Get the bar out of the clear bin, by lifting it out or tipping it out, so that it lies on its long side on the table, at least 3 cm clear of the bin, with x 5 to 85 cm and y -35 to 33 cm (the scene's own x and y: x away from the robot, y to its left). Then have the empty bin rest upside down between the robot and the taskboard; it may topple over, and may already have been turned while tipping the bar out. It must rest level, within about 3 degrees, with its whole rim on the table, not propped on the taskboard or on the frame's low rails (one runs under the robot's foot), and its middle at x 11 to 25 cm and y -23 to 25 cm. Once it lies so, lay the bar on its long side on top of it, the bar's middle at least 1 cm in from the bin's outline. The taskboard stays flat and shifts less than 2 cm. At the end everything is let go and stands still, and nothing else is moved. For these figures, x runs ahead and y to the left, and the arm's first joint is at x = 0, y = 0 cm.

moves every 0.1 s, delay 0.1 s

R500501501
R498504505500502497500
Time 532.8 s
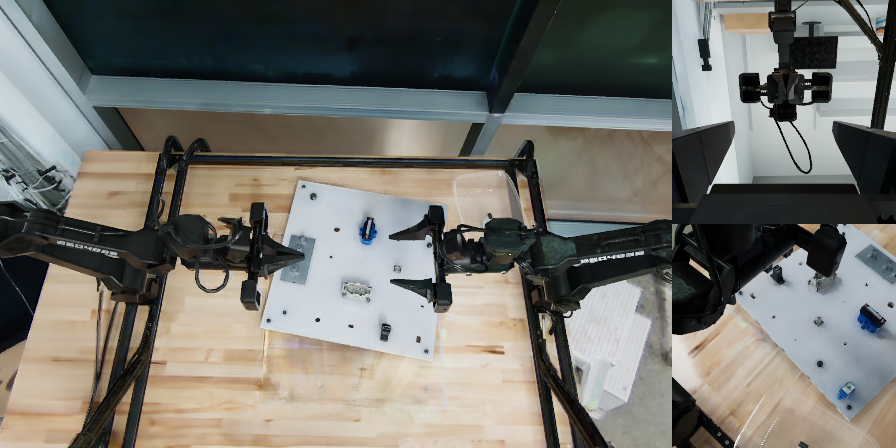C564 R522690330400509502498498400080

R496509511499503494500
R495514518498505491500
R495519524498507489500
R496522528497508487500
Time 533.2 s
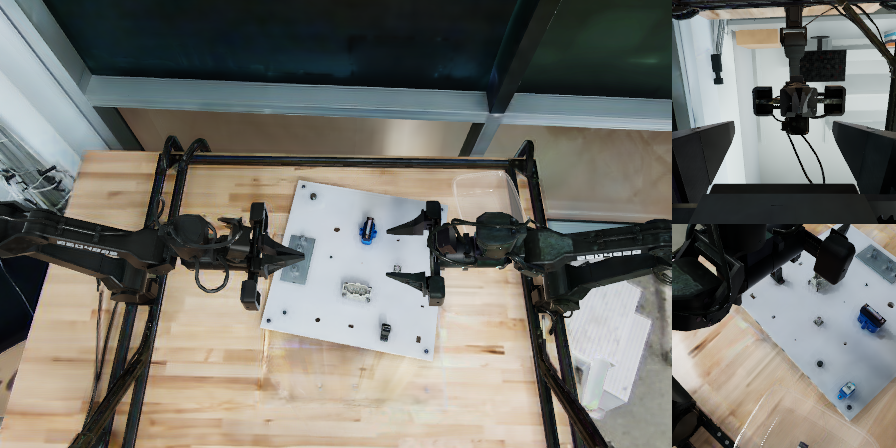C564 R521694335402518506493496400080

R498526534496510484500
R501529538495511482500
R506531541494513481500
R511533543492514480500
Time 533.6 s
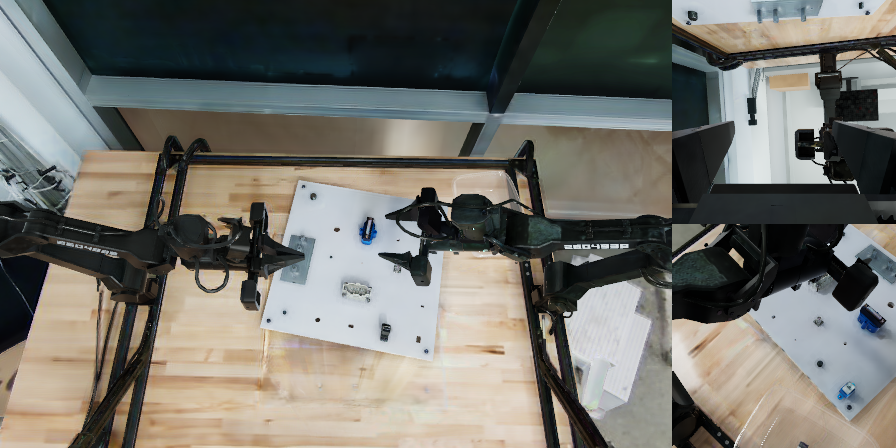C564 R521705349410540518477494403080

R517534545490515479500
R523534545489515478500
R529532543487516478500
R535532539486517478500
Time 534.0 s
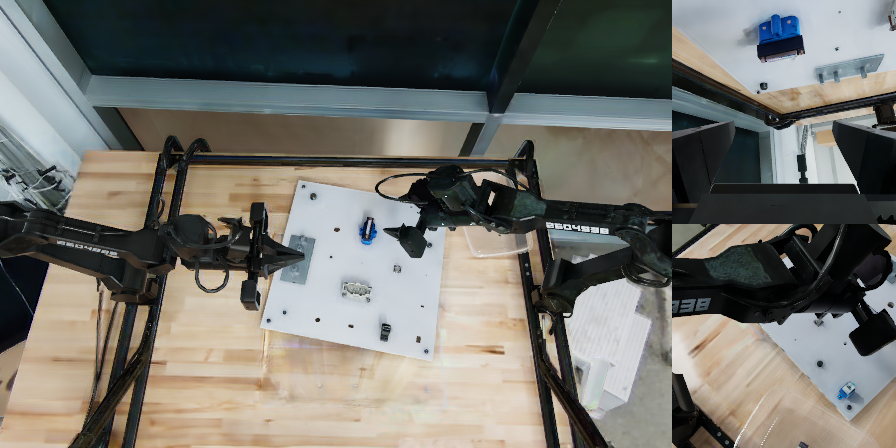C564 R529718367431567528455491411080

R540530535484518479500
R544527531483519479500
R547522527483519480500
R549519521482518481500
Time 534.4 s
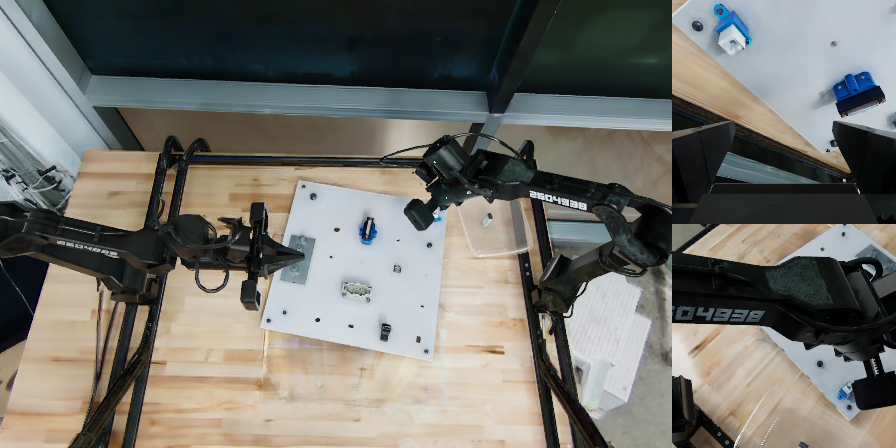C564 R546729380461589524431489428080

R549515515481518483500
R548510511481518484500
R546507506481518486500
R543503502481517487500
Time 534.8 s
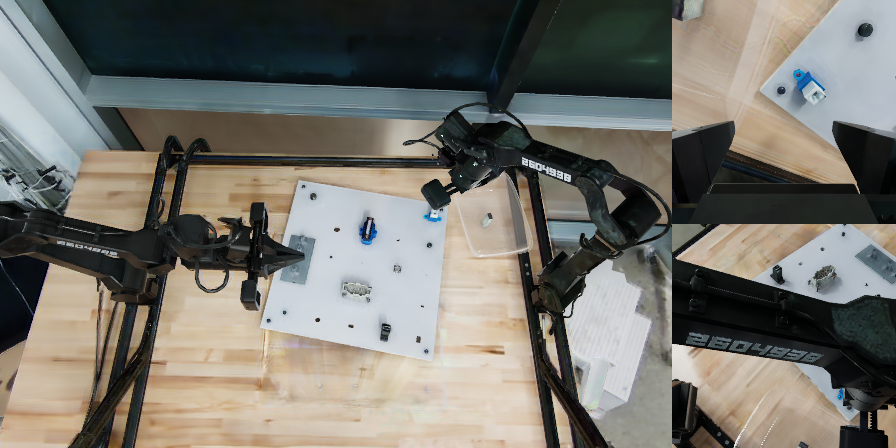C564 R565734386488599505413492451080

R539500499482516489500
R535497498483514490500
R531497497485513491500
R526495496486511493500
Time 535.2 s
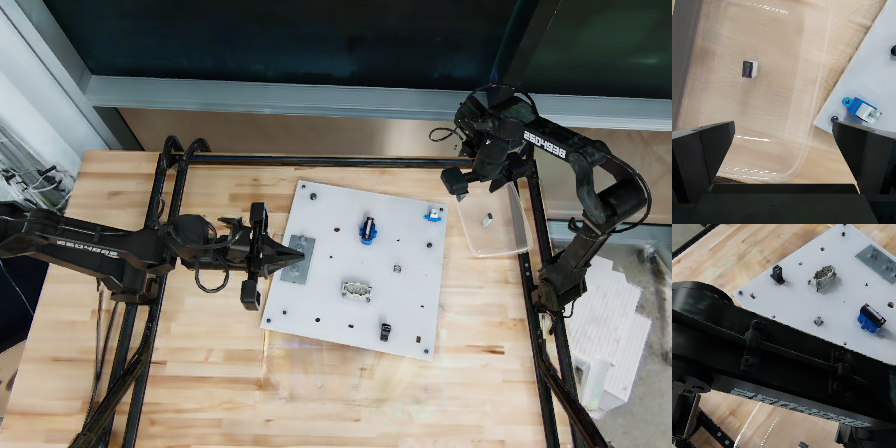C564 R580734386501598482404496472080

R521495495488510495500
R516495496491508496500
R512496497493506497500
R506497499496503498500
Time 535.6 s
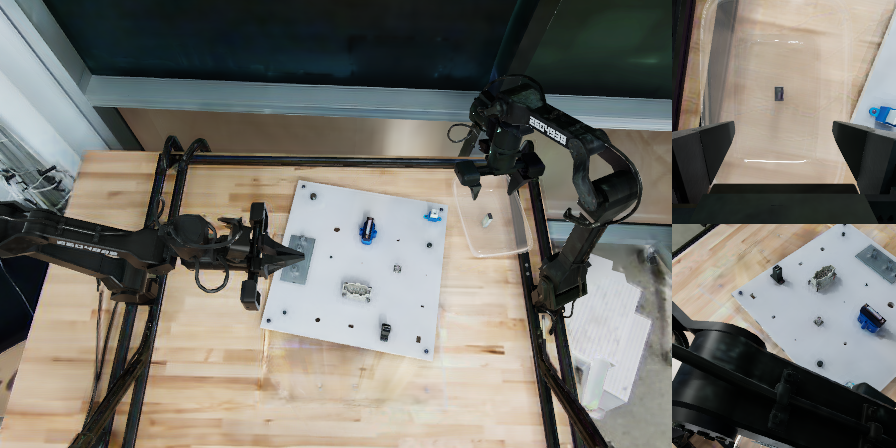C564 R588732384505594468401500485080

R502500499
hold
hold
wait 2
R500511497500499500480
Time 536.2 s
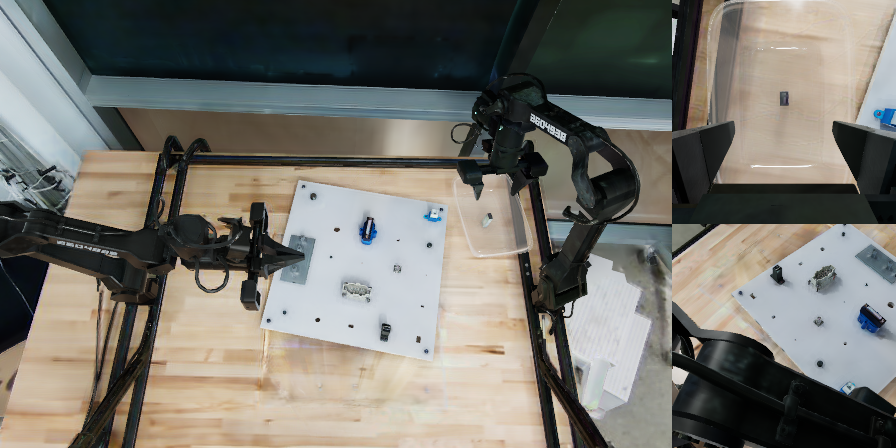C564 R590732384505593465401500487080

R500523494501498500480
R501530491500498500475
R501529491500498501486
R502526491500498500480
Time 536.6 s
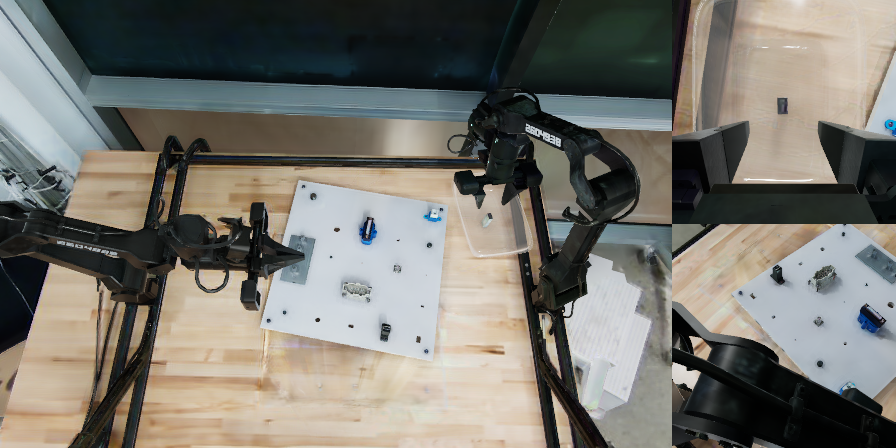C564 R590742380506594465401500485049

R501524492500498500487
R501519494500499500484
R501516494500500500491
R501508497500500500467
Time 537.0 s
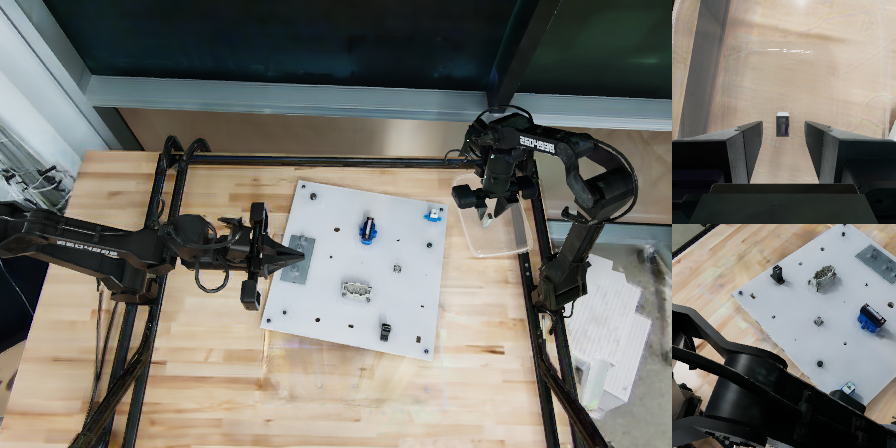C564 R590749378506594466401500483031

R501503499500500500471
R500500500500500500484
R500501500500500500491
R500501500500500500491
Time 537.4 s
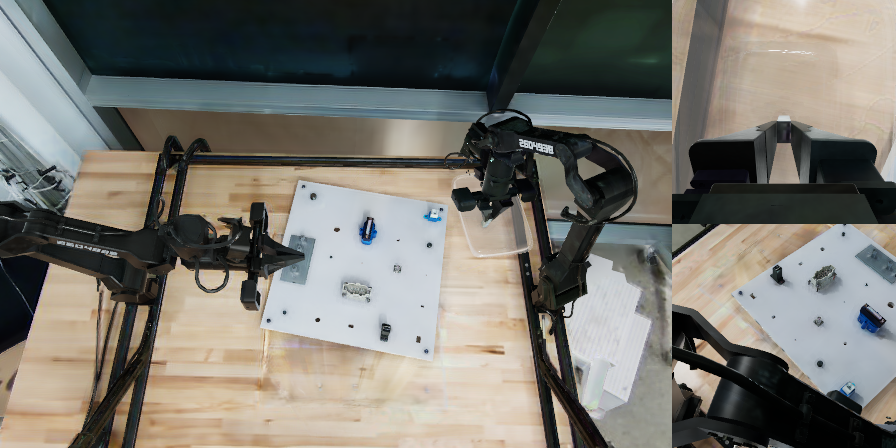C564 R590750377506594466401500483010

R500500500500500500491
R500487499
R500474500
R500460500
R500453500
R500449501504500502491
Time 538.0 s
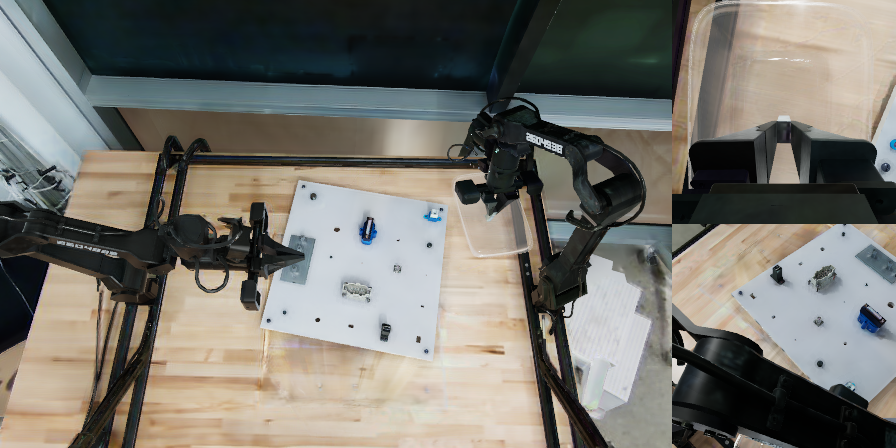C564 R590739378506594466401500483010

R500449500507500503491
R500470500505500502491
R500490500
hold
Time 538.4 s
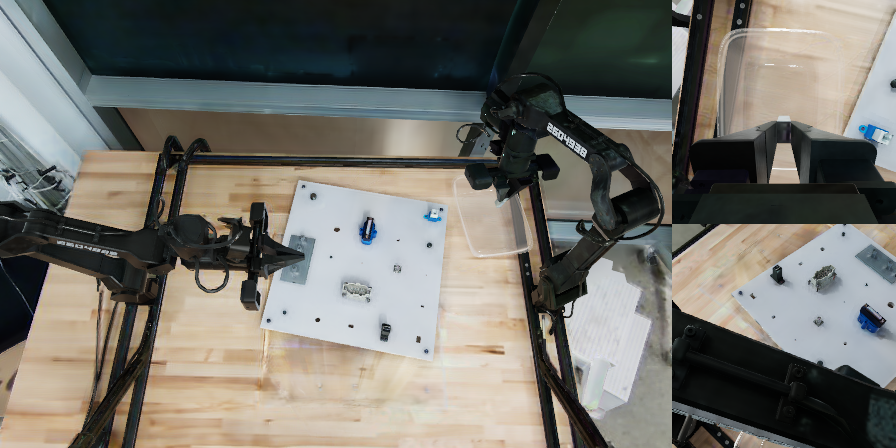C564 R590723377504596471401499483010

hold
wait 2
R498501500500498501491
R490502499501493503491
R478504497502486506491
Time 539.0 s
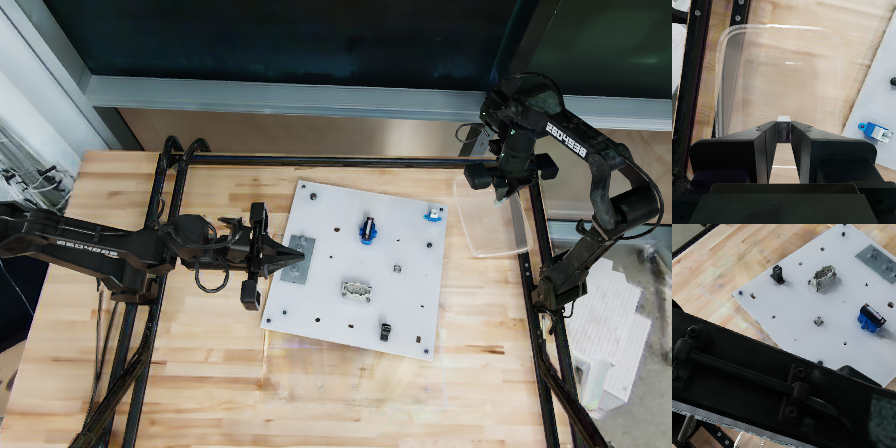C564 R589724378504596471402498481010

R466505494502480509491
R456506490503474512491
R448507484503468515491
R442507476504463517491
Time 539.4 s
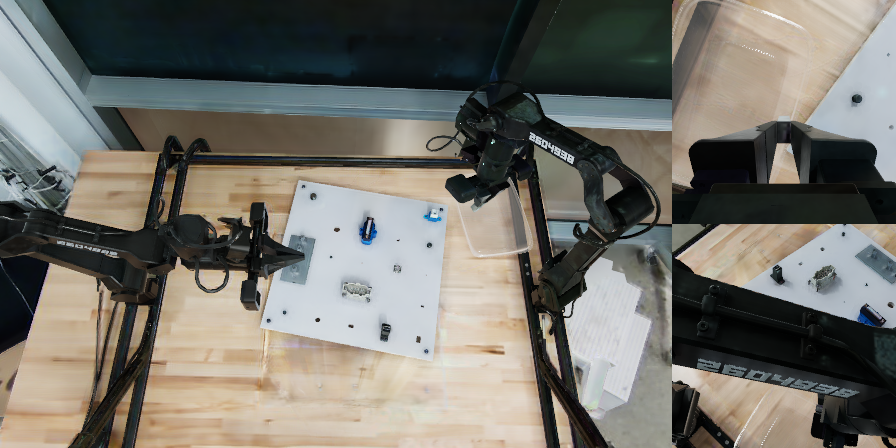C564 R575726375499597475413487453010

R438506466503458519491
R436505455503455520491
R437504444502453522491
R442502433501451522491
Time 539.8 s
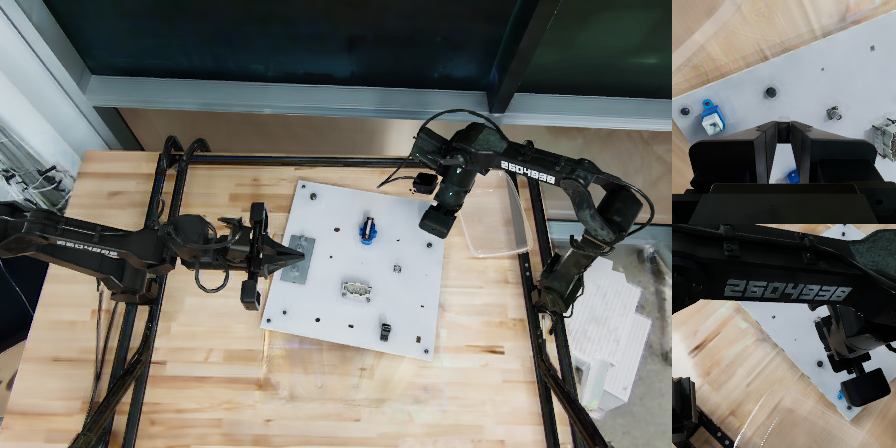C564 R547729357485596474468471410010

R449500423500450523491
R457498415499450524491
R468497411498452524491
R479495409497454523491
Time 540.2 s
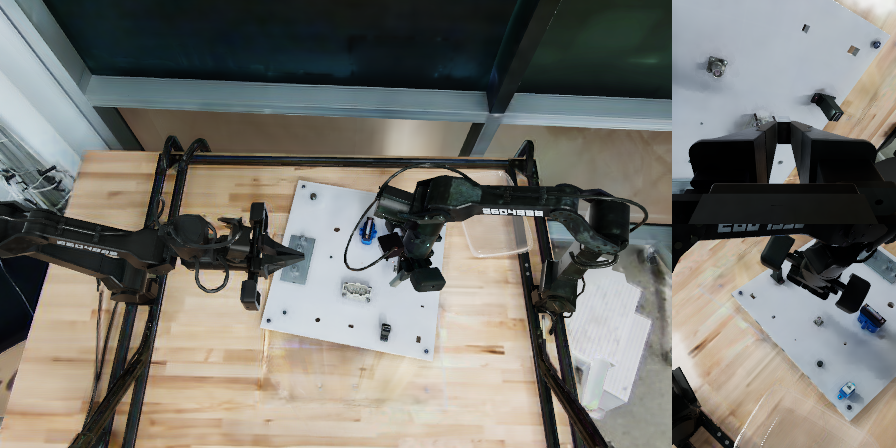C564 R531729329478590462534470411010

R490494411497456521491
R499493417496460520491
R506492425495464518491
R510493435495469516491
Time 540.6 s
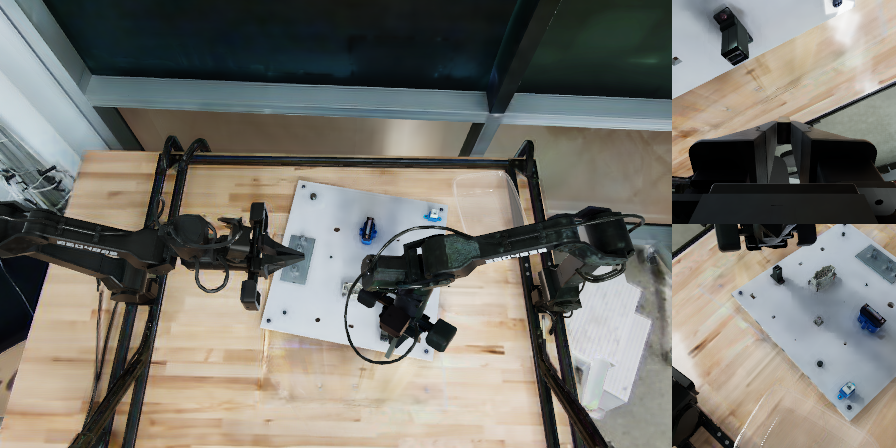C564 R527726295480581445584485448010

R512494447496475513491
R511496462497482509491
R508497478498489505491
R503499492499496502491
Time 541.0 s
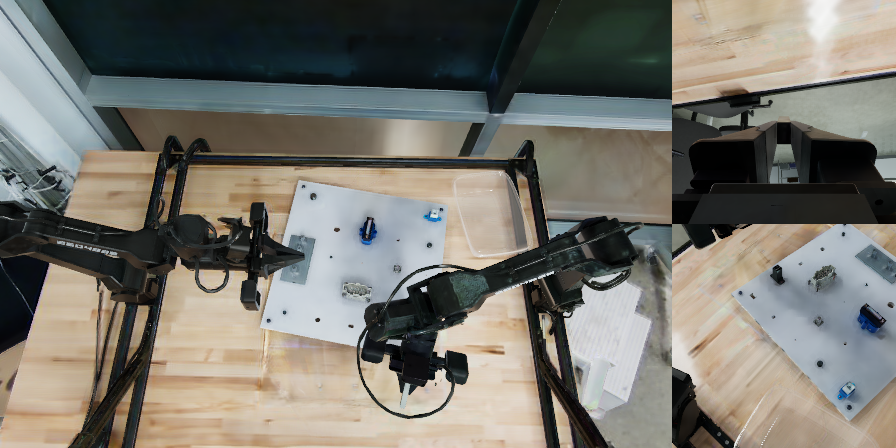C564 R531725276487575435597497477010

hold
hold
hold
hold
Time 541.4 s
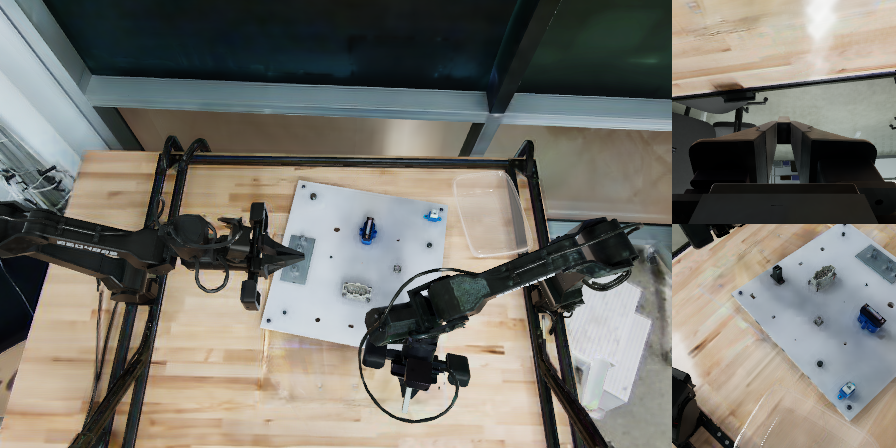C564 R531725274488575435598498480010

R500510499500500500507
R500521499
R500525499
R500525499
R499525499
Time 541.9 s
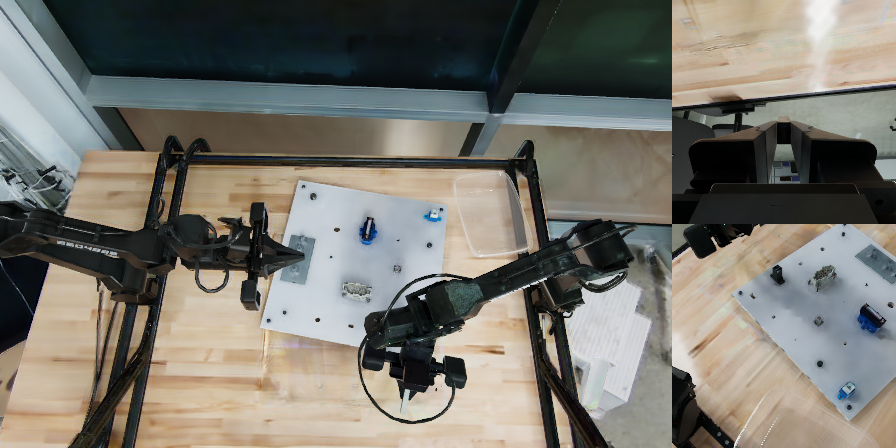C564 R531732274488575435598498480010

R500526498
R500526499
R500526499
R499524499
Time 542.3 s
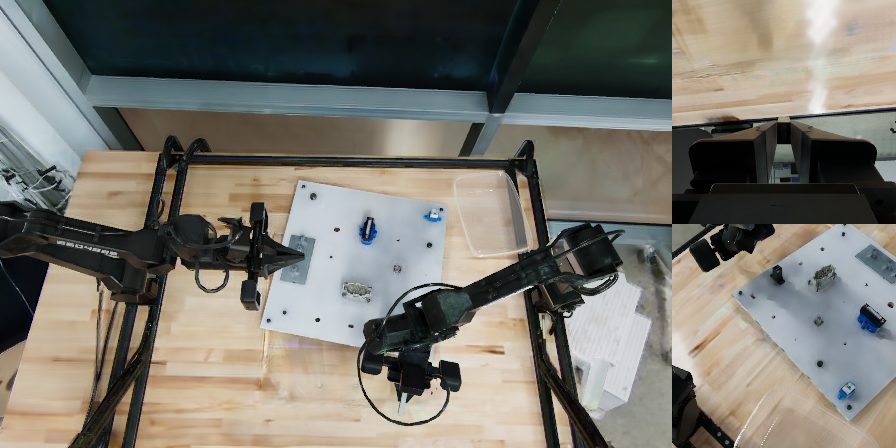C564 R531744274488575435598498480010

R499522499
R500516499
R500512499
R500511499
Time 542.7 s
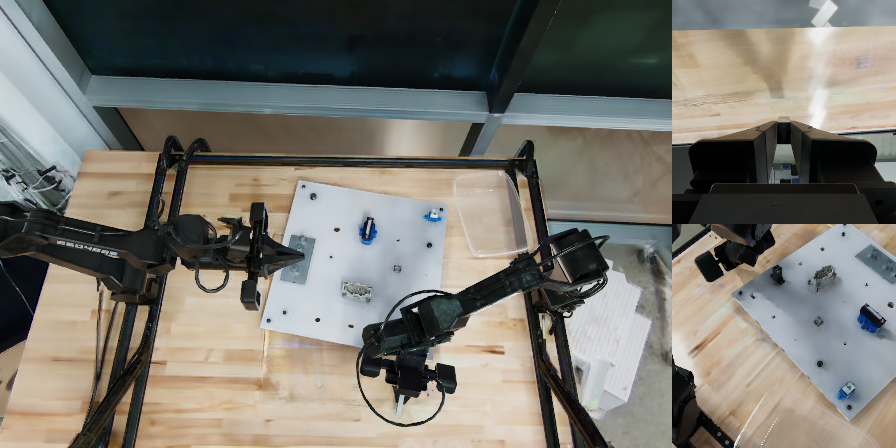C564 R531750274488575435598498480010

R500510500
R501508500
R500507502
R500507502
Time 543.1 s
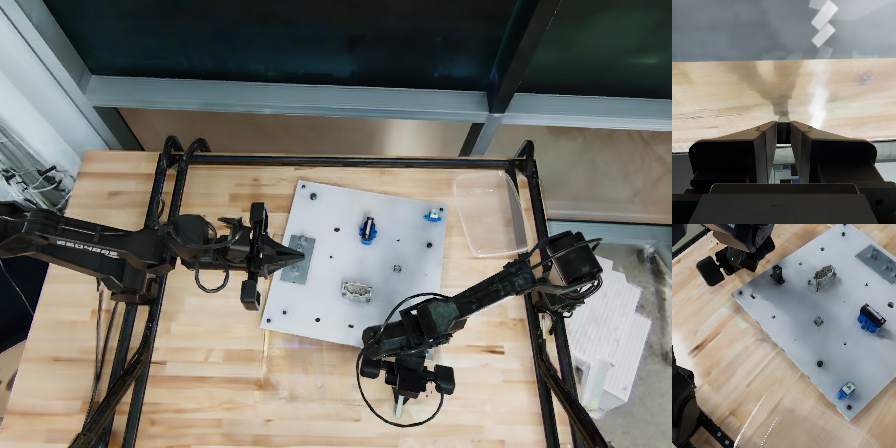C564 R531753273488574434598498480010

R501506501
R502506502
R501506503
R501507503
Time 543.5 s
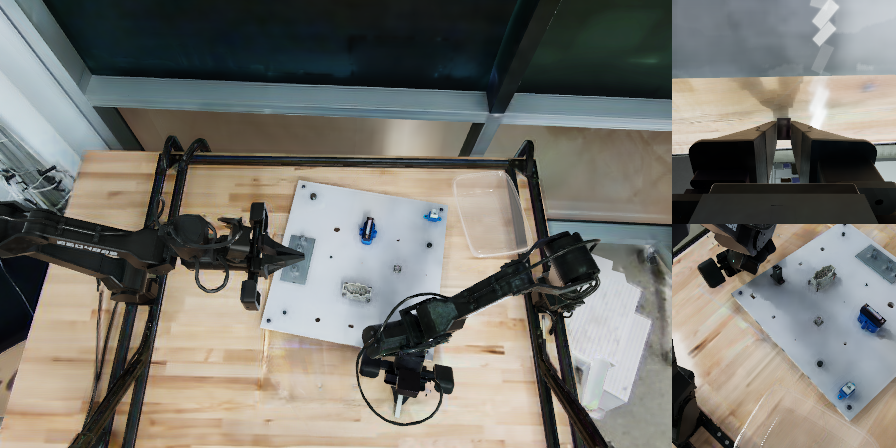C564 R531755274487574434598498479010

R501505501
R501503500
R501502501
R501501500
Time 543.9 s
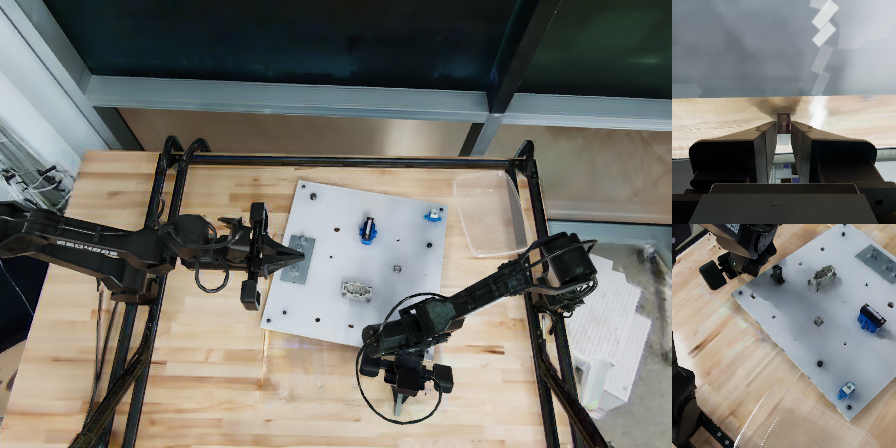C564 R531756274487574434598498479010

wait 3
R501501500500499500522
R500500501500499501522
R500499500500500501515
hold
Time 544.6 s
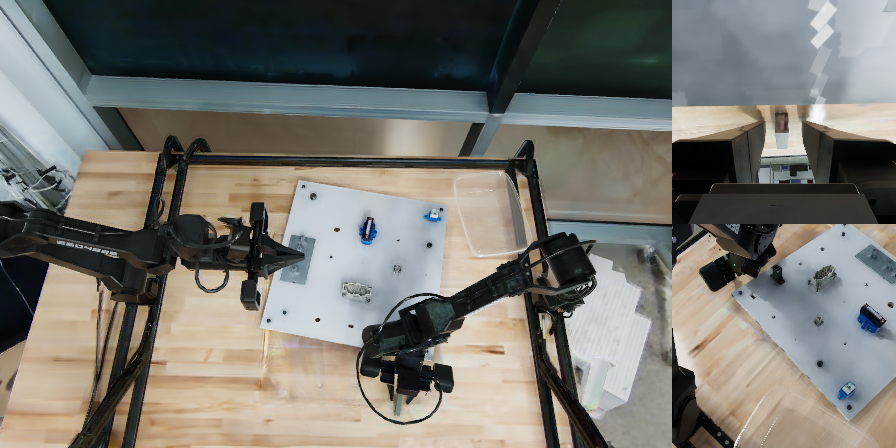C564 R532757275488575435598498480031

hold
hold
hold
R500484503
R501469505
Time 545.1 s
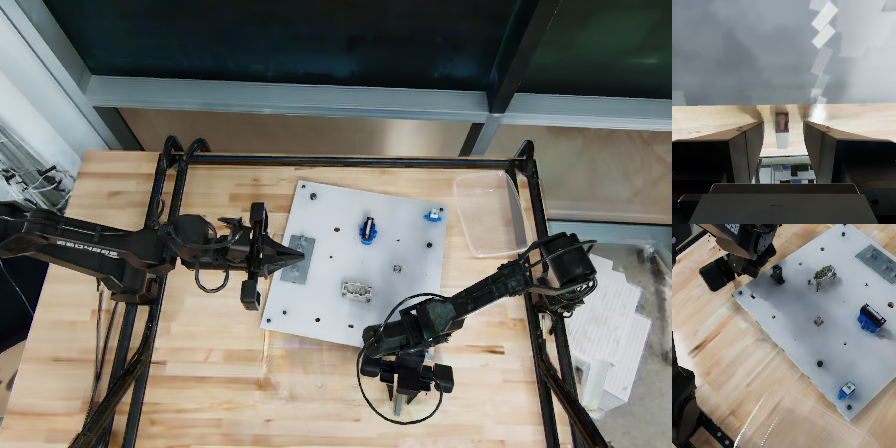C564 R532755275487574434598499480031

R500460505
R502460503
R500460502500500500505
R501461501500500500505
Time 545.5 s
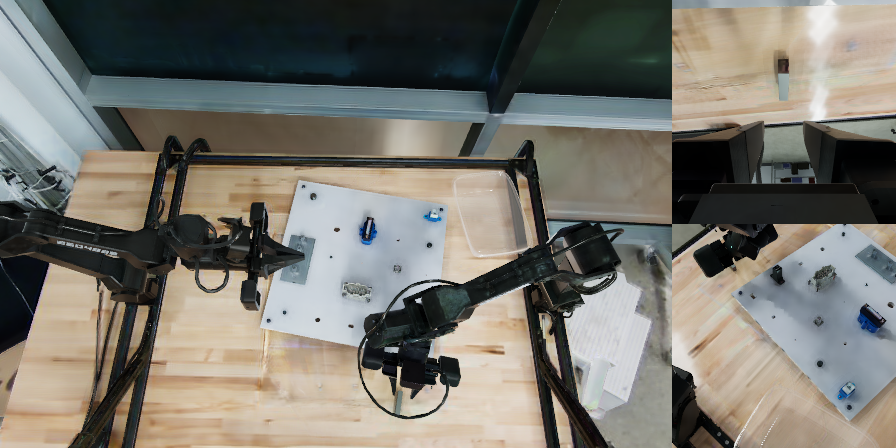C564 R532741276488575435598498479032

R500460500
R500460500
R500476501
R501493500
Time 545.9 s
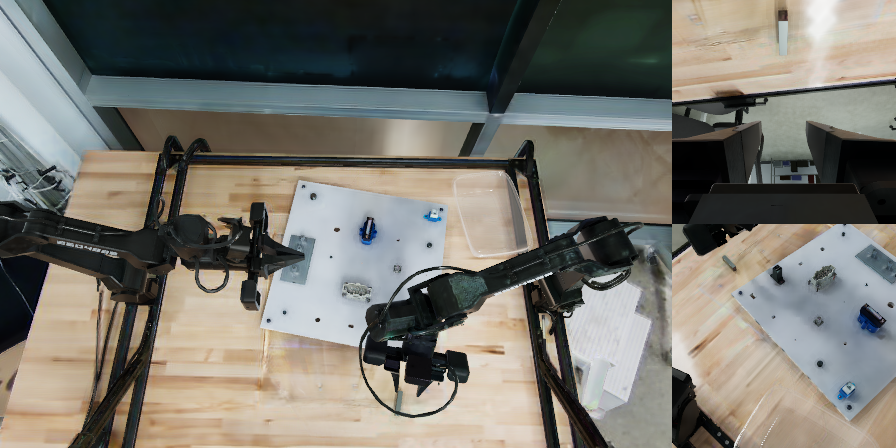C564 R532725276488574434598499480036

hold
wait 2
R500502502
R501505507504500501500
R503511516509501501500
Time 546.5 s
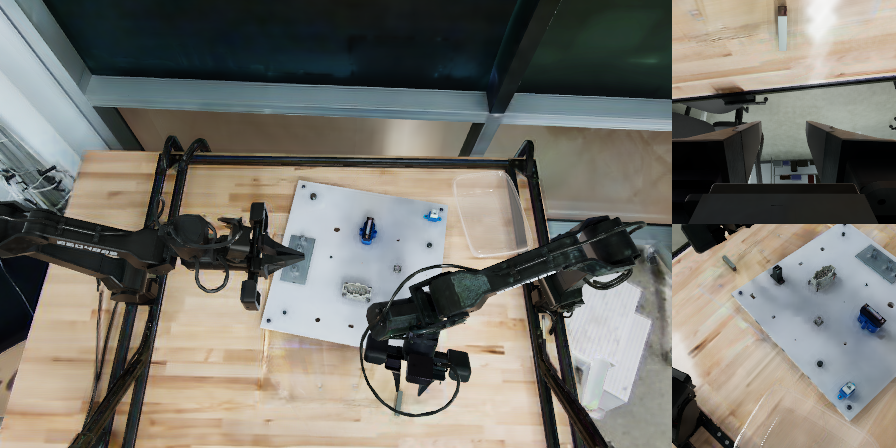C564 R532726277487575435598499480036

R506516524513502501500
R508520532517502501500
R512523538521501501500
R516524545524500500500
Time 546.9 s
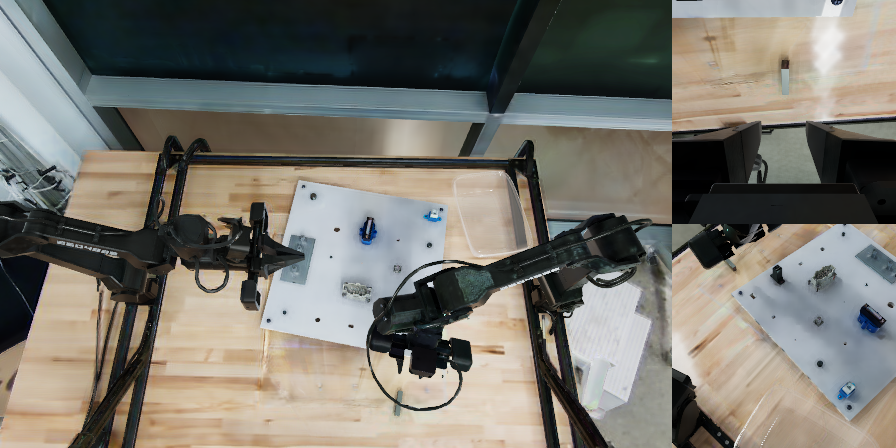C564 R535732287486586451598504479036

R519523551527499500500
R524520555529497498500
R528517559530496497500
R530513561530495495500
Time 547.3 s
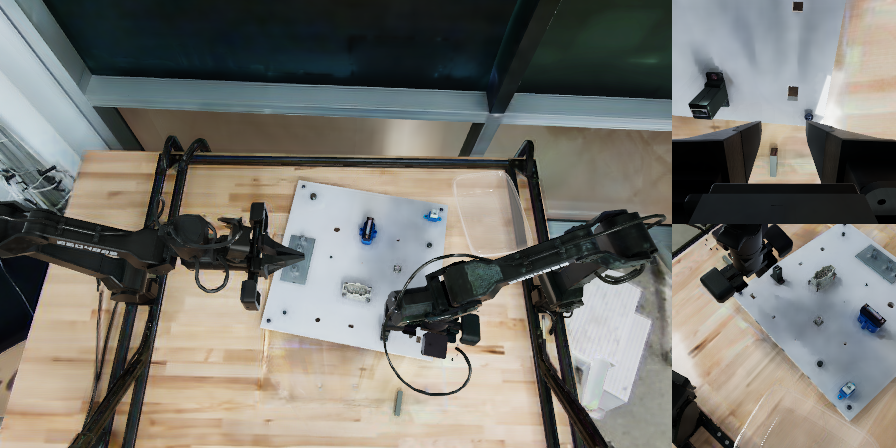C564 R545741310489599491599510486036

R533509561531493493500
R534503560531492492500
R534497557530492491500
R533493552528491489500
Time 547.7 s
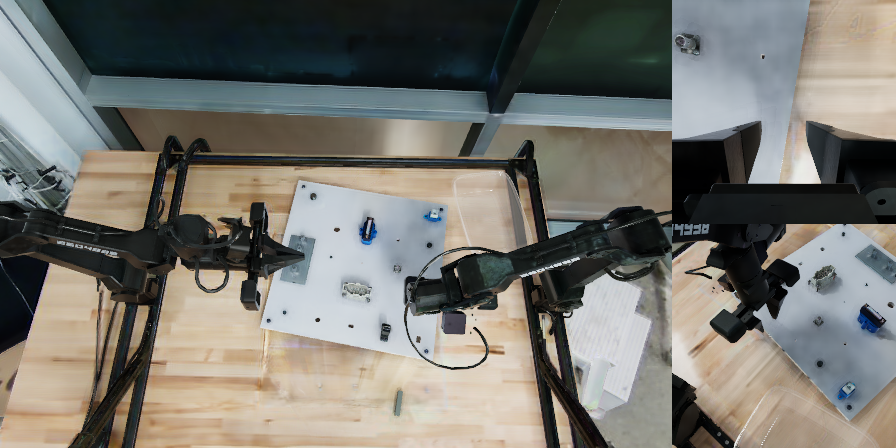C564 R557743331497596526600503498036

R532490547527491488500
R529488541524491488500
R525487535521492489500
R521487528518493490500
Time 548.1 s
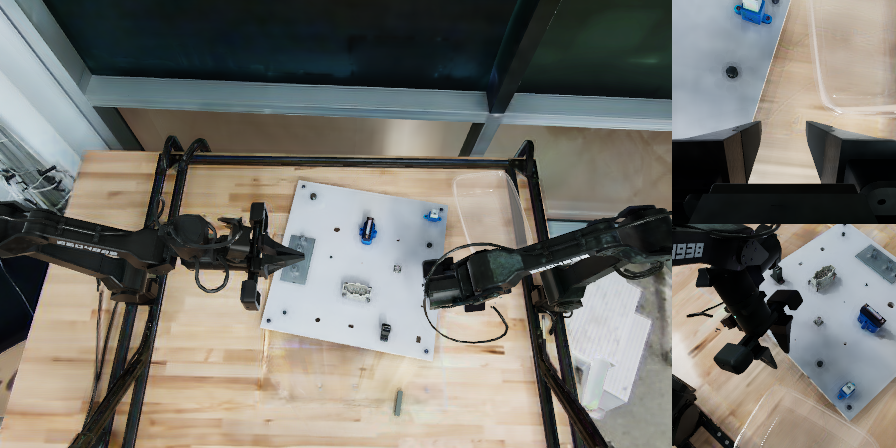C564 R569739349506581558599486509036

R516488522514494491500
R511490515510496494500
R507494509506498496500
R503498503503499498500
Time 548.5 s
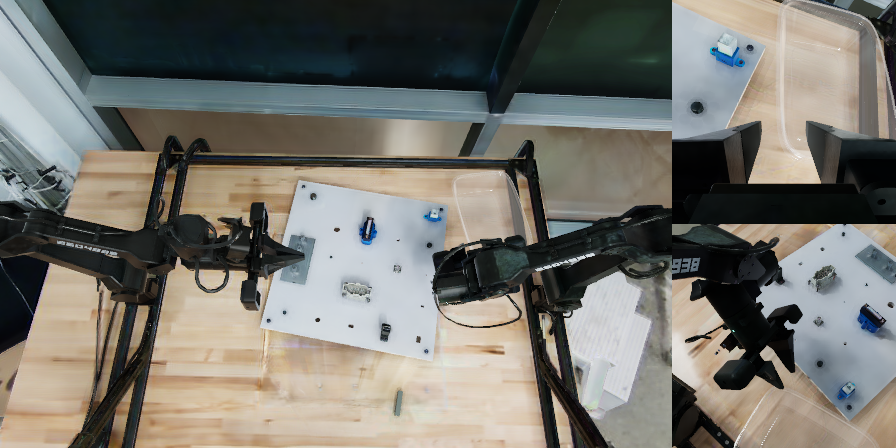C564 R575734357510568572595473513036

hold
hold
hold
hold
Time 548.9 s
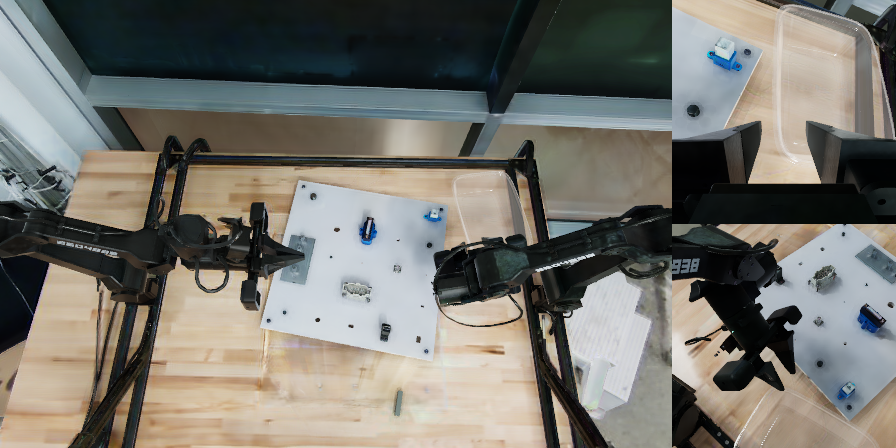C564 R575734357510568573595472513036

R501509506
R501517511
R502522513
R501521512
R502519511
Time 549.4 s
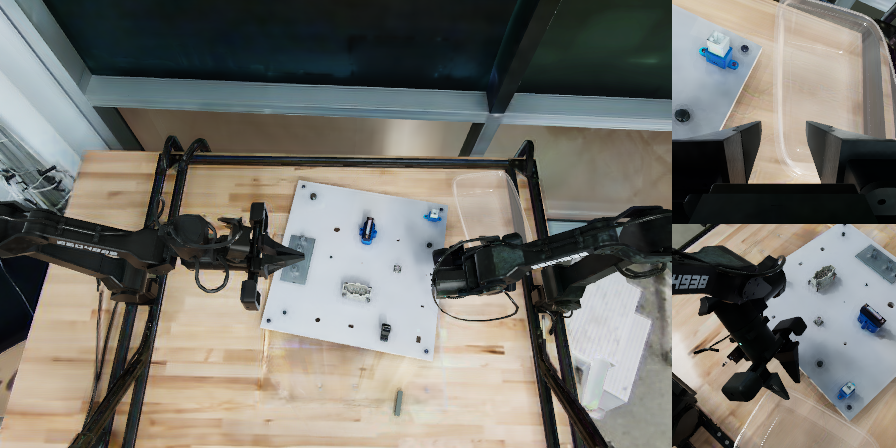C564 R576741361510568573595472513036

R500516509
R501513506
R500510506
R500505503501500501464
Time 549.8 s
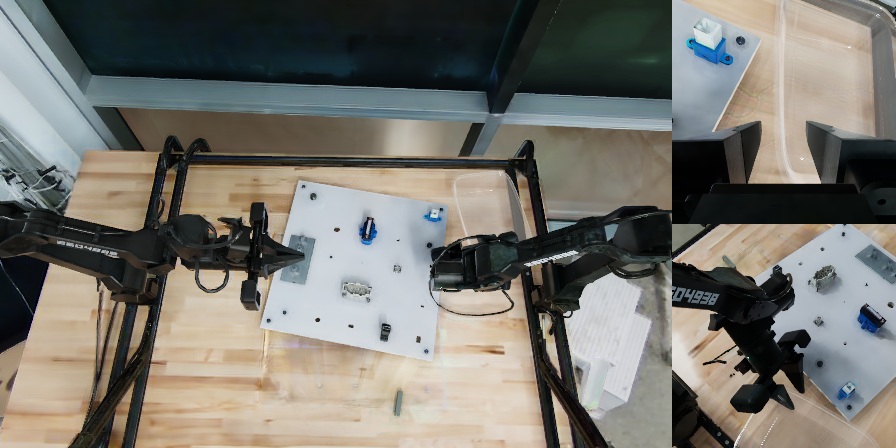C564 R577747365510568573595472513036

R500502501500500500464
R499500500500500500477
R501500500500500500494
R500500500500500500494
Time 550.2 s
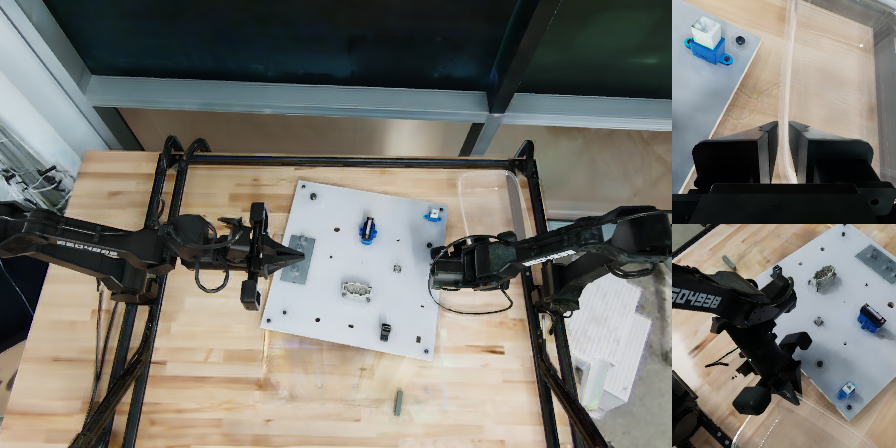C564 R576747365510568573595472514007

R501501500500500500494
R490483490491500500494
R481464480483500501494
R476455474479500502495
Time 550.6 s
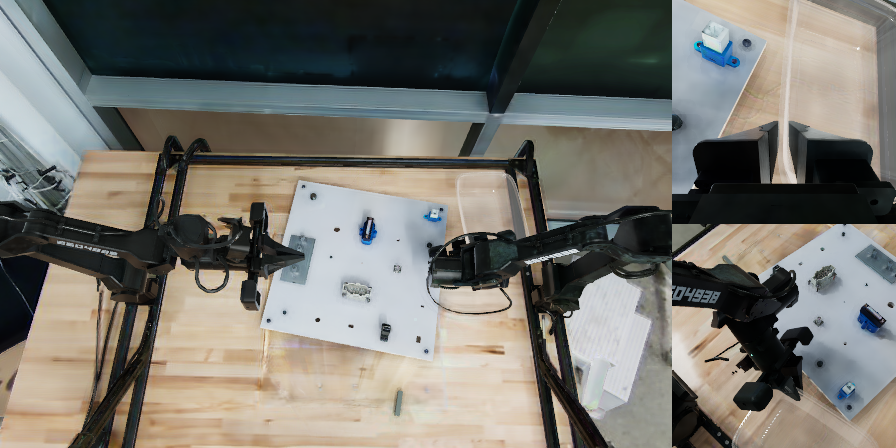C564 R574744363510573568595473515006

R479456475480500501495
R480464475479499501495
R482470475479499501495
R490484485487500501495
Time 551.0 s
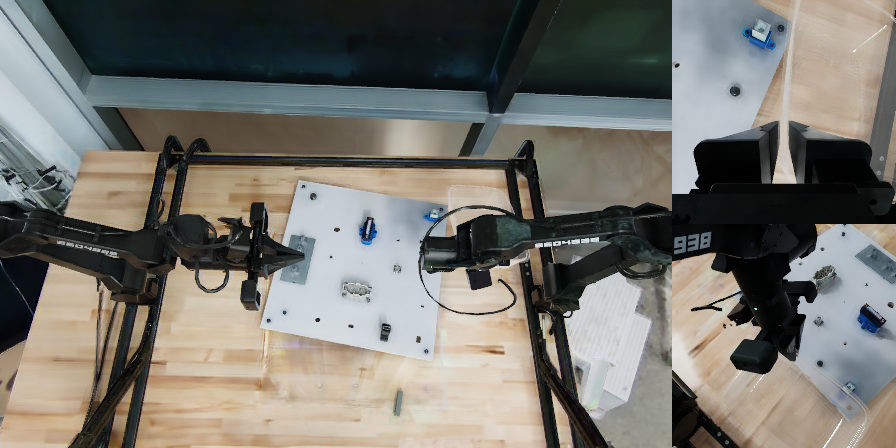C564 R566728353509590544596480522006

R496494495496500501495
hold
hold
hold
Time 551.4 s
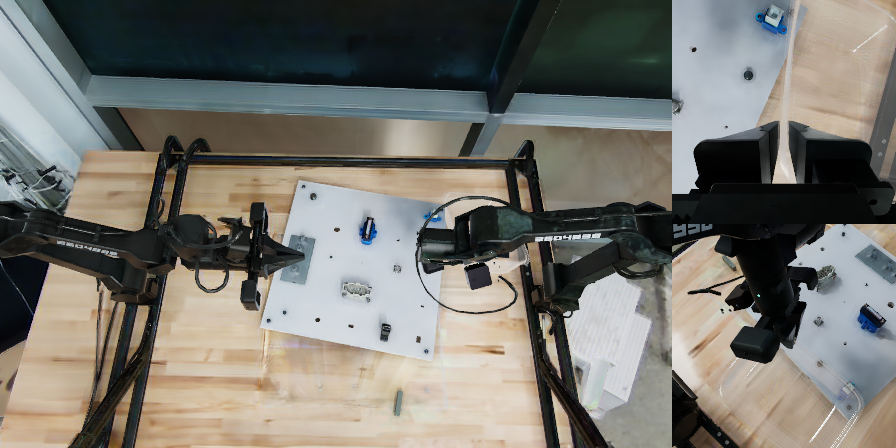C564 R564725350508593537596482523006

hold
R494492490492500500495
R489485480483500501495
R487483473478500501495
R489485474479499501495
R491487474479499501495
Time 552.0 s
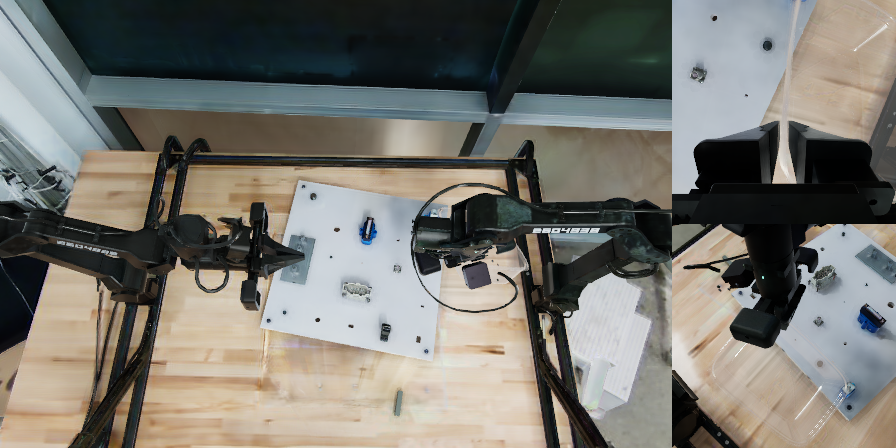C564 R559719341507599512596490526006

R492488474479500501495
R493491474479500500495
R494492474479500501495
R495494474479500501495
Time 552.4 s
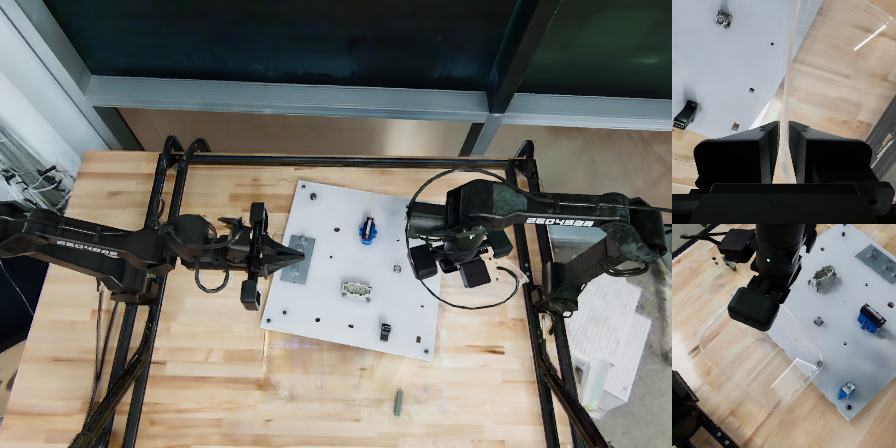C564 R556716333505599487596499527006

R496495474478500501495
R497493474479499501495
R498492474479499501495
R499492474479500501495
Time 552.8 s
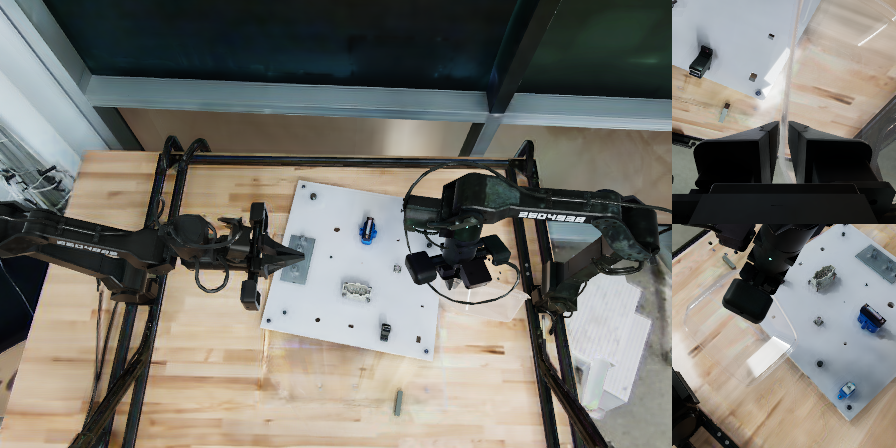C564 R554713322503591459596508526006

R500494475478500500495
R500496475479500501495
R501498475479500501495
R502502474479500501495
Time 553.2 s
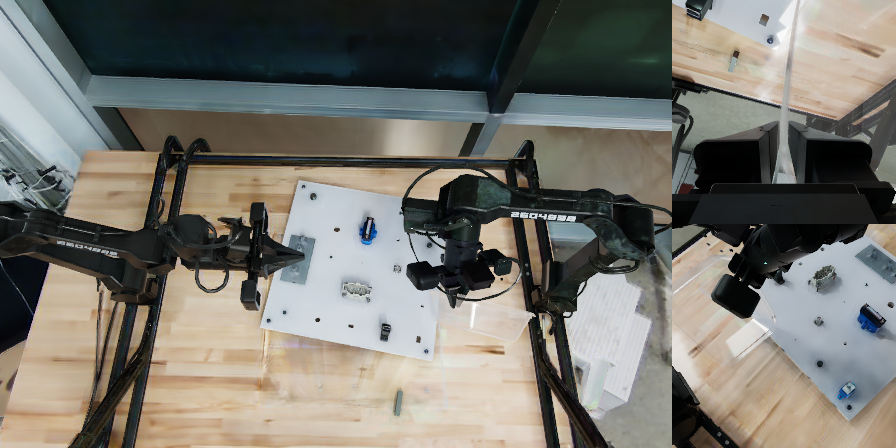C564 R555711312503575434596516522006

R502505475478499501496
R501509475478499501496
R502512475479500501495
R502516477481500501495
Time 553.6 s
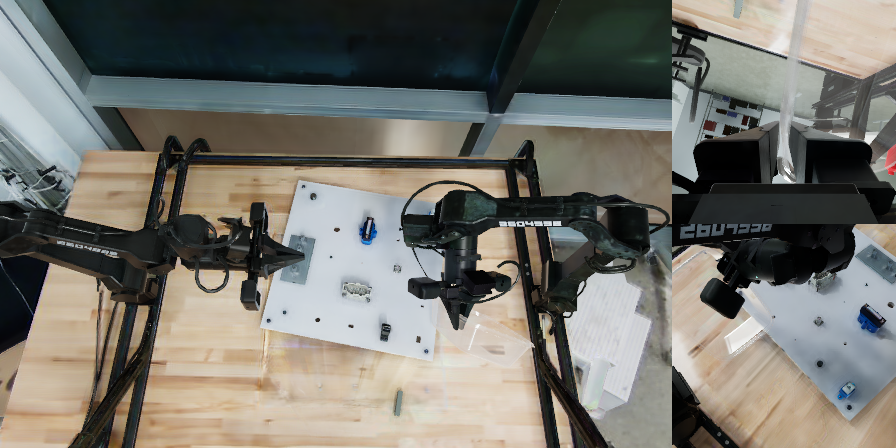C564 R555712302501550414596524514006

R502519482485499500495
R500500500500500500495
R500500500500500500495
R496501508
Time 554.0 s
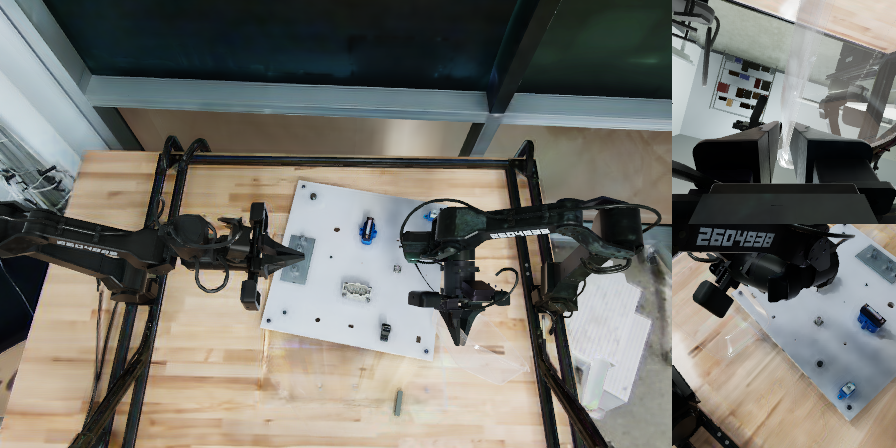C564 R555713297499538408596525510006

R498499502
R499500503500500501495
R500501501500500501495
hold
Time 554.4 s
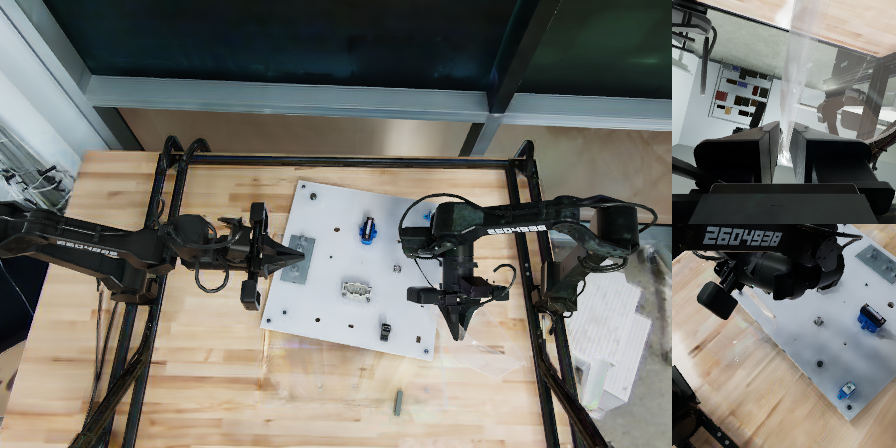C564 R555713298500538408597524510005

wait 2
R508503498508497497496
R516505495514495495496
R518508493518494494496
R517508493517494493496
R514512493517494493496
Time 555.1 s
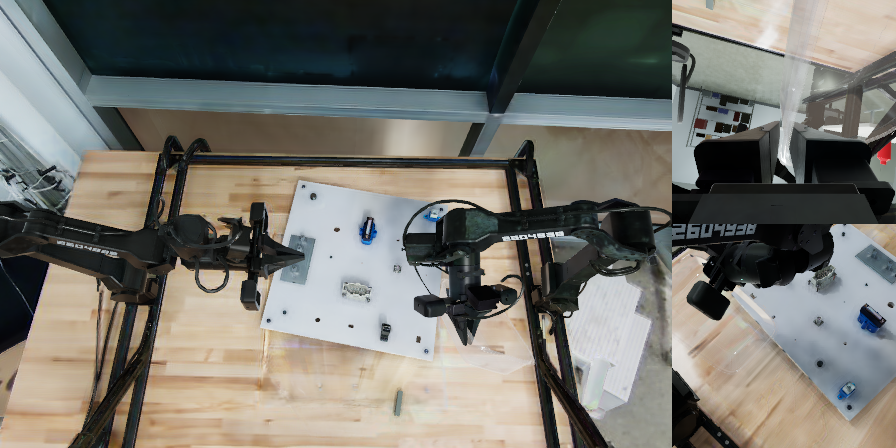C564 R560716296509555417597515521005

R512515493517494493496
R510520493518494493496
R509523494518494493496
R508526494518494493496
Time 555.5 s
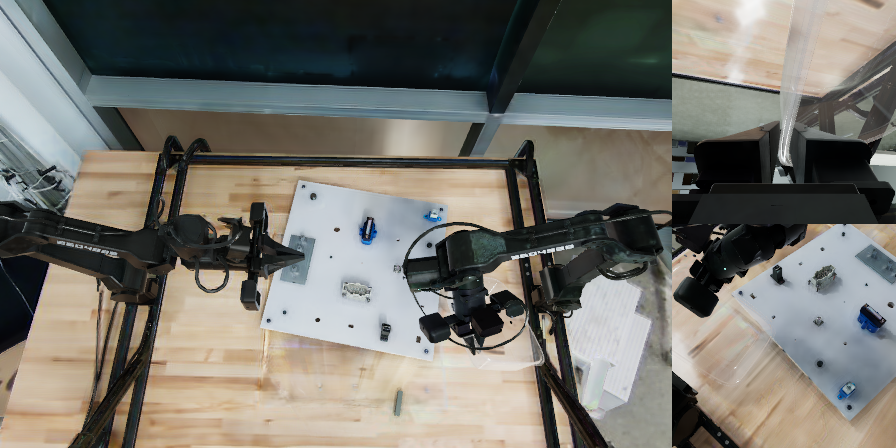C564 R565722293523571434595499531005

R507527493517494493496
R506527494516494493496
R505524495514495494496
R504520496511496495496
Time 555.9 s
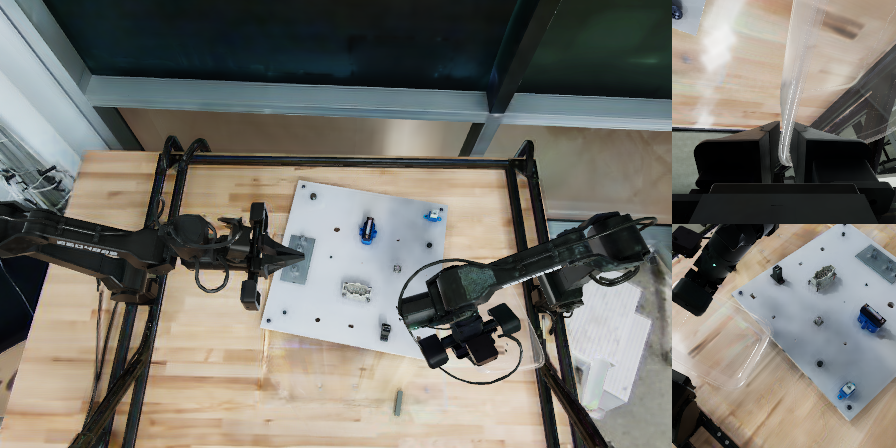C564 R568733291535581454591482537005

R504516497509497496496
R502513498507498498496
R502510498505498498496
R501508498504499498496
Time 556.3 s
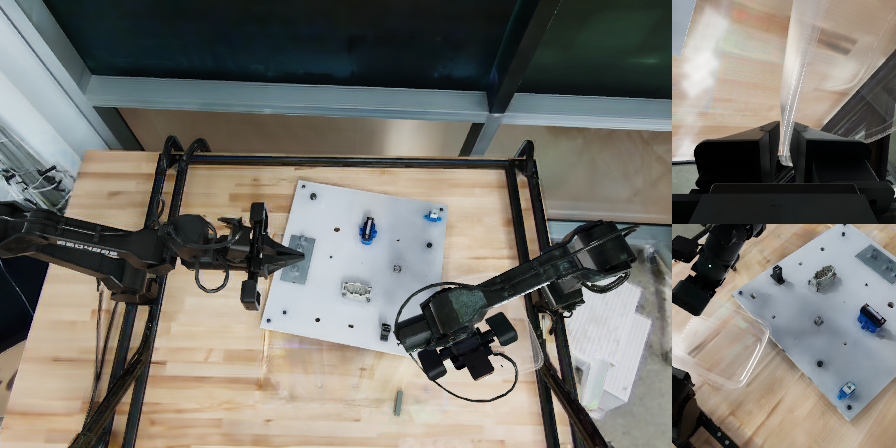C564 R570740290541584466588472538005

R501507499504499499496
R502506499504499499496
R502506499503499499496
R501506499503499498496
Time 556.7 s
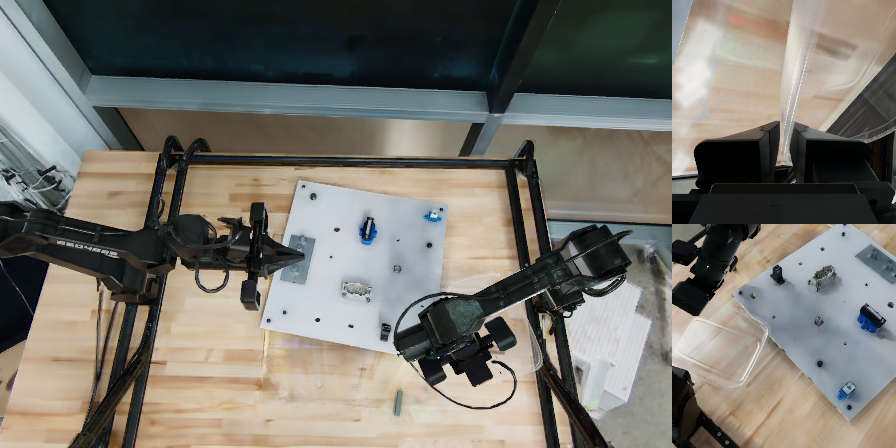C564 R570742289543585471587469539005

R500505499503499499496
R500503500
hold
hold
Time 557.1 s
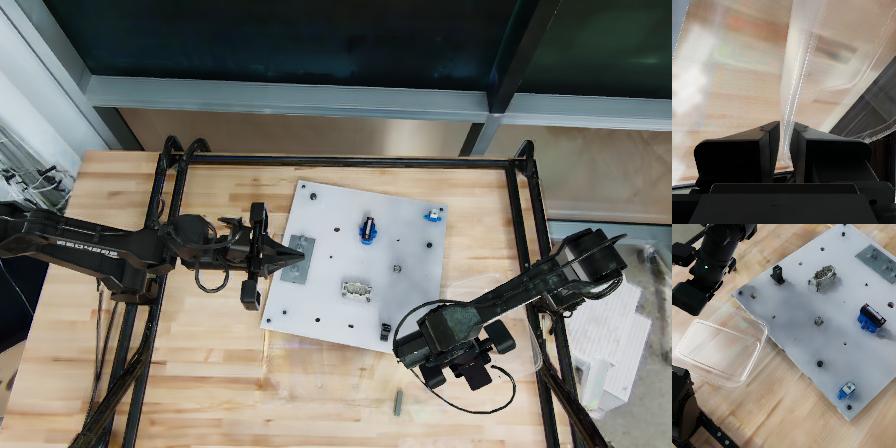C564 R571744289545585474586467539005

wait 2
R500505500500502500496
R500510500500504500496
R500511499500504500496
R500509499500503500496
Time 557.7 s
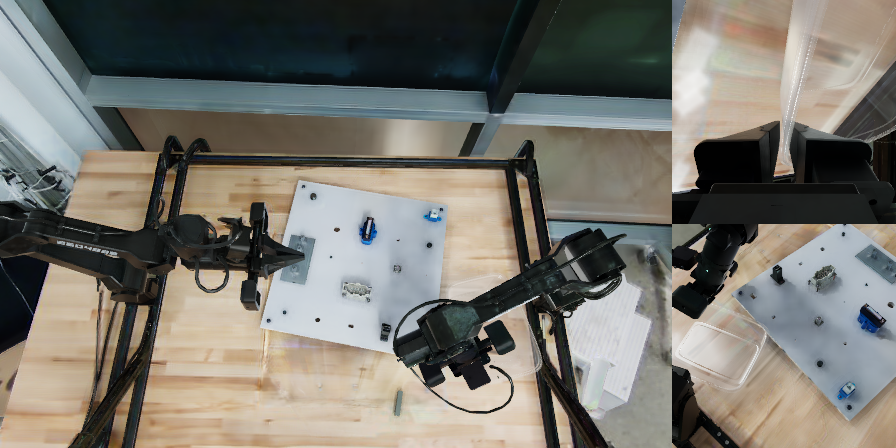C564 R571746289544585472587467536005

R501505500500502499529
R501503500500500500529
R500500500500500500522
R501500500500500500505
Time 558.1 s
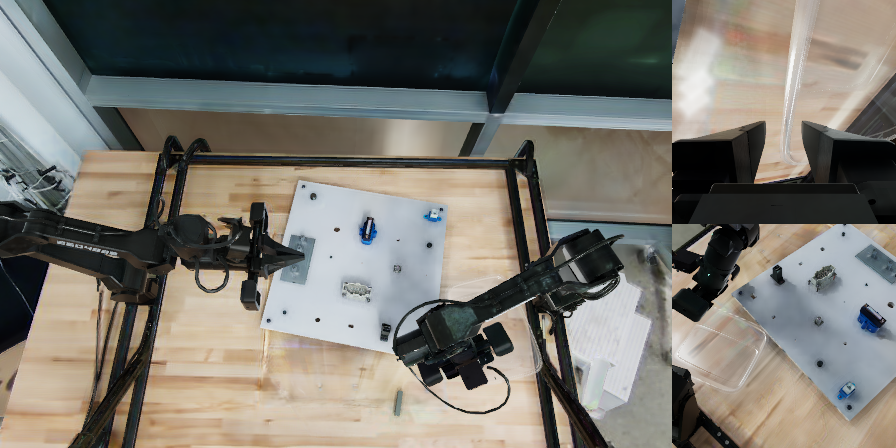C564 R571748289543585471588466534032

hold
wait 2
R499498500506499503500
R498497501513498506500
R497496501517497508500
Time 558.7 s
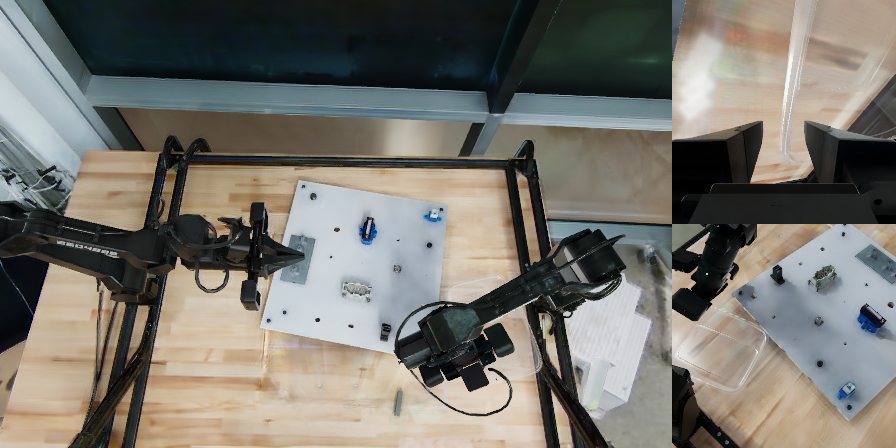C564 R570748289540589479589467533033

R498496501518497508500
R498496501517497508500
R498497501517497508500
R498497502517498508500
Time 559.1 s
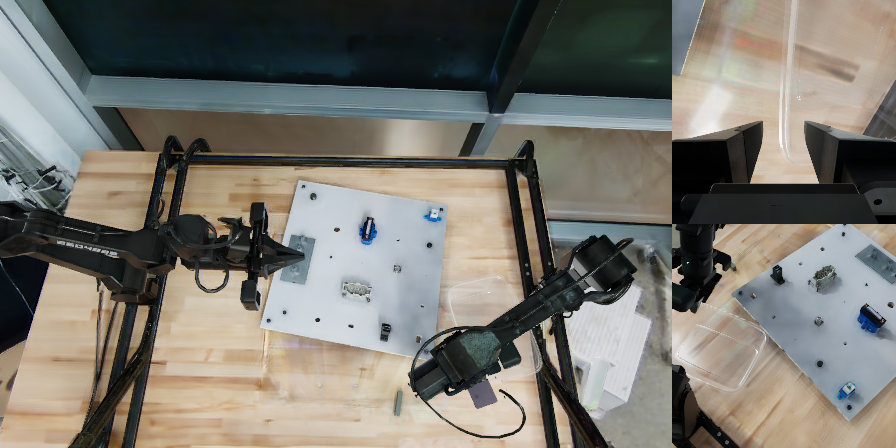C564 R570747289532595501590469530033

R497497501517498508500
R498497502517497508500
R498497502517497508500
R498497502517497509500
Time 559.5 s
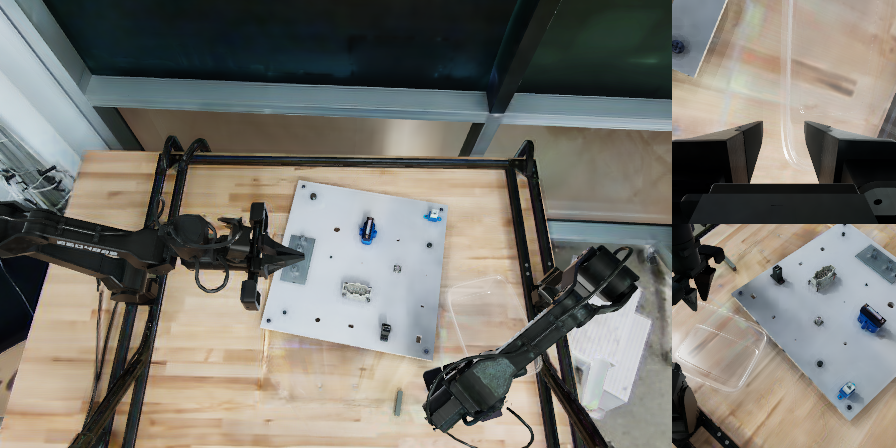C564 R569745290520594527593473526033

R497497501517498509500
R497497501517497508500
R498497501517497508500
R498497501517497508500
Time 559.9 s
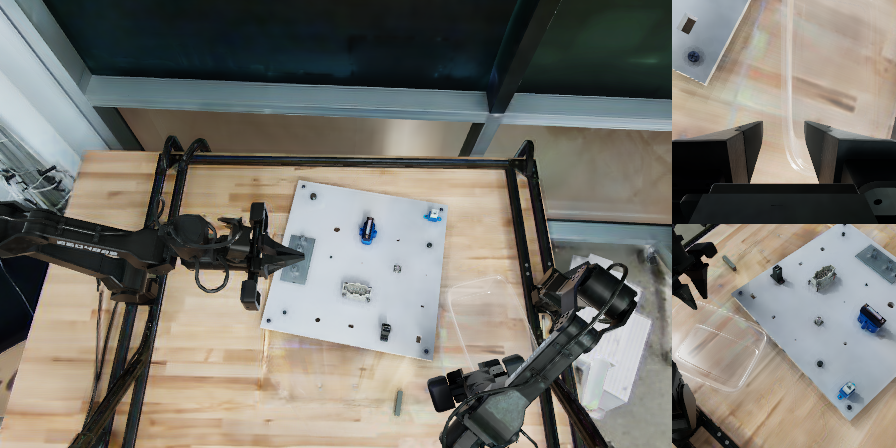C564 R568744290509588547594477524033

R498498501518498508500
R498497501517498508500
R498497501517497508500
R499498500510498505500
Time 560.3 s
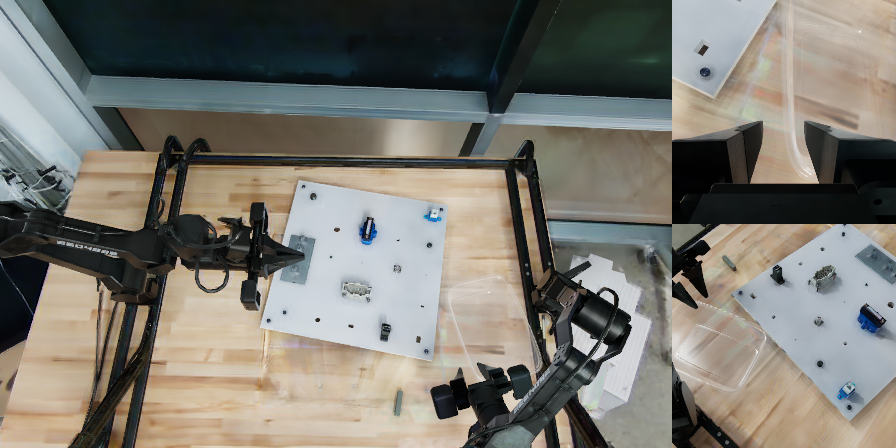C564 R567743291498574567596482523033

R499500500504499502500
hold
hold
hold
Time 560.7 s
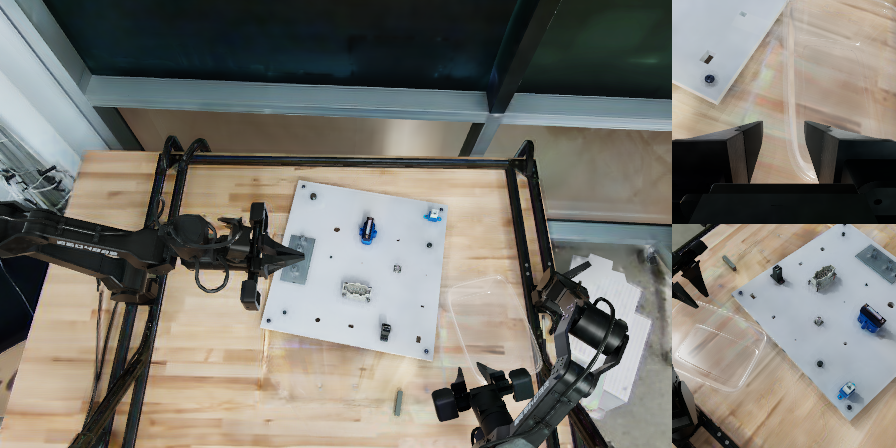C564 R567743291495570572596483523033

hold
R503505503500499500500
R506510505500497500500
R504511506500497500500
R501510505
R500505503500499500467
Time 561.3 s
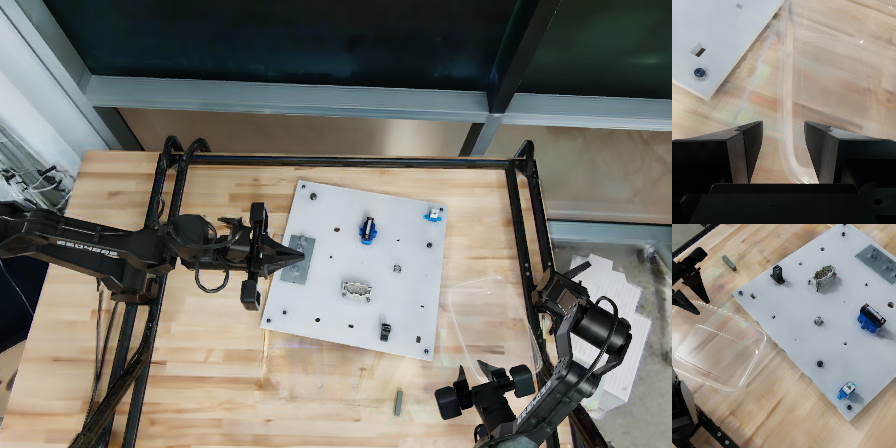C564 R568747293493570571595483526033

R500501501500499500467
R500500501500499500479
R500500501500500500492
R500500500500500500492
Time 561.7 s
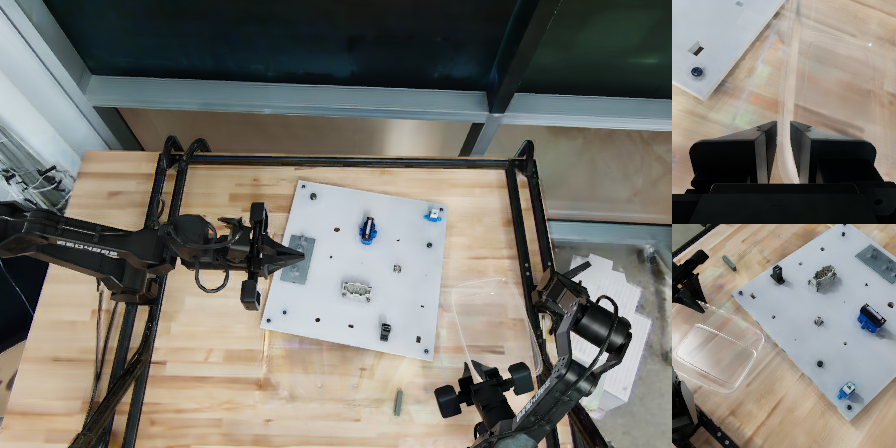C564 R568747294493570571595482527009

R499500500500500501492
R498479499491500500492
R497458499483500499492
R496449499479500499493
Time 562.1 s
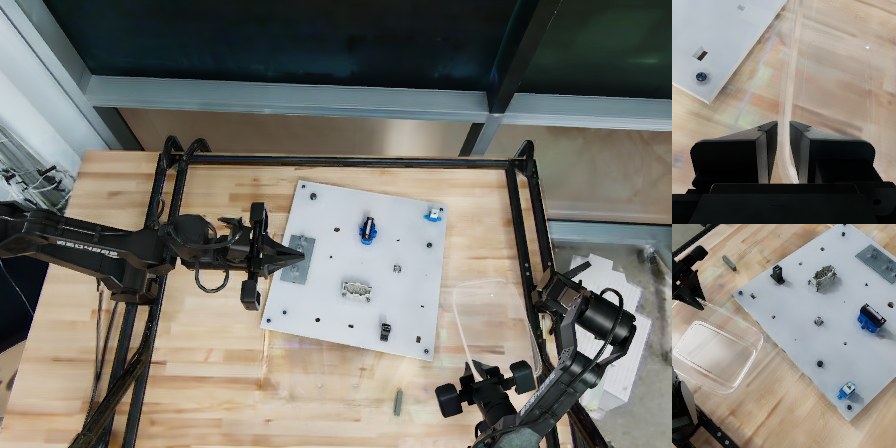C564 R568742293492575566595485528007

R497452499480500499494
R498462498480499499495
R498471498480499499495
R499485499488499499495
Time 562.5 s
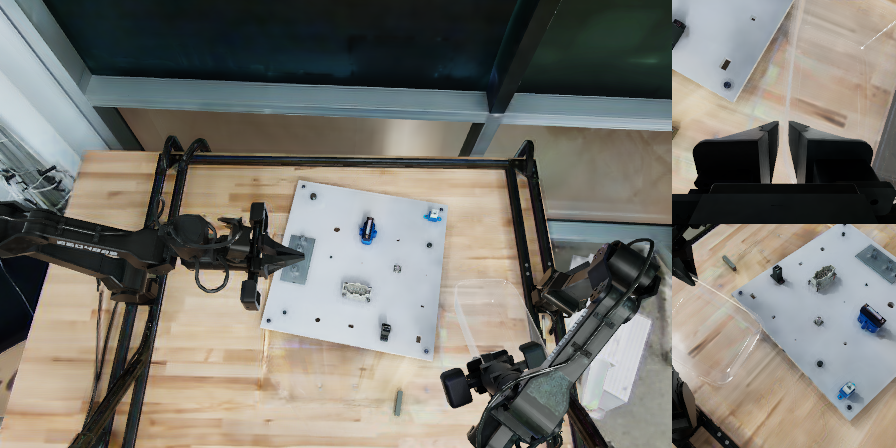C564 R566725292493590542595492531006

R499495499496500499495
hold
hold
hold
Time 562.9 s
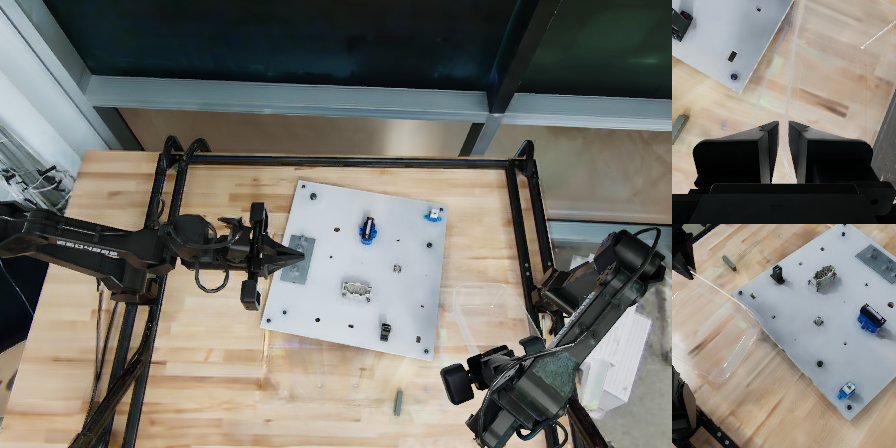C564 R566723292494593535594494533006

hold
R500493499492500499495
R497486498484500499495
R497485497480499499495
R497486496480499499495
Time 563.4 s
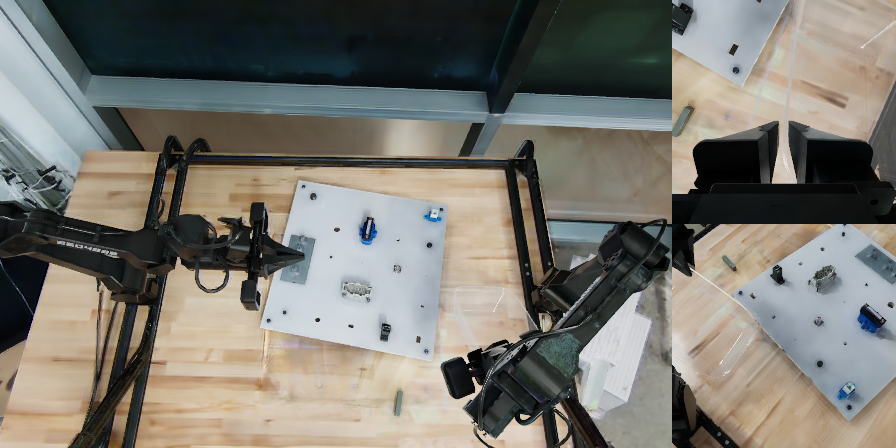C564 R566719292495597523595497532006

R498488496481499498495
R498489497481499498495
R498491497481499498495
R498493496481499499495
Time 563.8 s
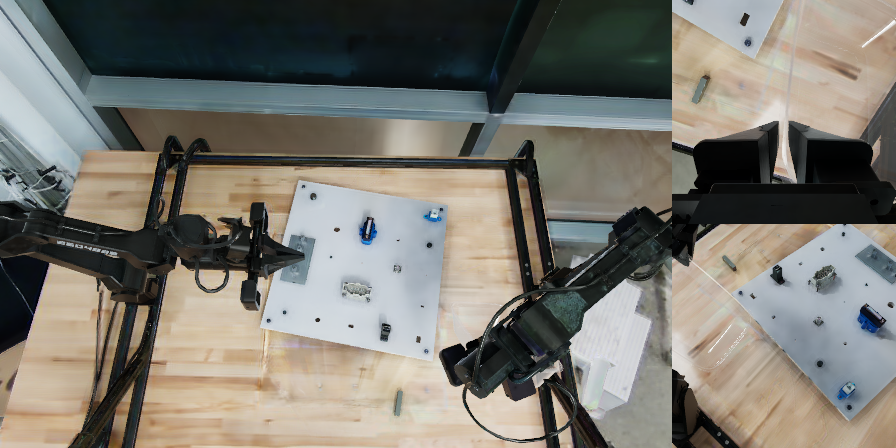C564 R564714290497600496594504533006

R499495496481500499495
R498495496480500498495
R498495497480499498495
R499495497480499499495
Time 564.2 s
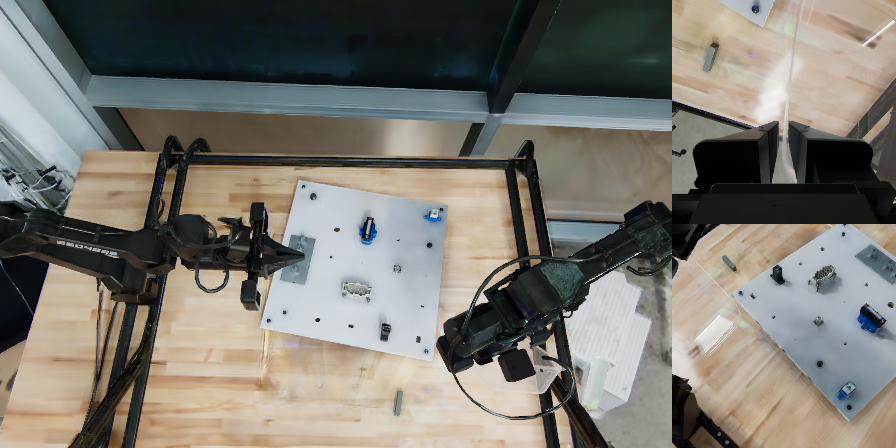C564 R563712289499595469595511530006

R498493497481499499495
R498492496481499498495
R497494497481499498495
R497495497480499499495
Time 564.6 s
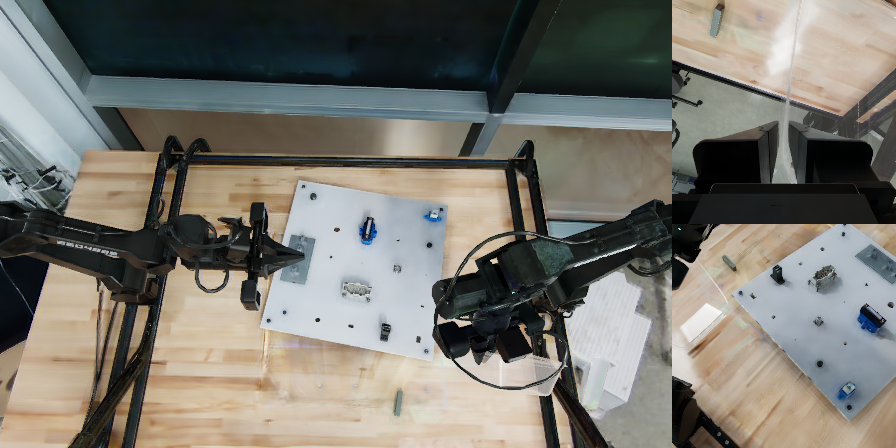C564 R562709288501581442595517526006

R496498497480499499495
R496499497481499499495
R495503497481500498495
R495506497480500498495
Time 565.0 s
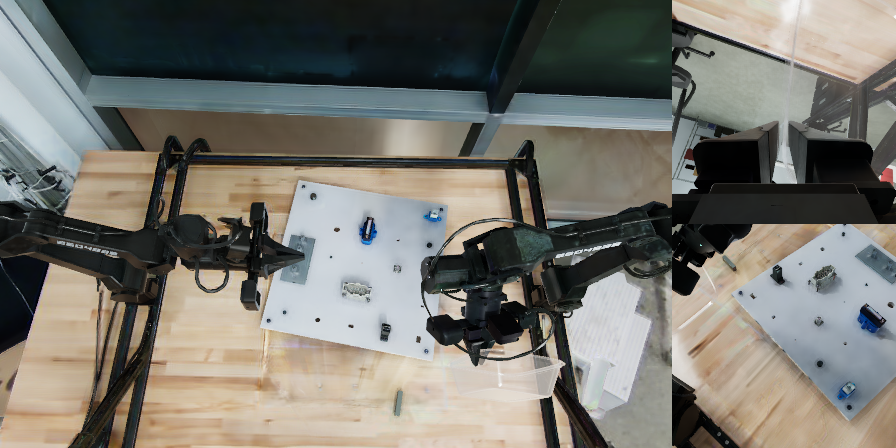C564 R561709287502565424595522521006

R494510498480499498495
R493512498481499499495
R493514498482500499495
R494515498484500499495
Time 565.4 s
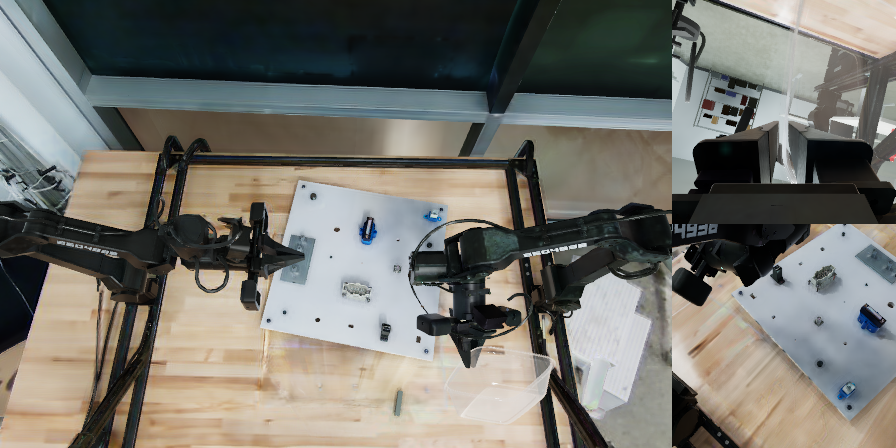C564 R558714286503539408596526514006

R495512499487500499495
R496510499491500499495
R497508499493500499495
R497507499494499500495
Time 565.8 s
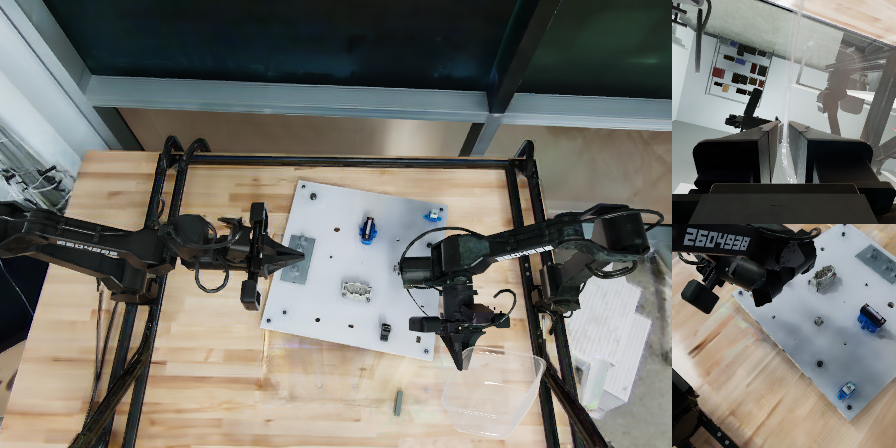C564 R556718285503526403596526510006

R498506500495500500495
R498505500496500500495
R498506500496500499495
R498506500496500500495
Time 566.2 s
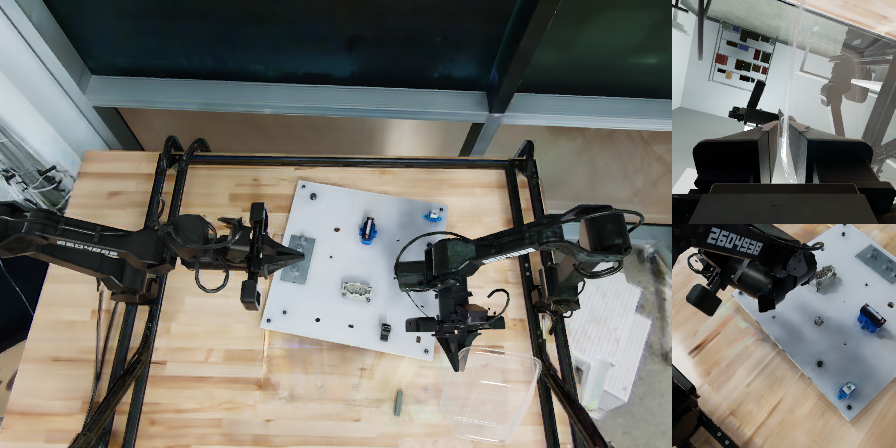C564 R555720285503520402596527509006

R499504500497500500495
R500502499
hold
hold
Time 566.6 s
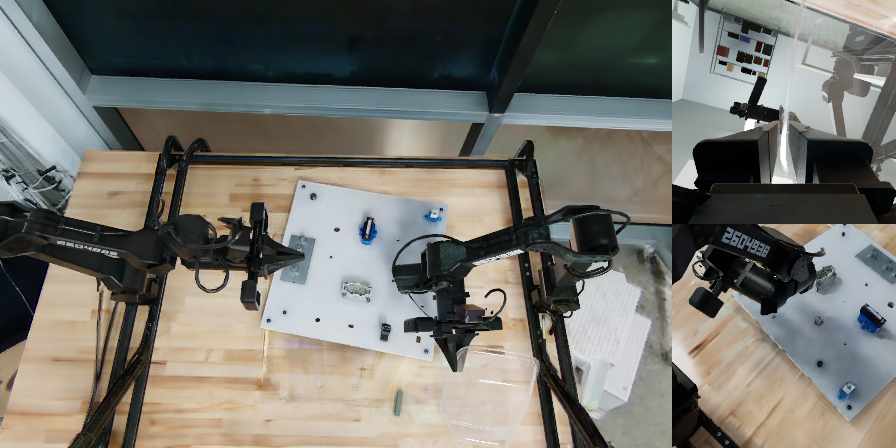C564 R555721285503516401596528508006

hold
hold
hold
R500501500500500499531
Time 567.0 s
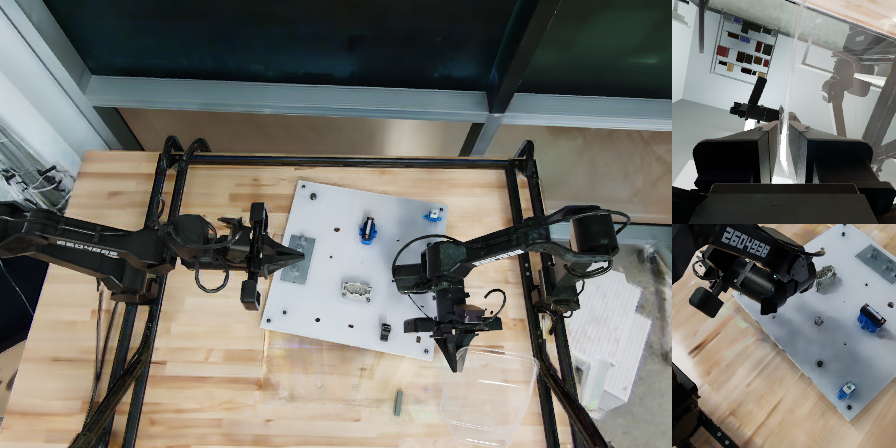C564 R555721285503516401596528508006

R499500501500500500531
R501504512500506497523
R502508524501512494505
R502512531501516492500
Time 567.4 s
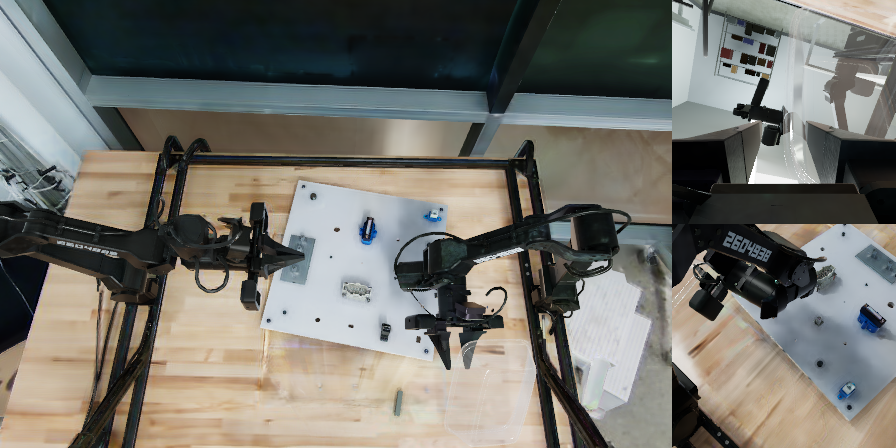C564 R556722288499517401597525503035

R502513530501516493500
R504514528501516492500
R505515528501515492500
R505518527501515493500
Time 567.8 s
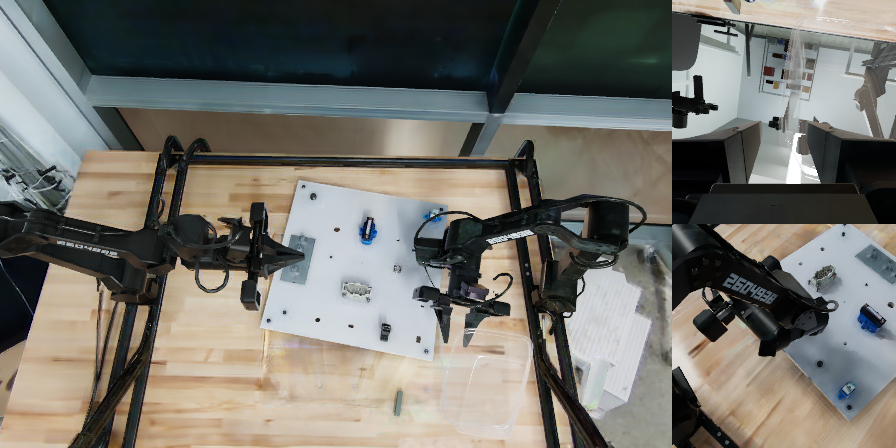C564 R557727300479519404597514481035

R505520524501514493500
R506523522500514492500
R505524522501515493500
R507524520501515493500
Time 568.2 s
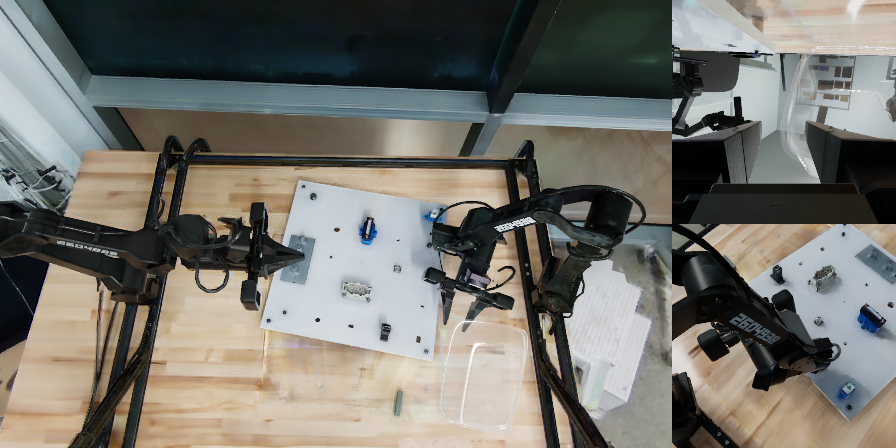C564 R560736310460524411592504460035

R507525519501515493500
R507515521501509496500
R508505522500503498500
R509499522
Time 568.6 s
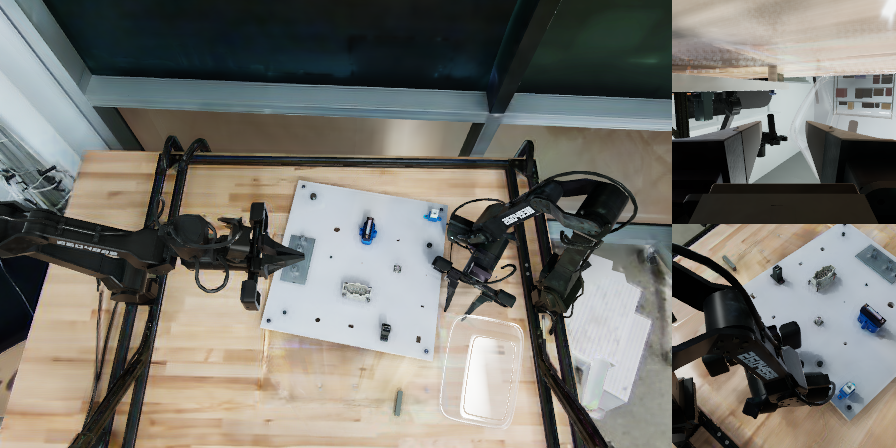C564 R562743317450528418585499448035

R509500522
R506483516
R503465511
R501455505
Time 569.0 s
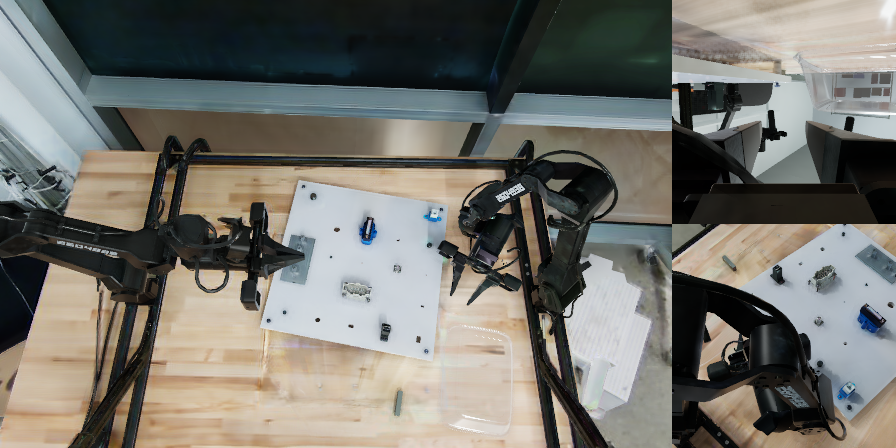C564 R565736325450527417586499448035

R500453503
R500472501
R500491500
hold
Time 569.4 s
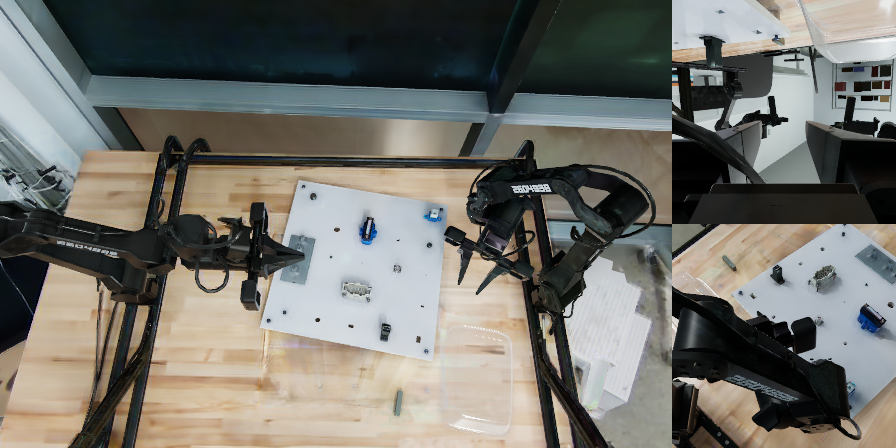C564 R565724326451527417586498448035

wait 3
R500500499500499499500
R500502498501497497500
R499505495502493495500
R499508493504489492500
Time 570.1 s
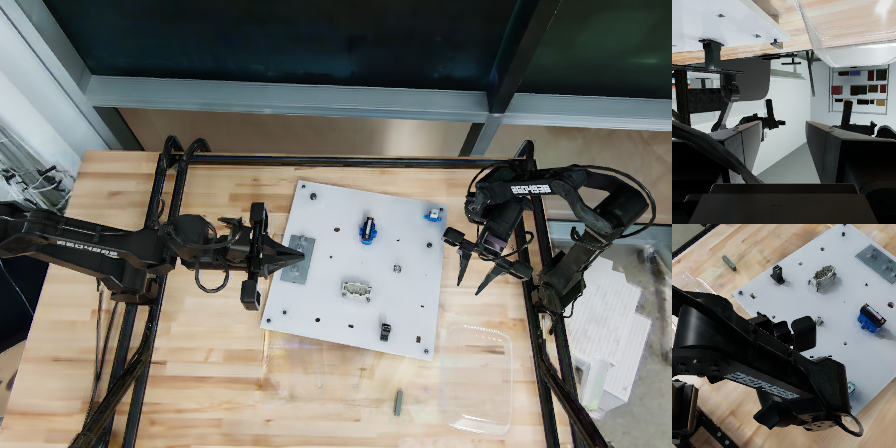C564 R565725325454529416587497451035

R498511491506486490500
R497514490508485488500
R495516489510484487500
R493516489513483486500
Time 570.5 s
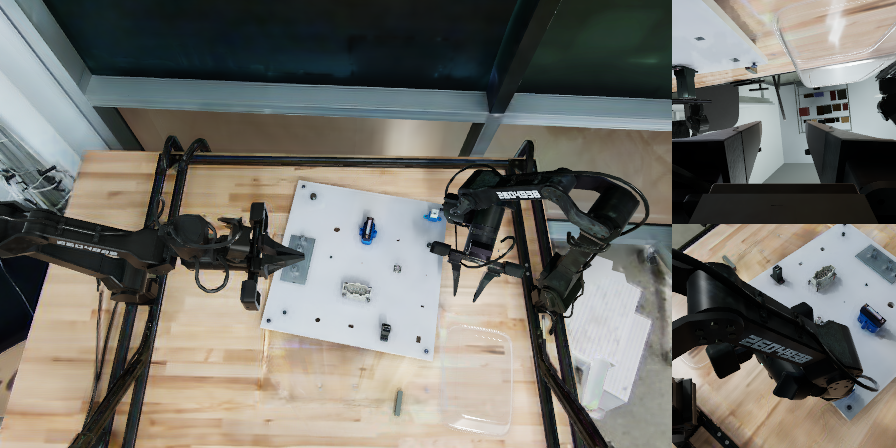C564 R564730322475542413594488468035

R490517488516483487500
R486517487519485488500
R482517486521487490500
R477515484522489493500
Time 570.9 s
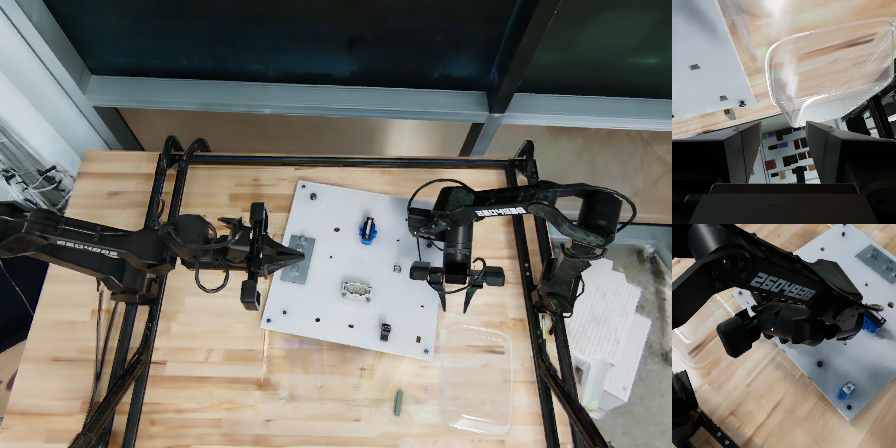C564 R559737316507566425596474486035

R474513480522492495500
R471509475522495498500
R470507471521496502500
R469504467519498505500
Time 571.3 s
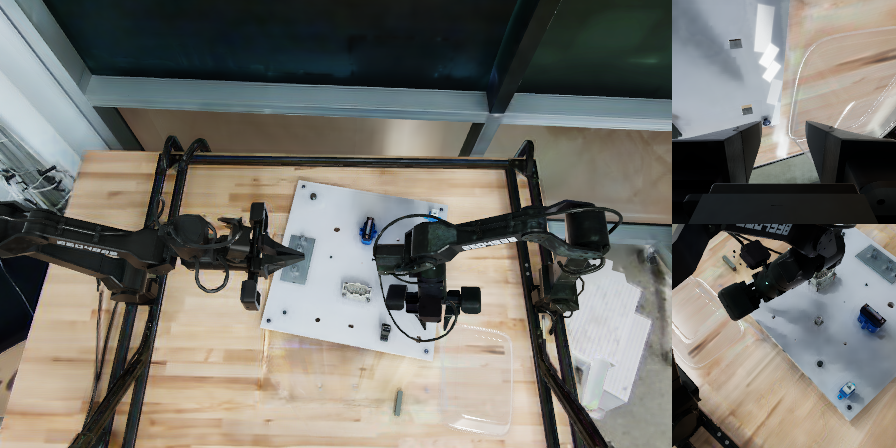C564 R549742308516583446596474488035

R470500463517500507500
R473497460514502509500
R478495459511503509500
R481494461508503509500
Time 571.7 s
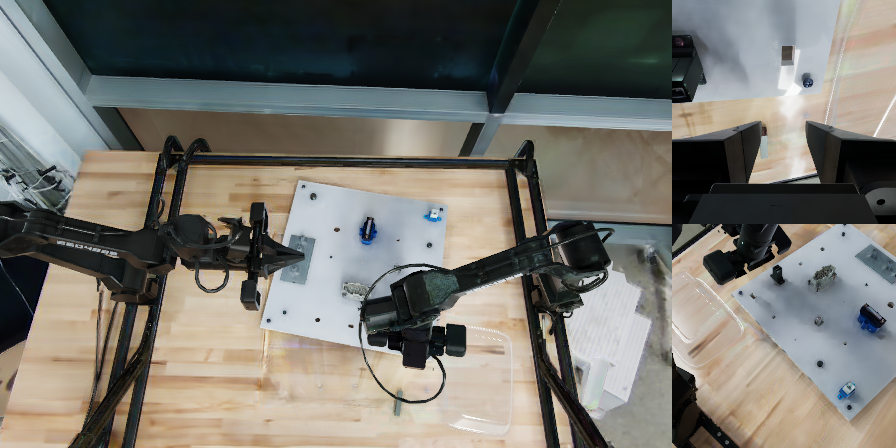C564 R539742293508594467598486484035

R485493465505503508500
R489493469503503508500
R493495477502503506500
R496497486501501503500
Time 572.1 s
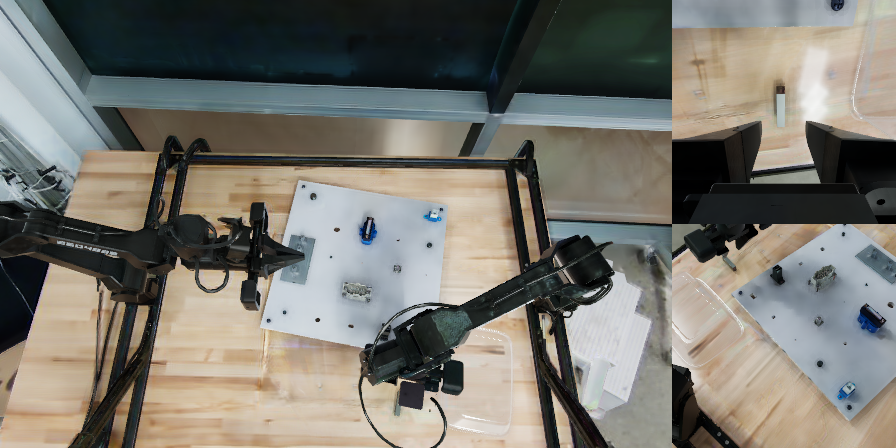C564 R533740280496596474598498480035

R498499495
hold
hold
hold
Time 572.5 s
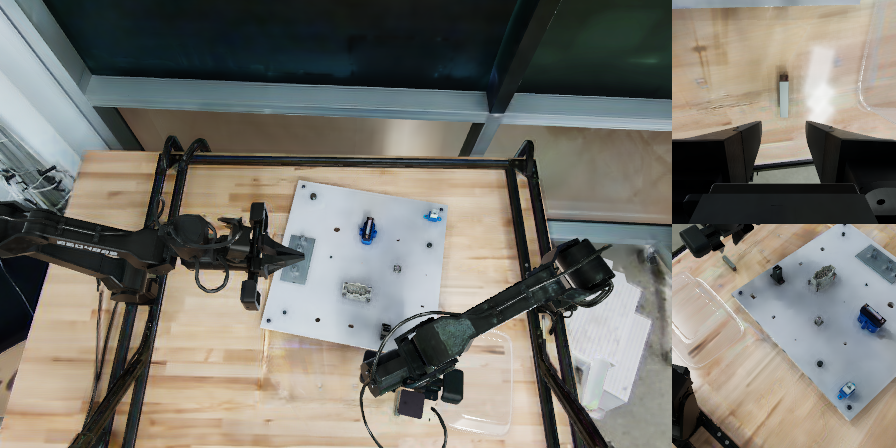C564 R532739278495597474598500479035

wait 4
R499510497
R498522494
R498528492
R498527492
R499524493
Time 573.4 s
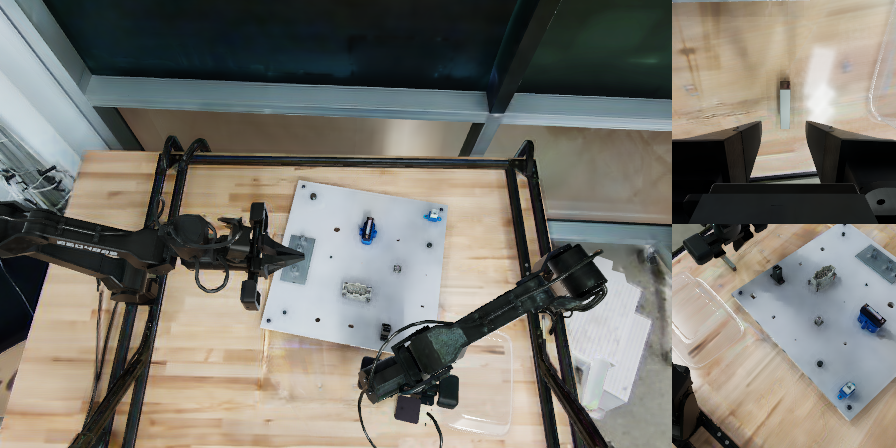C564 R531747275495597474598500479035

R499522495
R499517496500501500493
R500514496500501500493
R500508498500500500467
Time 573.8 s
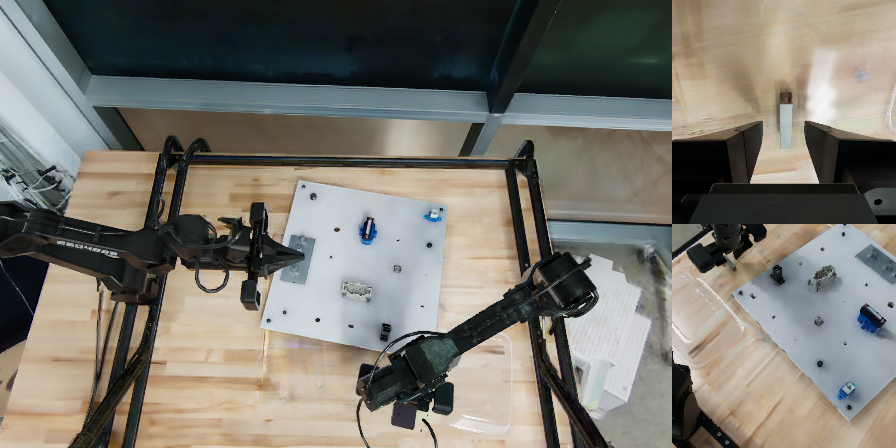C564 R531755273494597475598500479031

R500503500500500500471
R500500500500500500484
R500500500500500500491
R501500500500500500491
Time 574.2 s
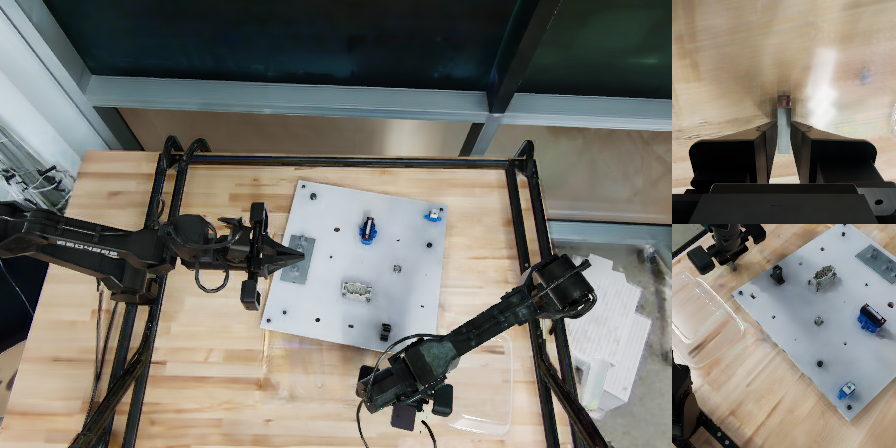C564 R531757273494597475598500479010

R500499500500500500491
R501489500
R500478500
R500464499
R500457500
R500472501
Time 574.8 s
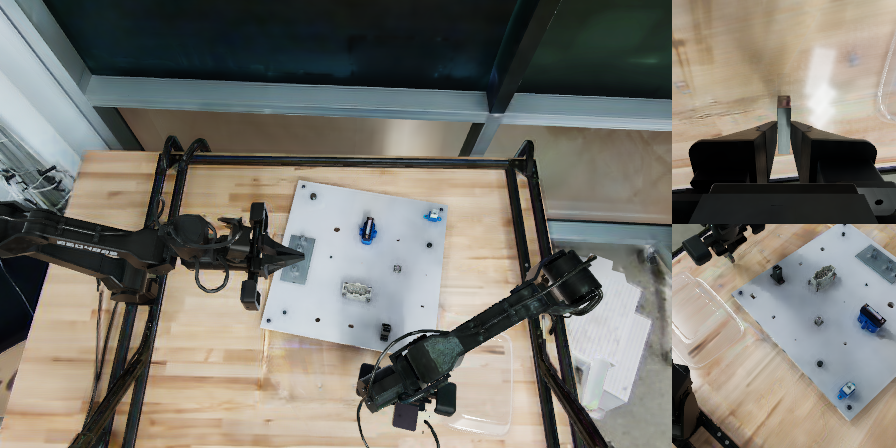C564 R531747273495597475598500479010

R500490500
hold
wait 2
R505498501
R518492503500498500491
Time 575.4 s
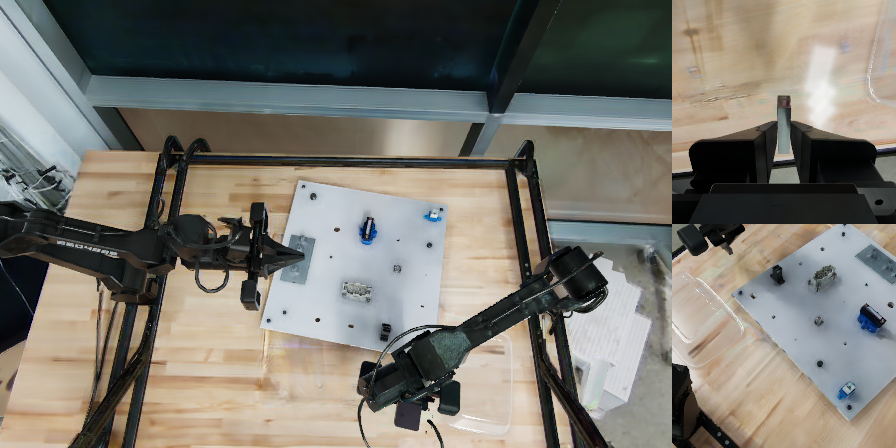C564 R531742273495597475598500479010

R537486507500495500491
R552483511501493500491
R561484515501491500491
R565488520500491500491
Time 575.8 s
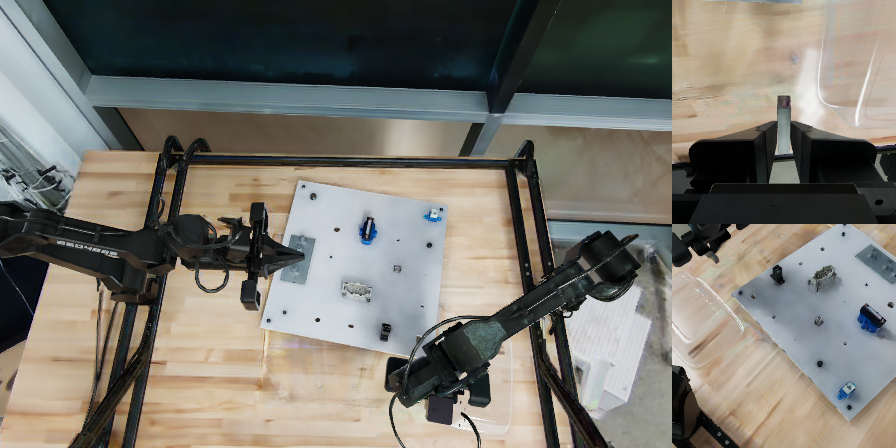C564 R547736276496597475599500486010

R563494522500491499491
R555500521500492499491
R543503518500494500491
R526503511500496500491
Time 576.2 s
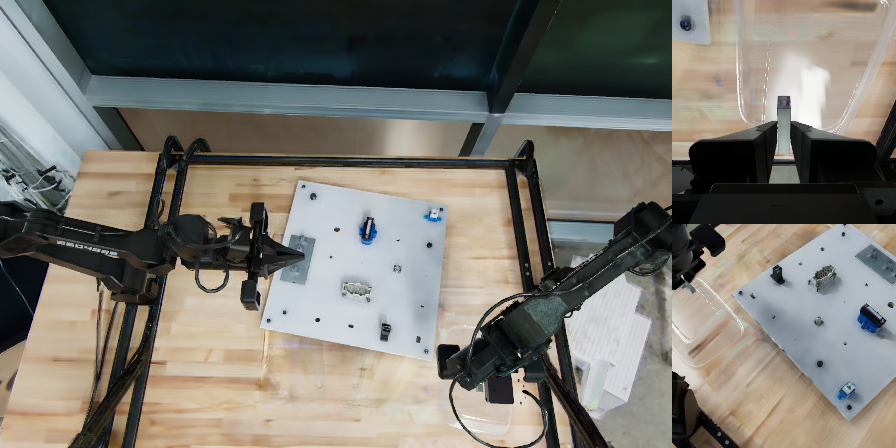C564 R570733284500597474600499497010

R511501505
R502499501
hold
hold
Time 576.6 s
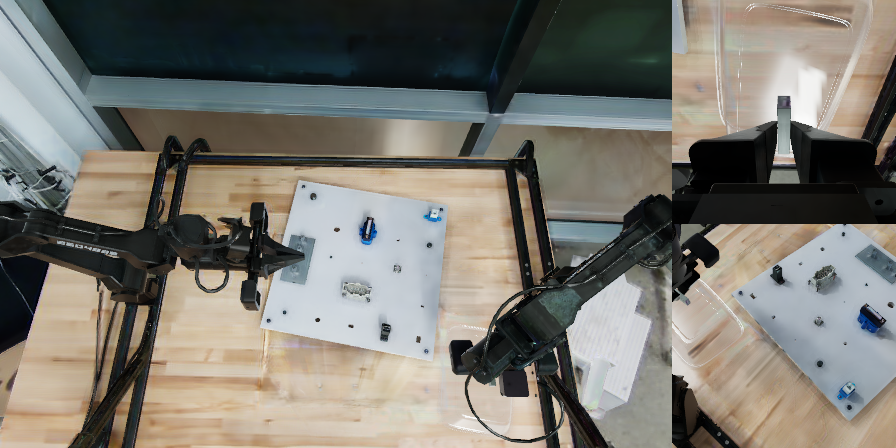C564 R575734286501597475600499500010

hold
R500506500
R500510500
R501512500
R500509501
R501506500
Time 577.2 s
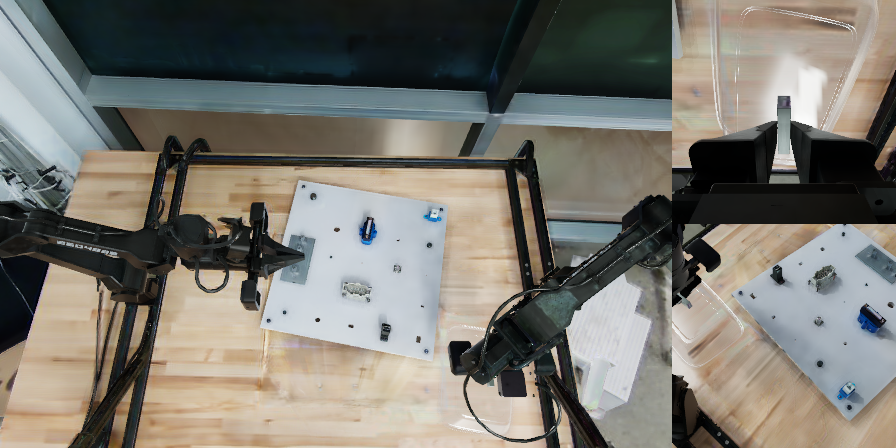C564 R575737286500597474600500500010

R500505500
R501506500
R500507501
R500506500
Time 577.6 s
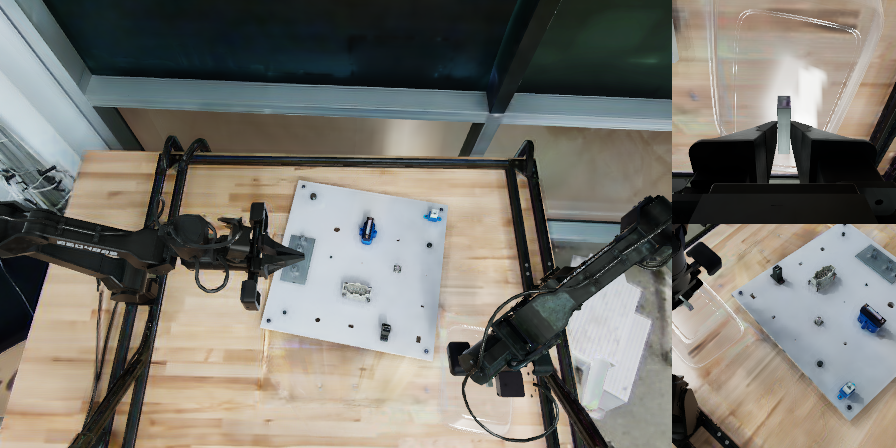C564 R575739286500597474600500500010

R501505500
R501503500
hold
hold
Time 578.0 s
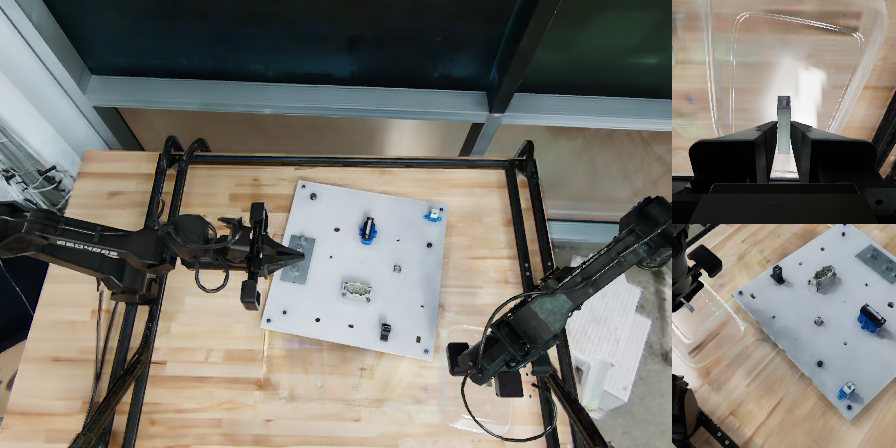C564 R575741286500597474600500500010

hold
hold
R500500501500500500523
R500501501500500500523
R500501500500500500518
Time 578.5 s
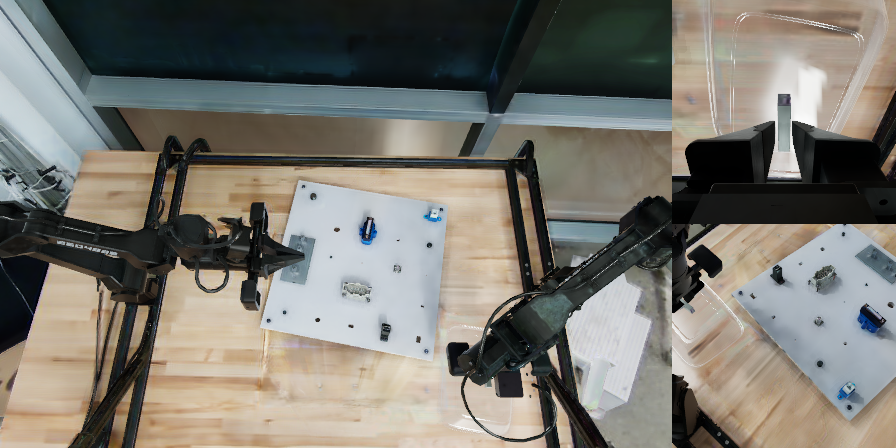C564 R575741286500597474600500500021

hold
hold
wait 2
R500487500500500500506
R501475501500500500506
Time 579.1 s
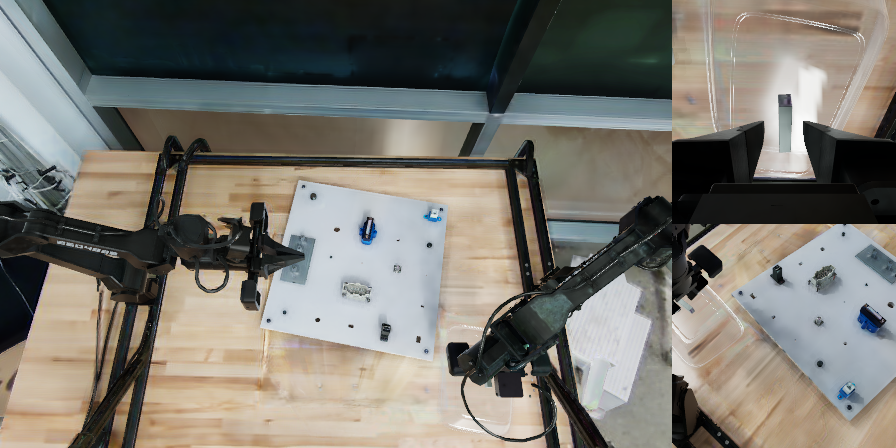C564 R574740286500597474600500500032

R500462501500500500510
R500456502500500500507
R500453502500500501509
R501454503500500500506
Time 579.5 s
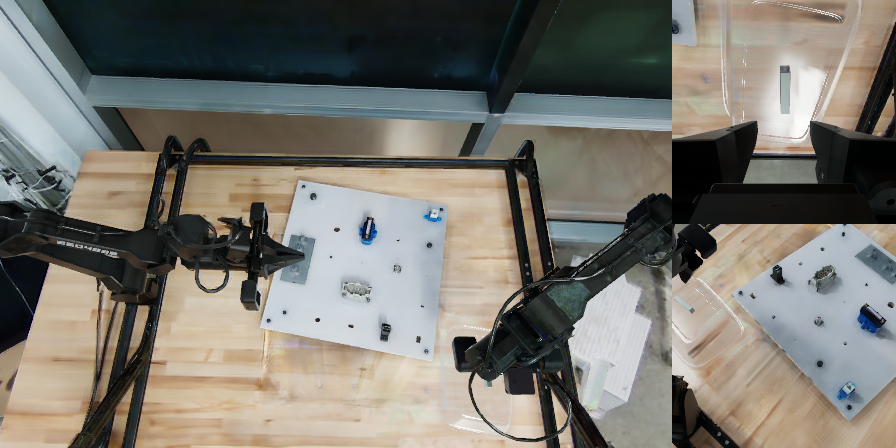C564 R575723286500597474600500500044

R500473502
R500491501
hold
hold
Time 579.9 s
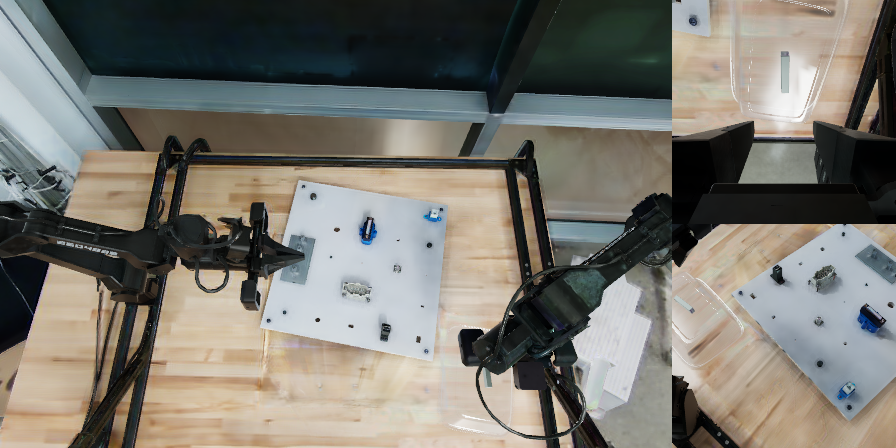C564 R575716287500597474600500500048

hold
hold
hold
hold
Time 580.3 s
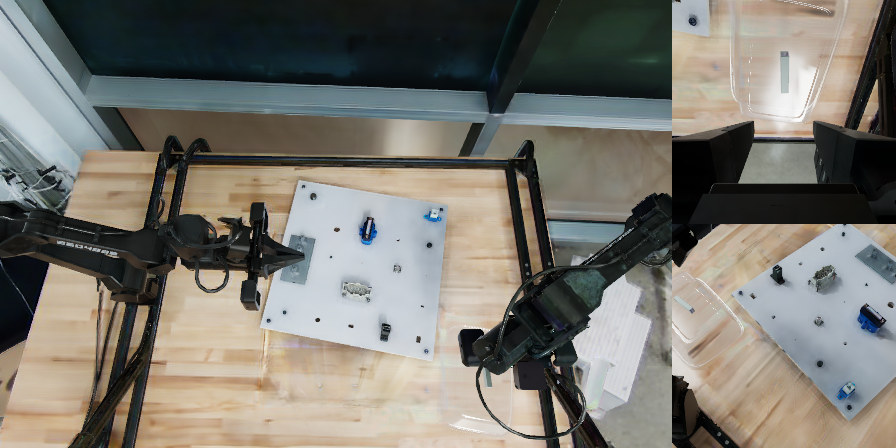C564 R575716287500597474600500500048

hold
hold
hold
hold
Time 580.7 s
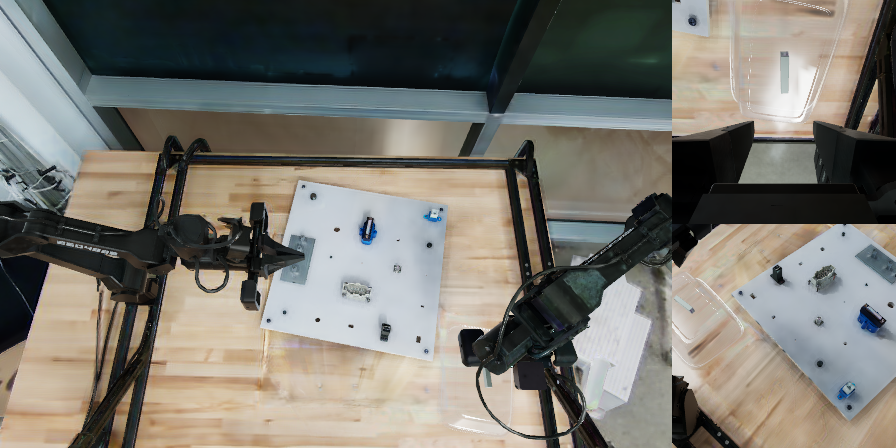C564 R575716287500597474600500500048

hold
hold
hold
hold
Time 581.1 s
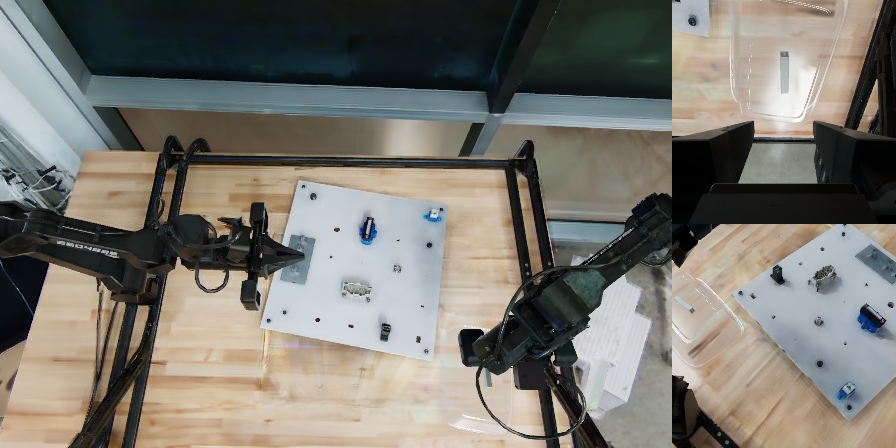C564 R575716287500597474600500500048

done
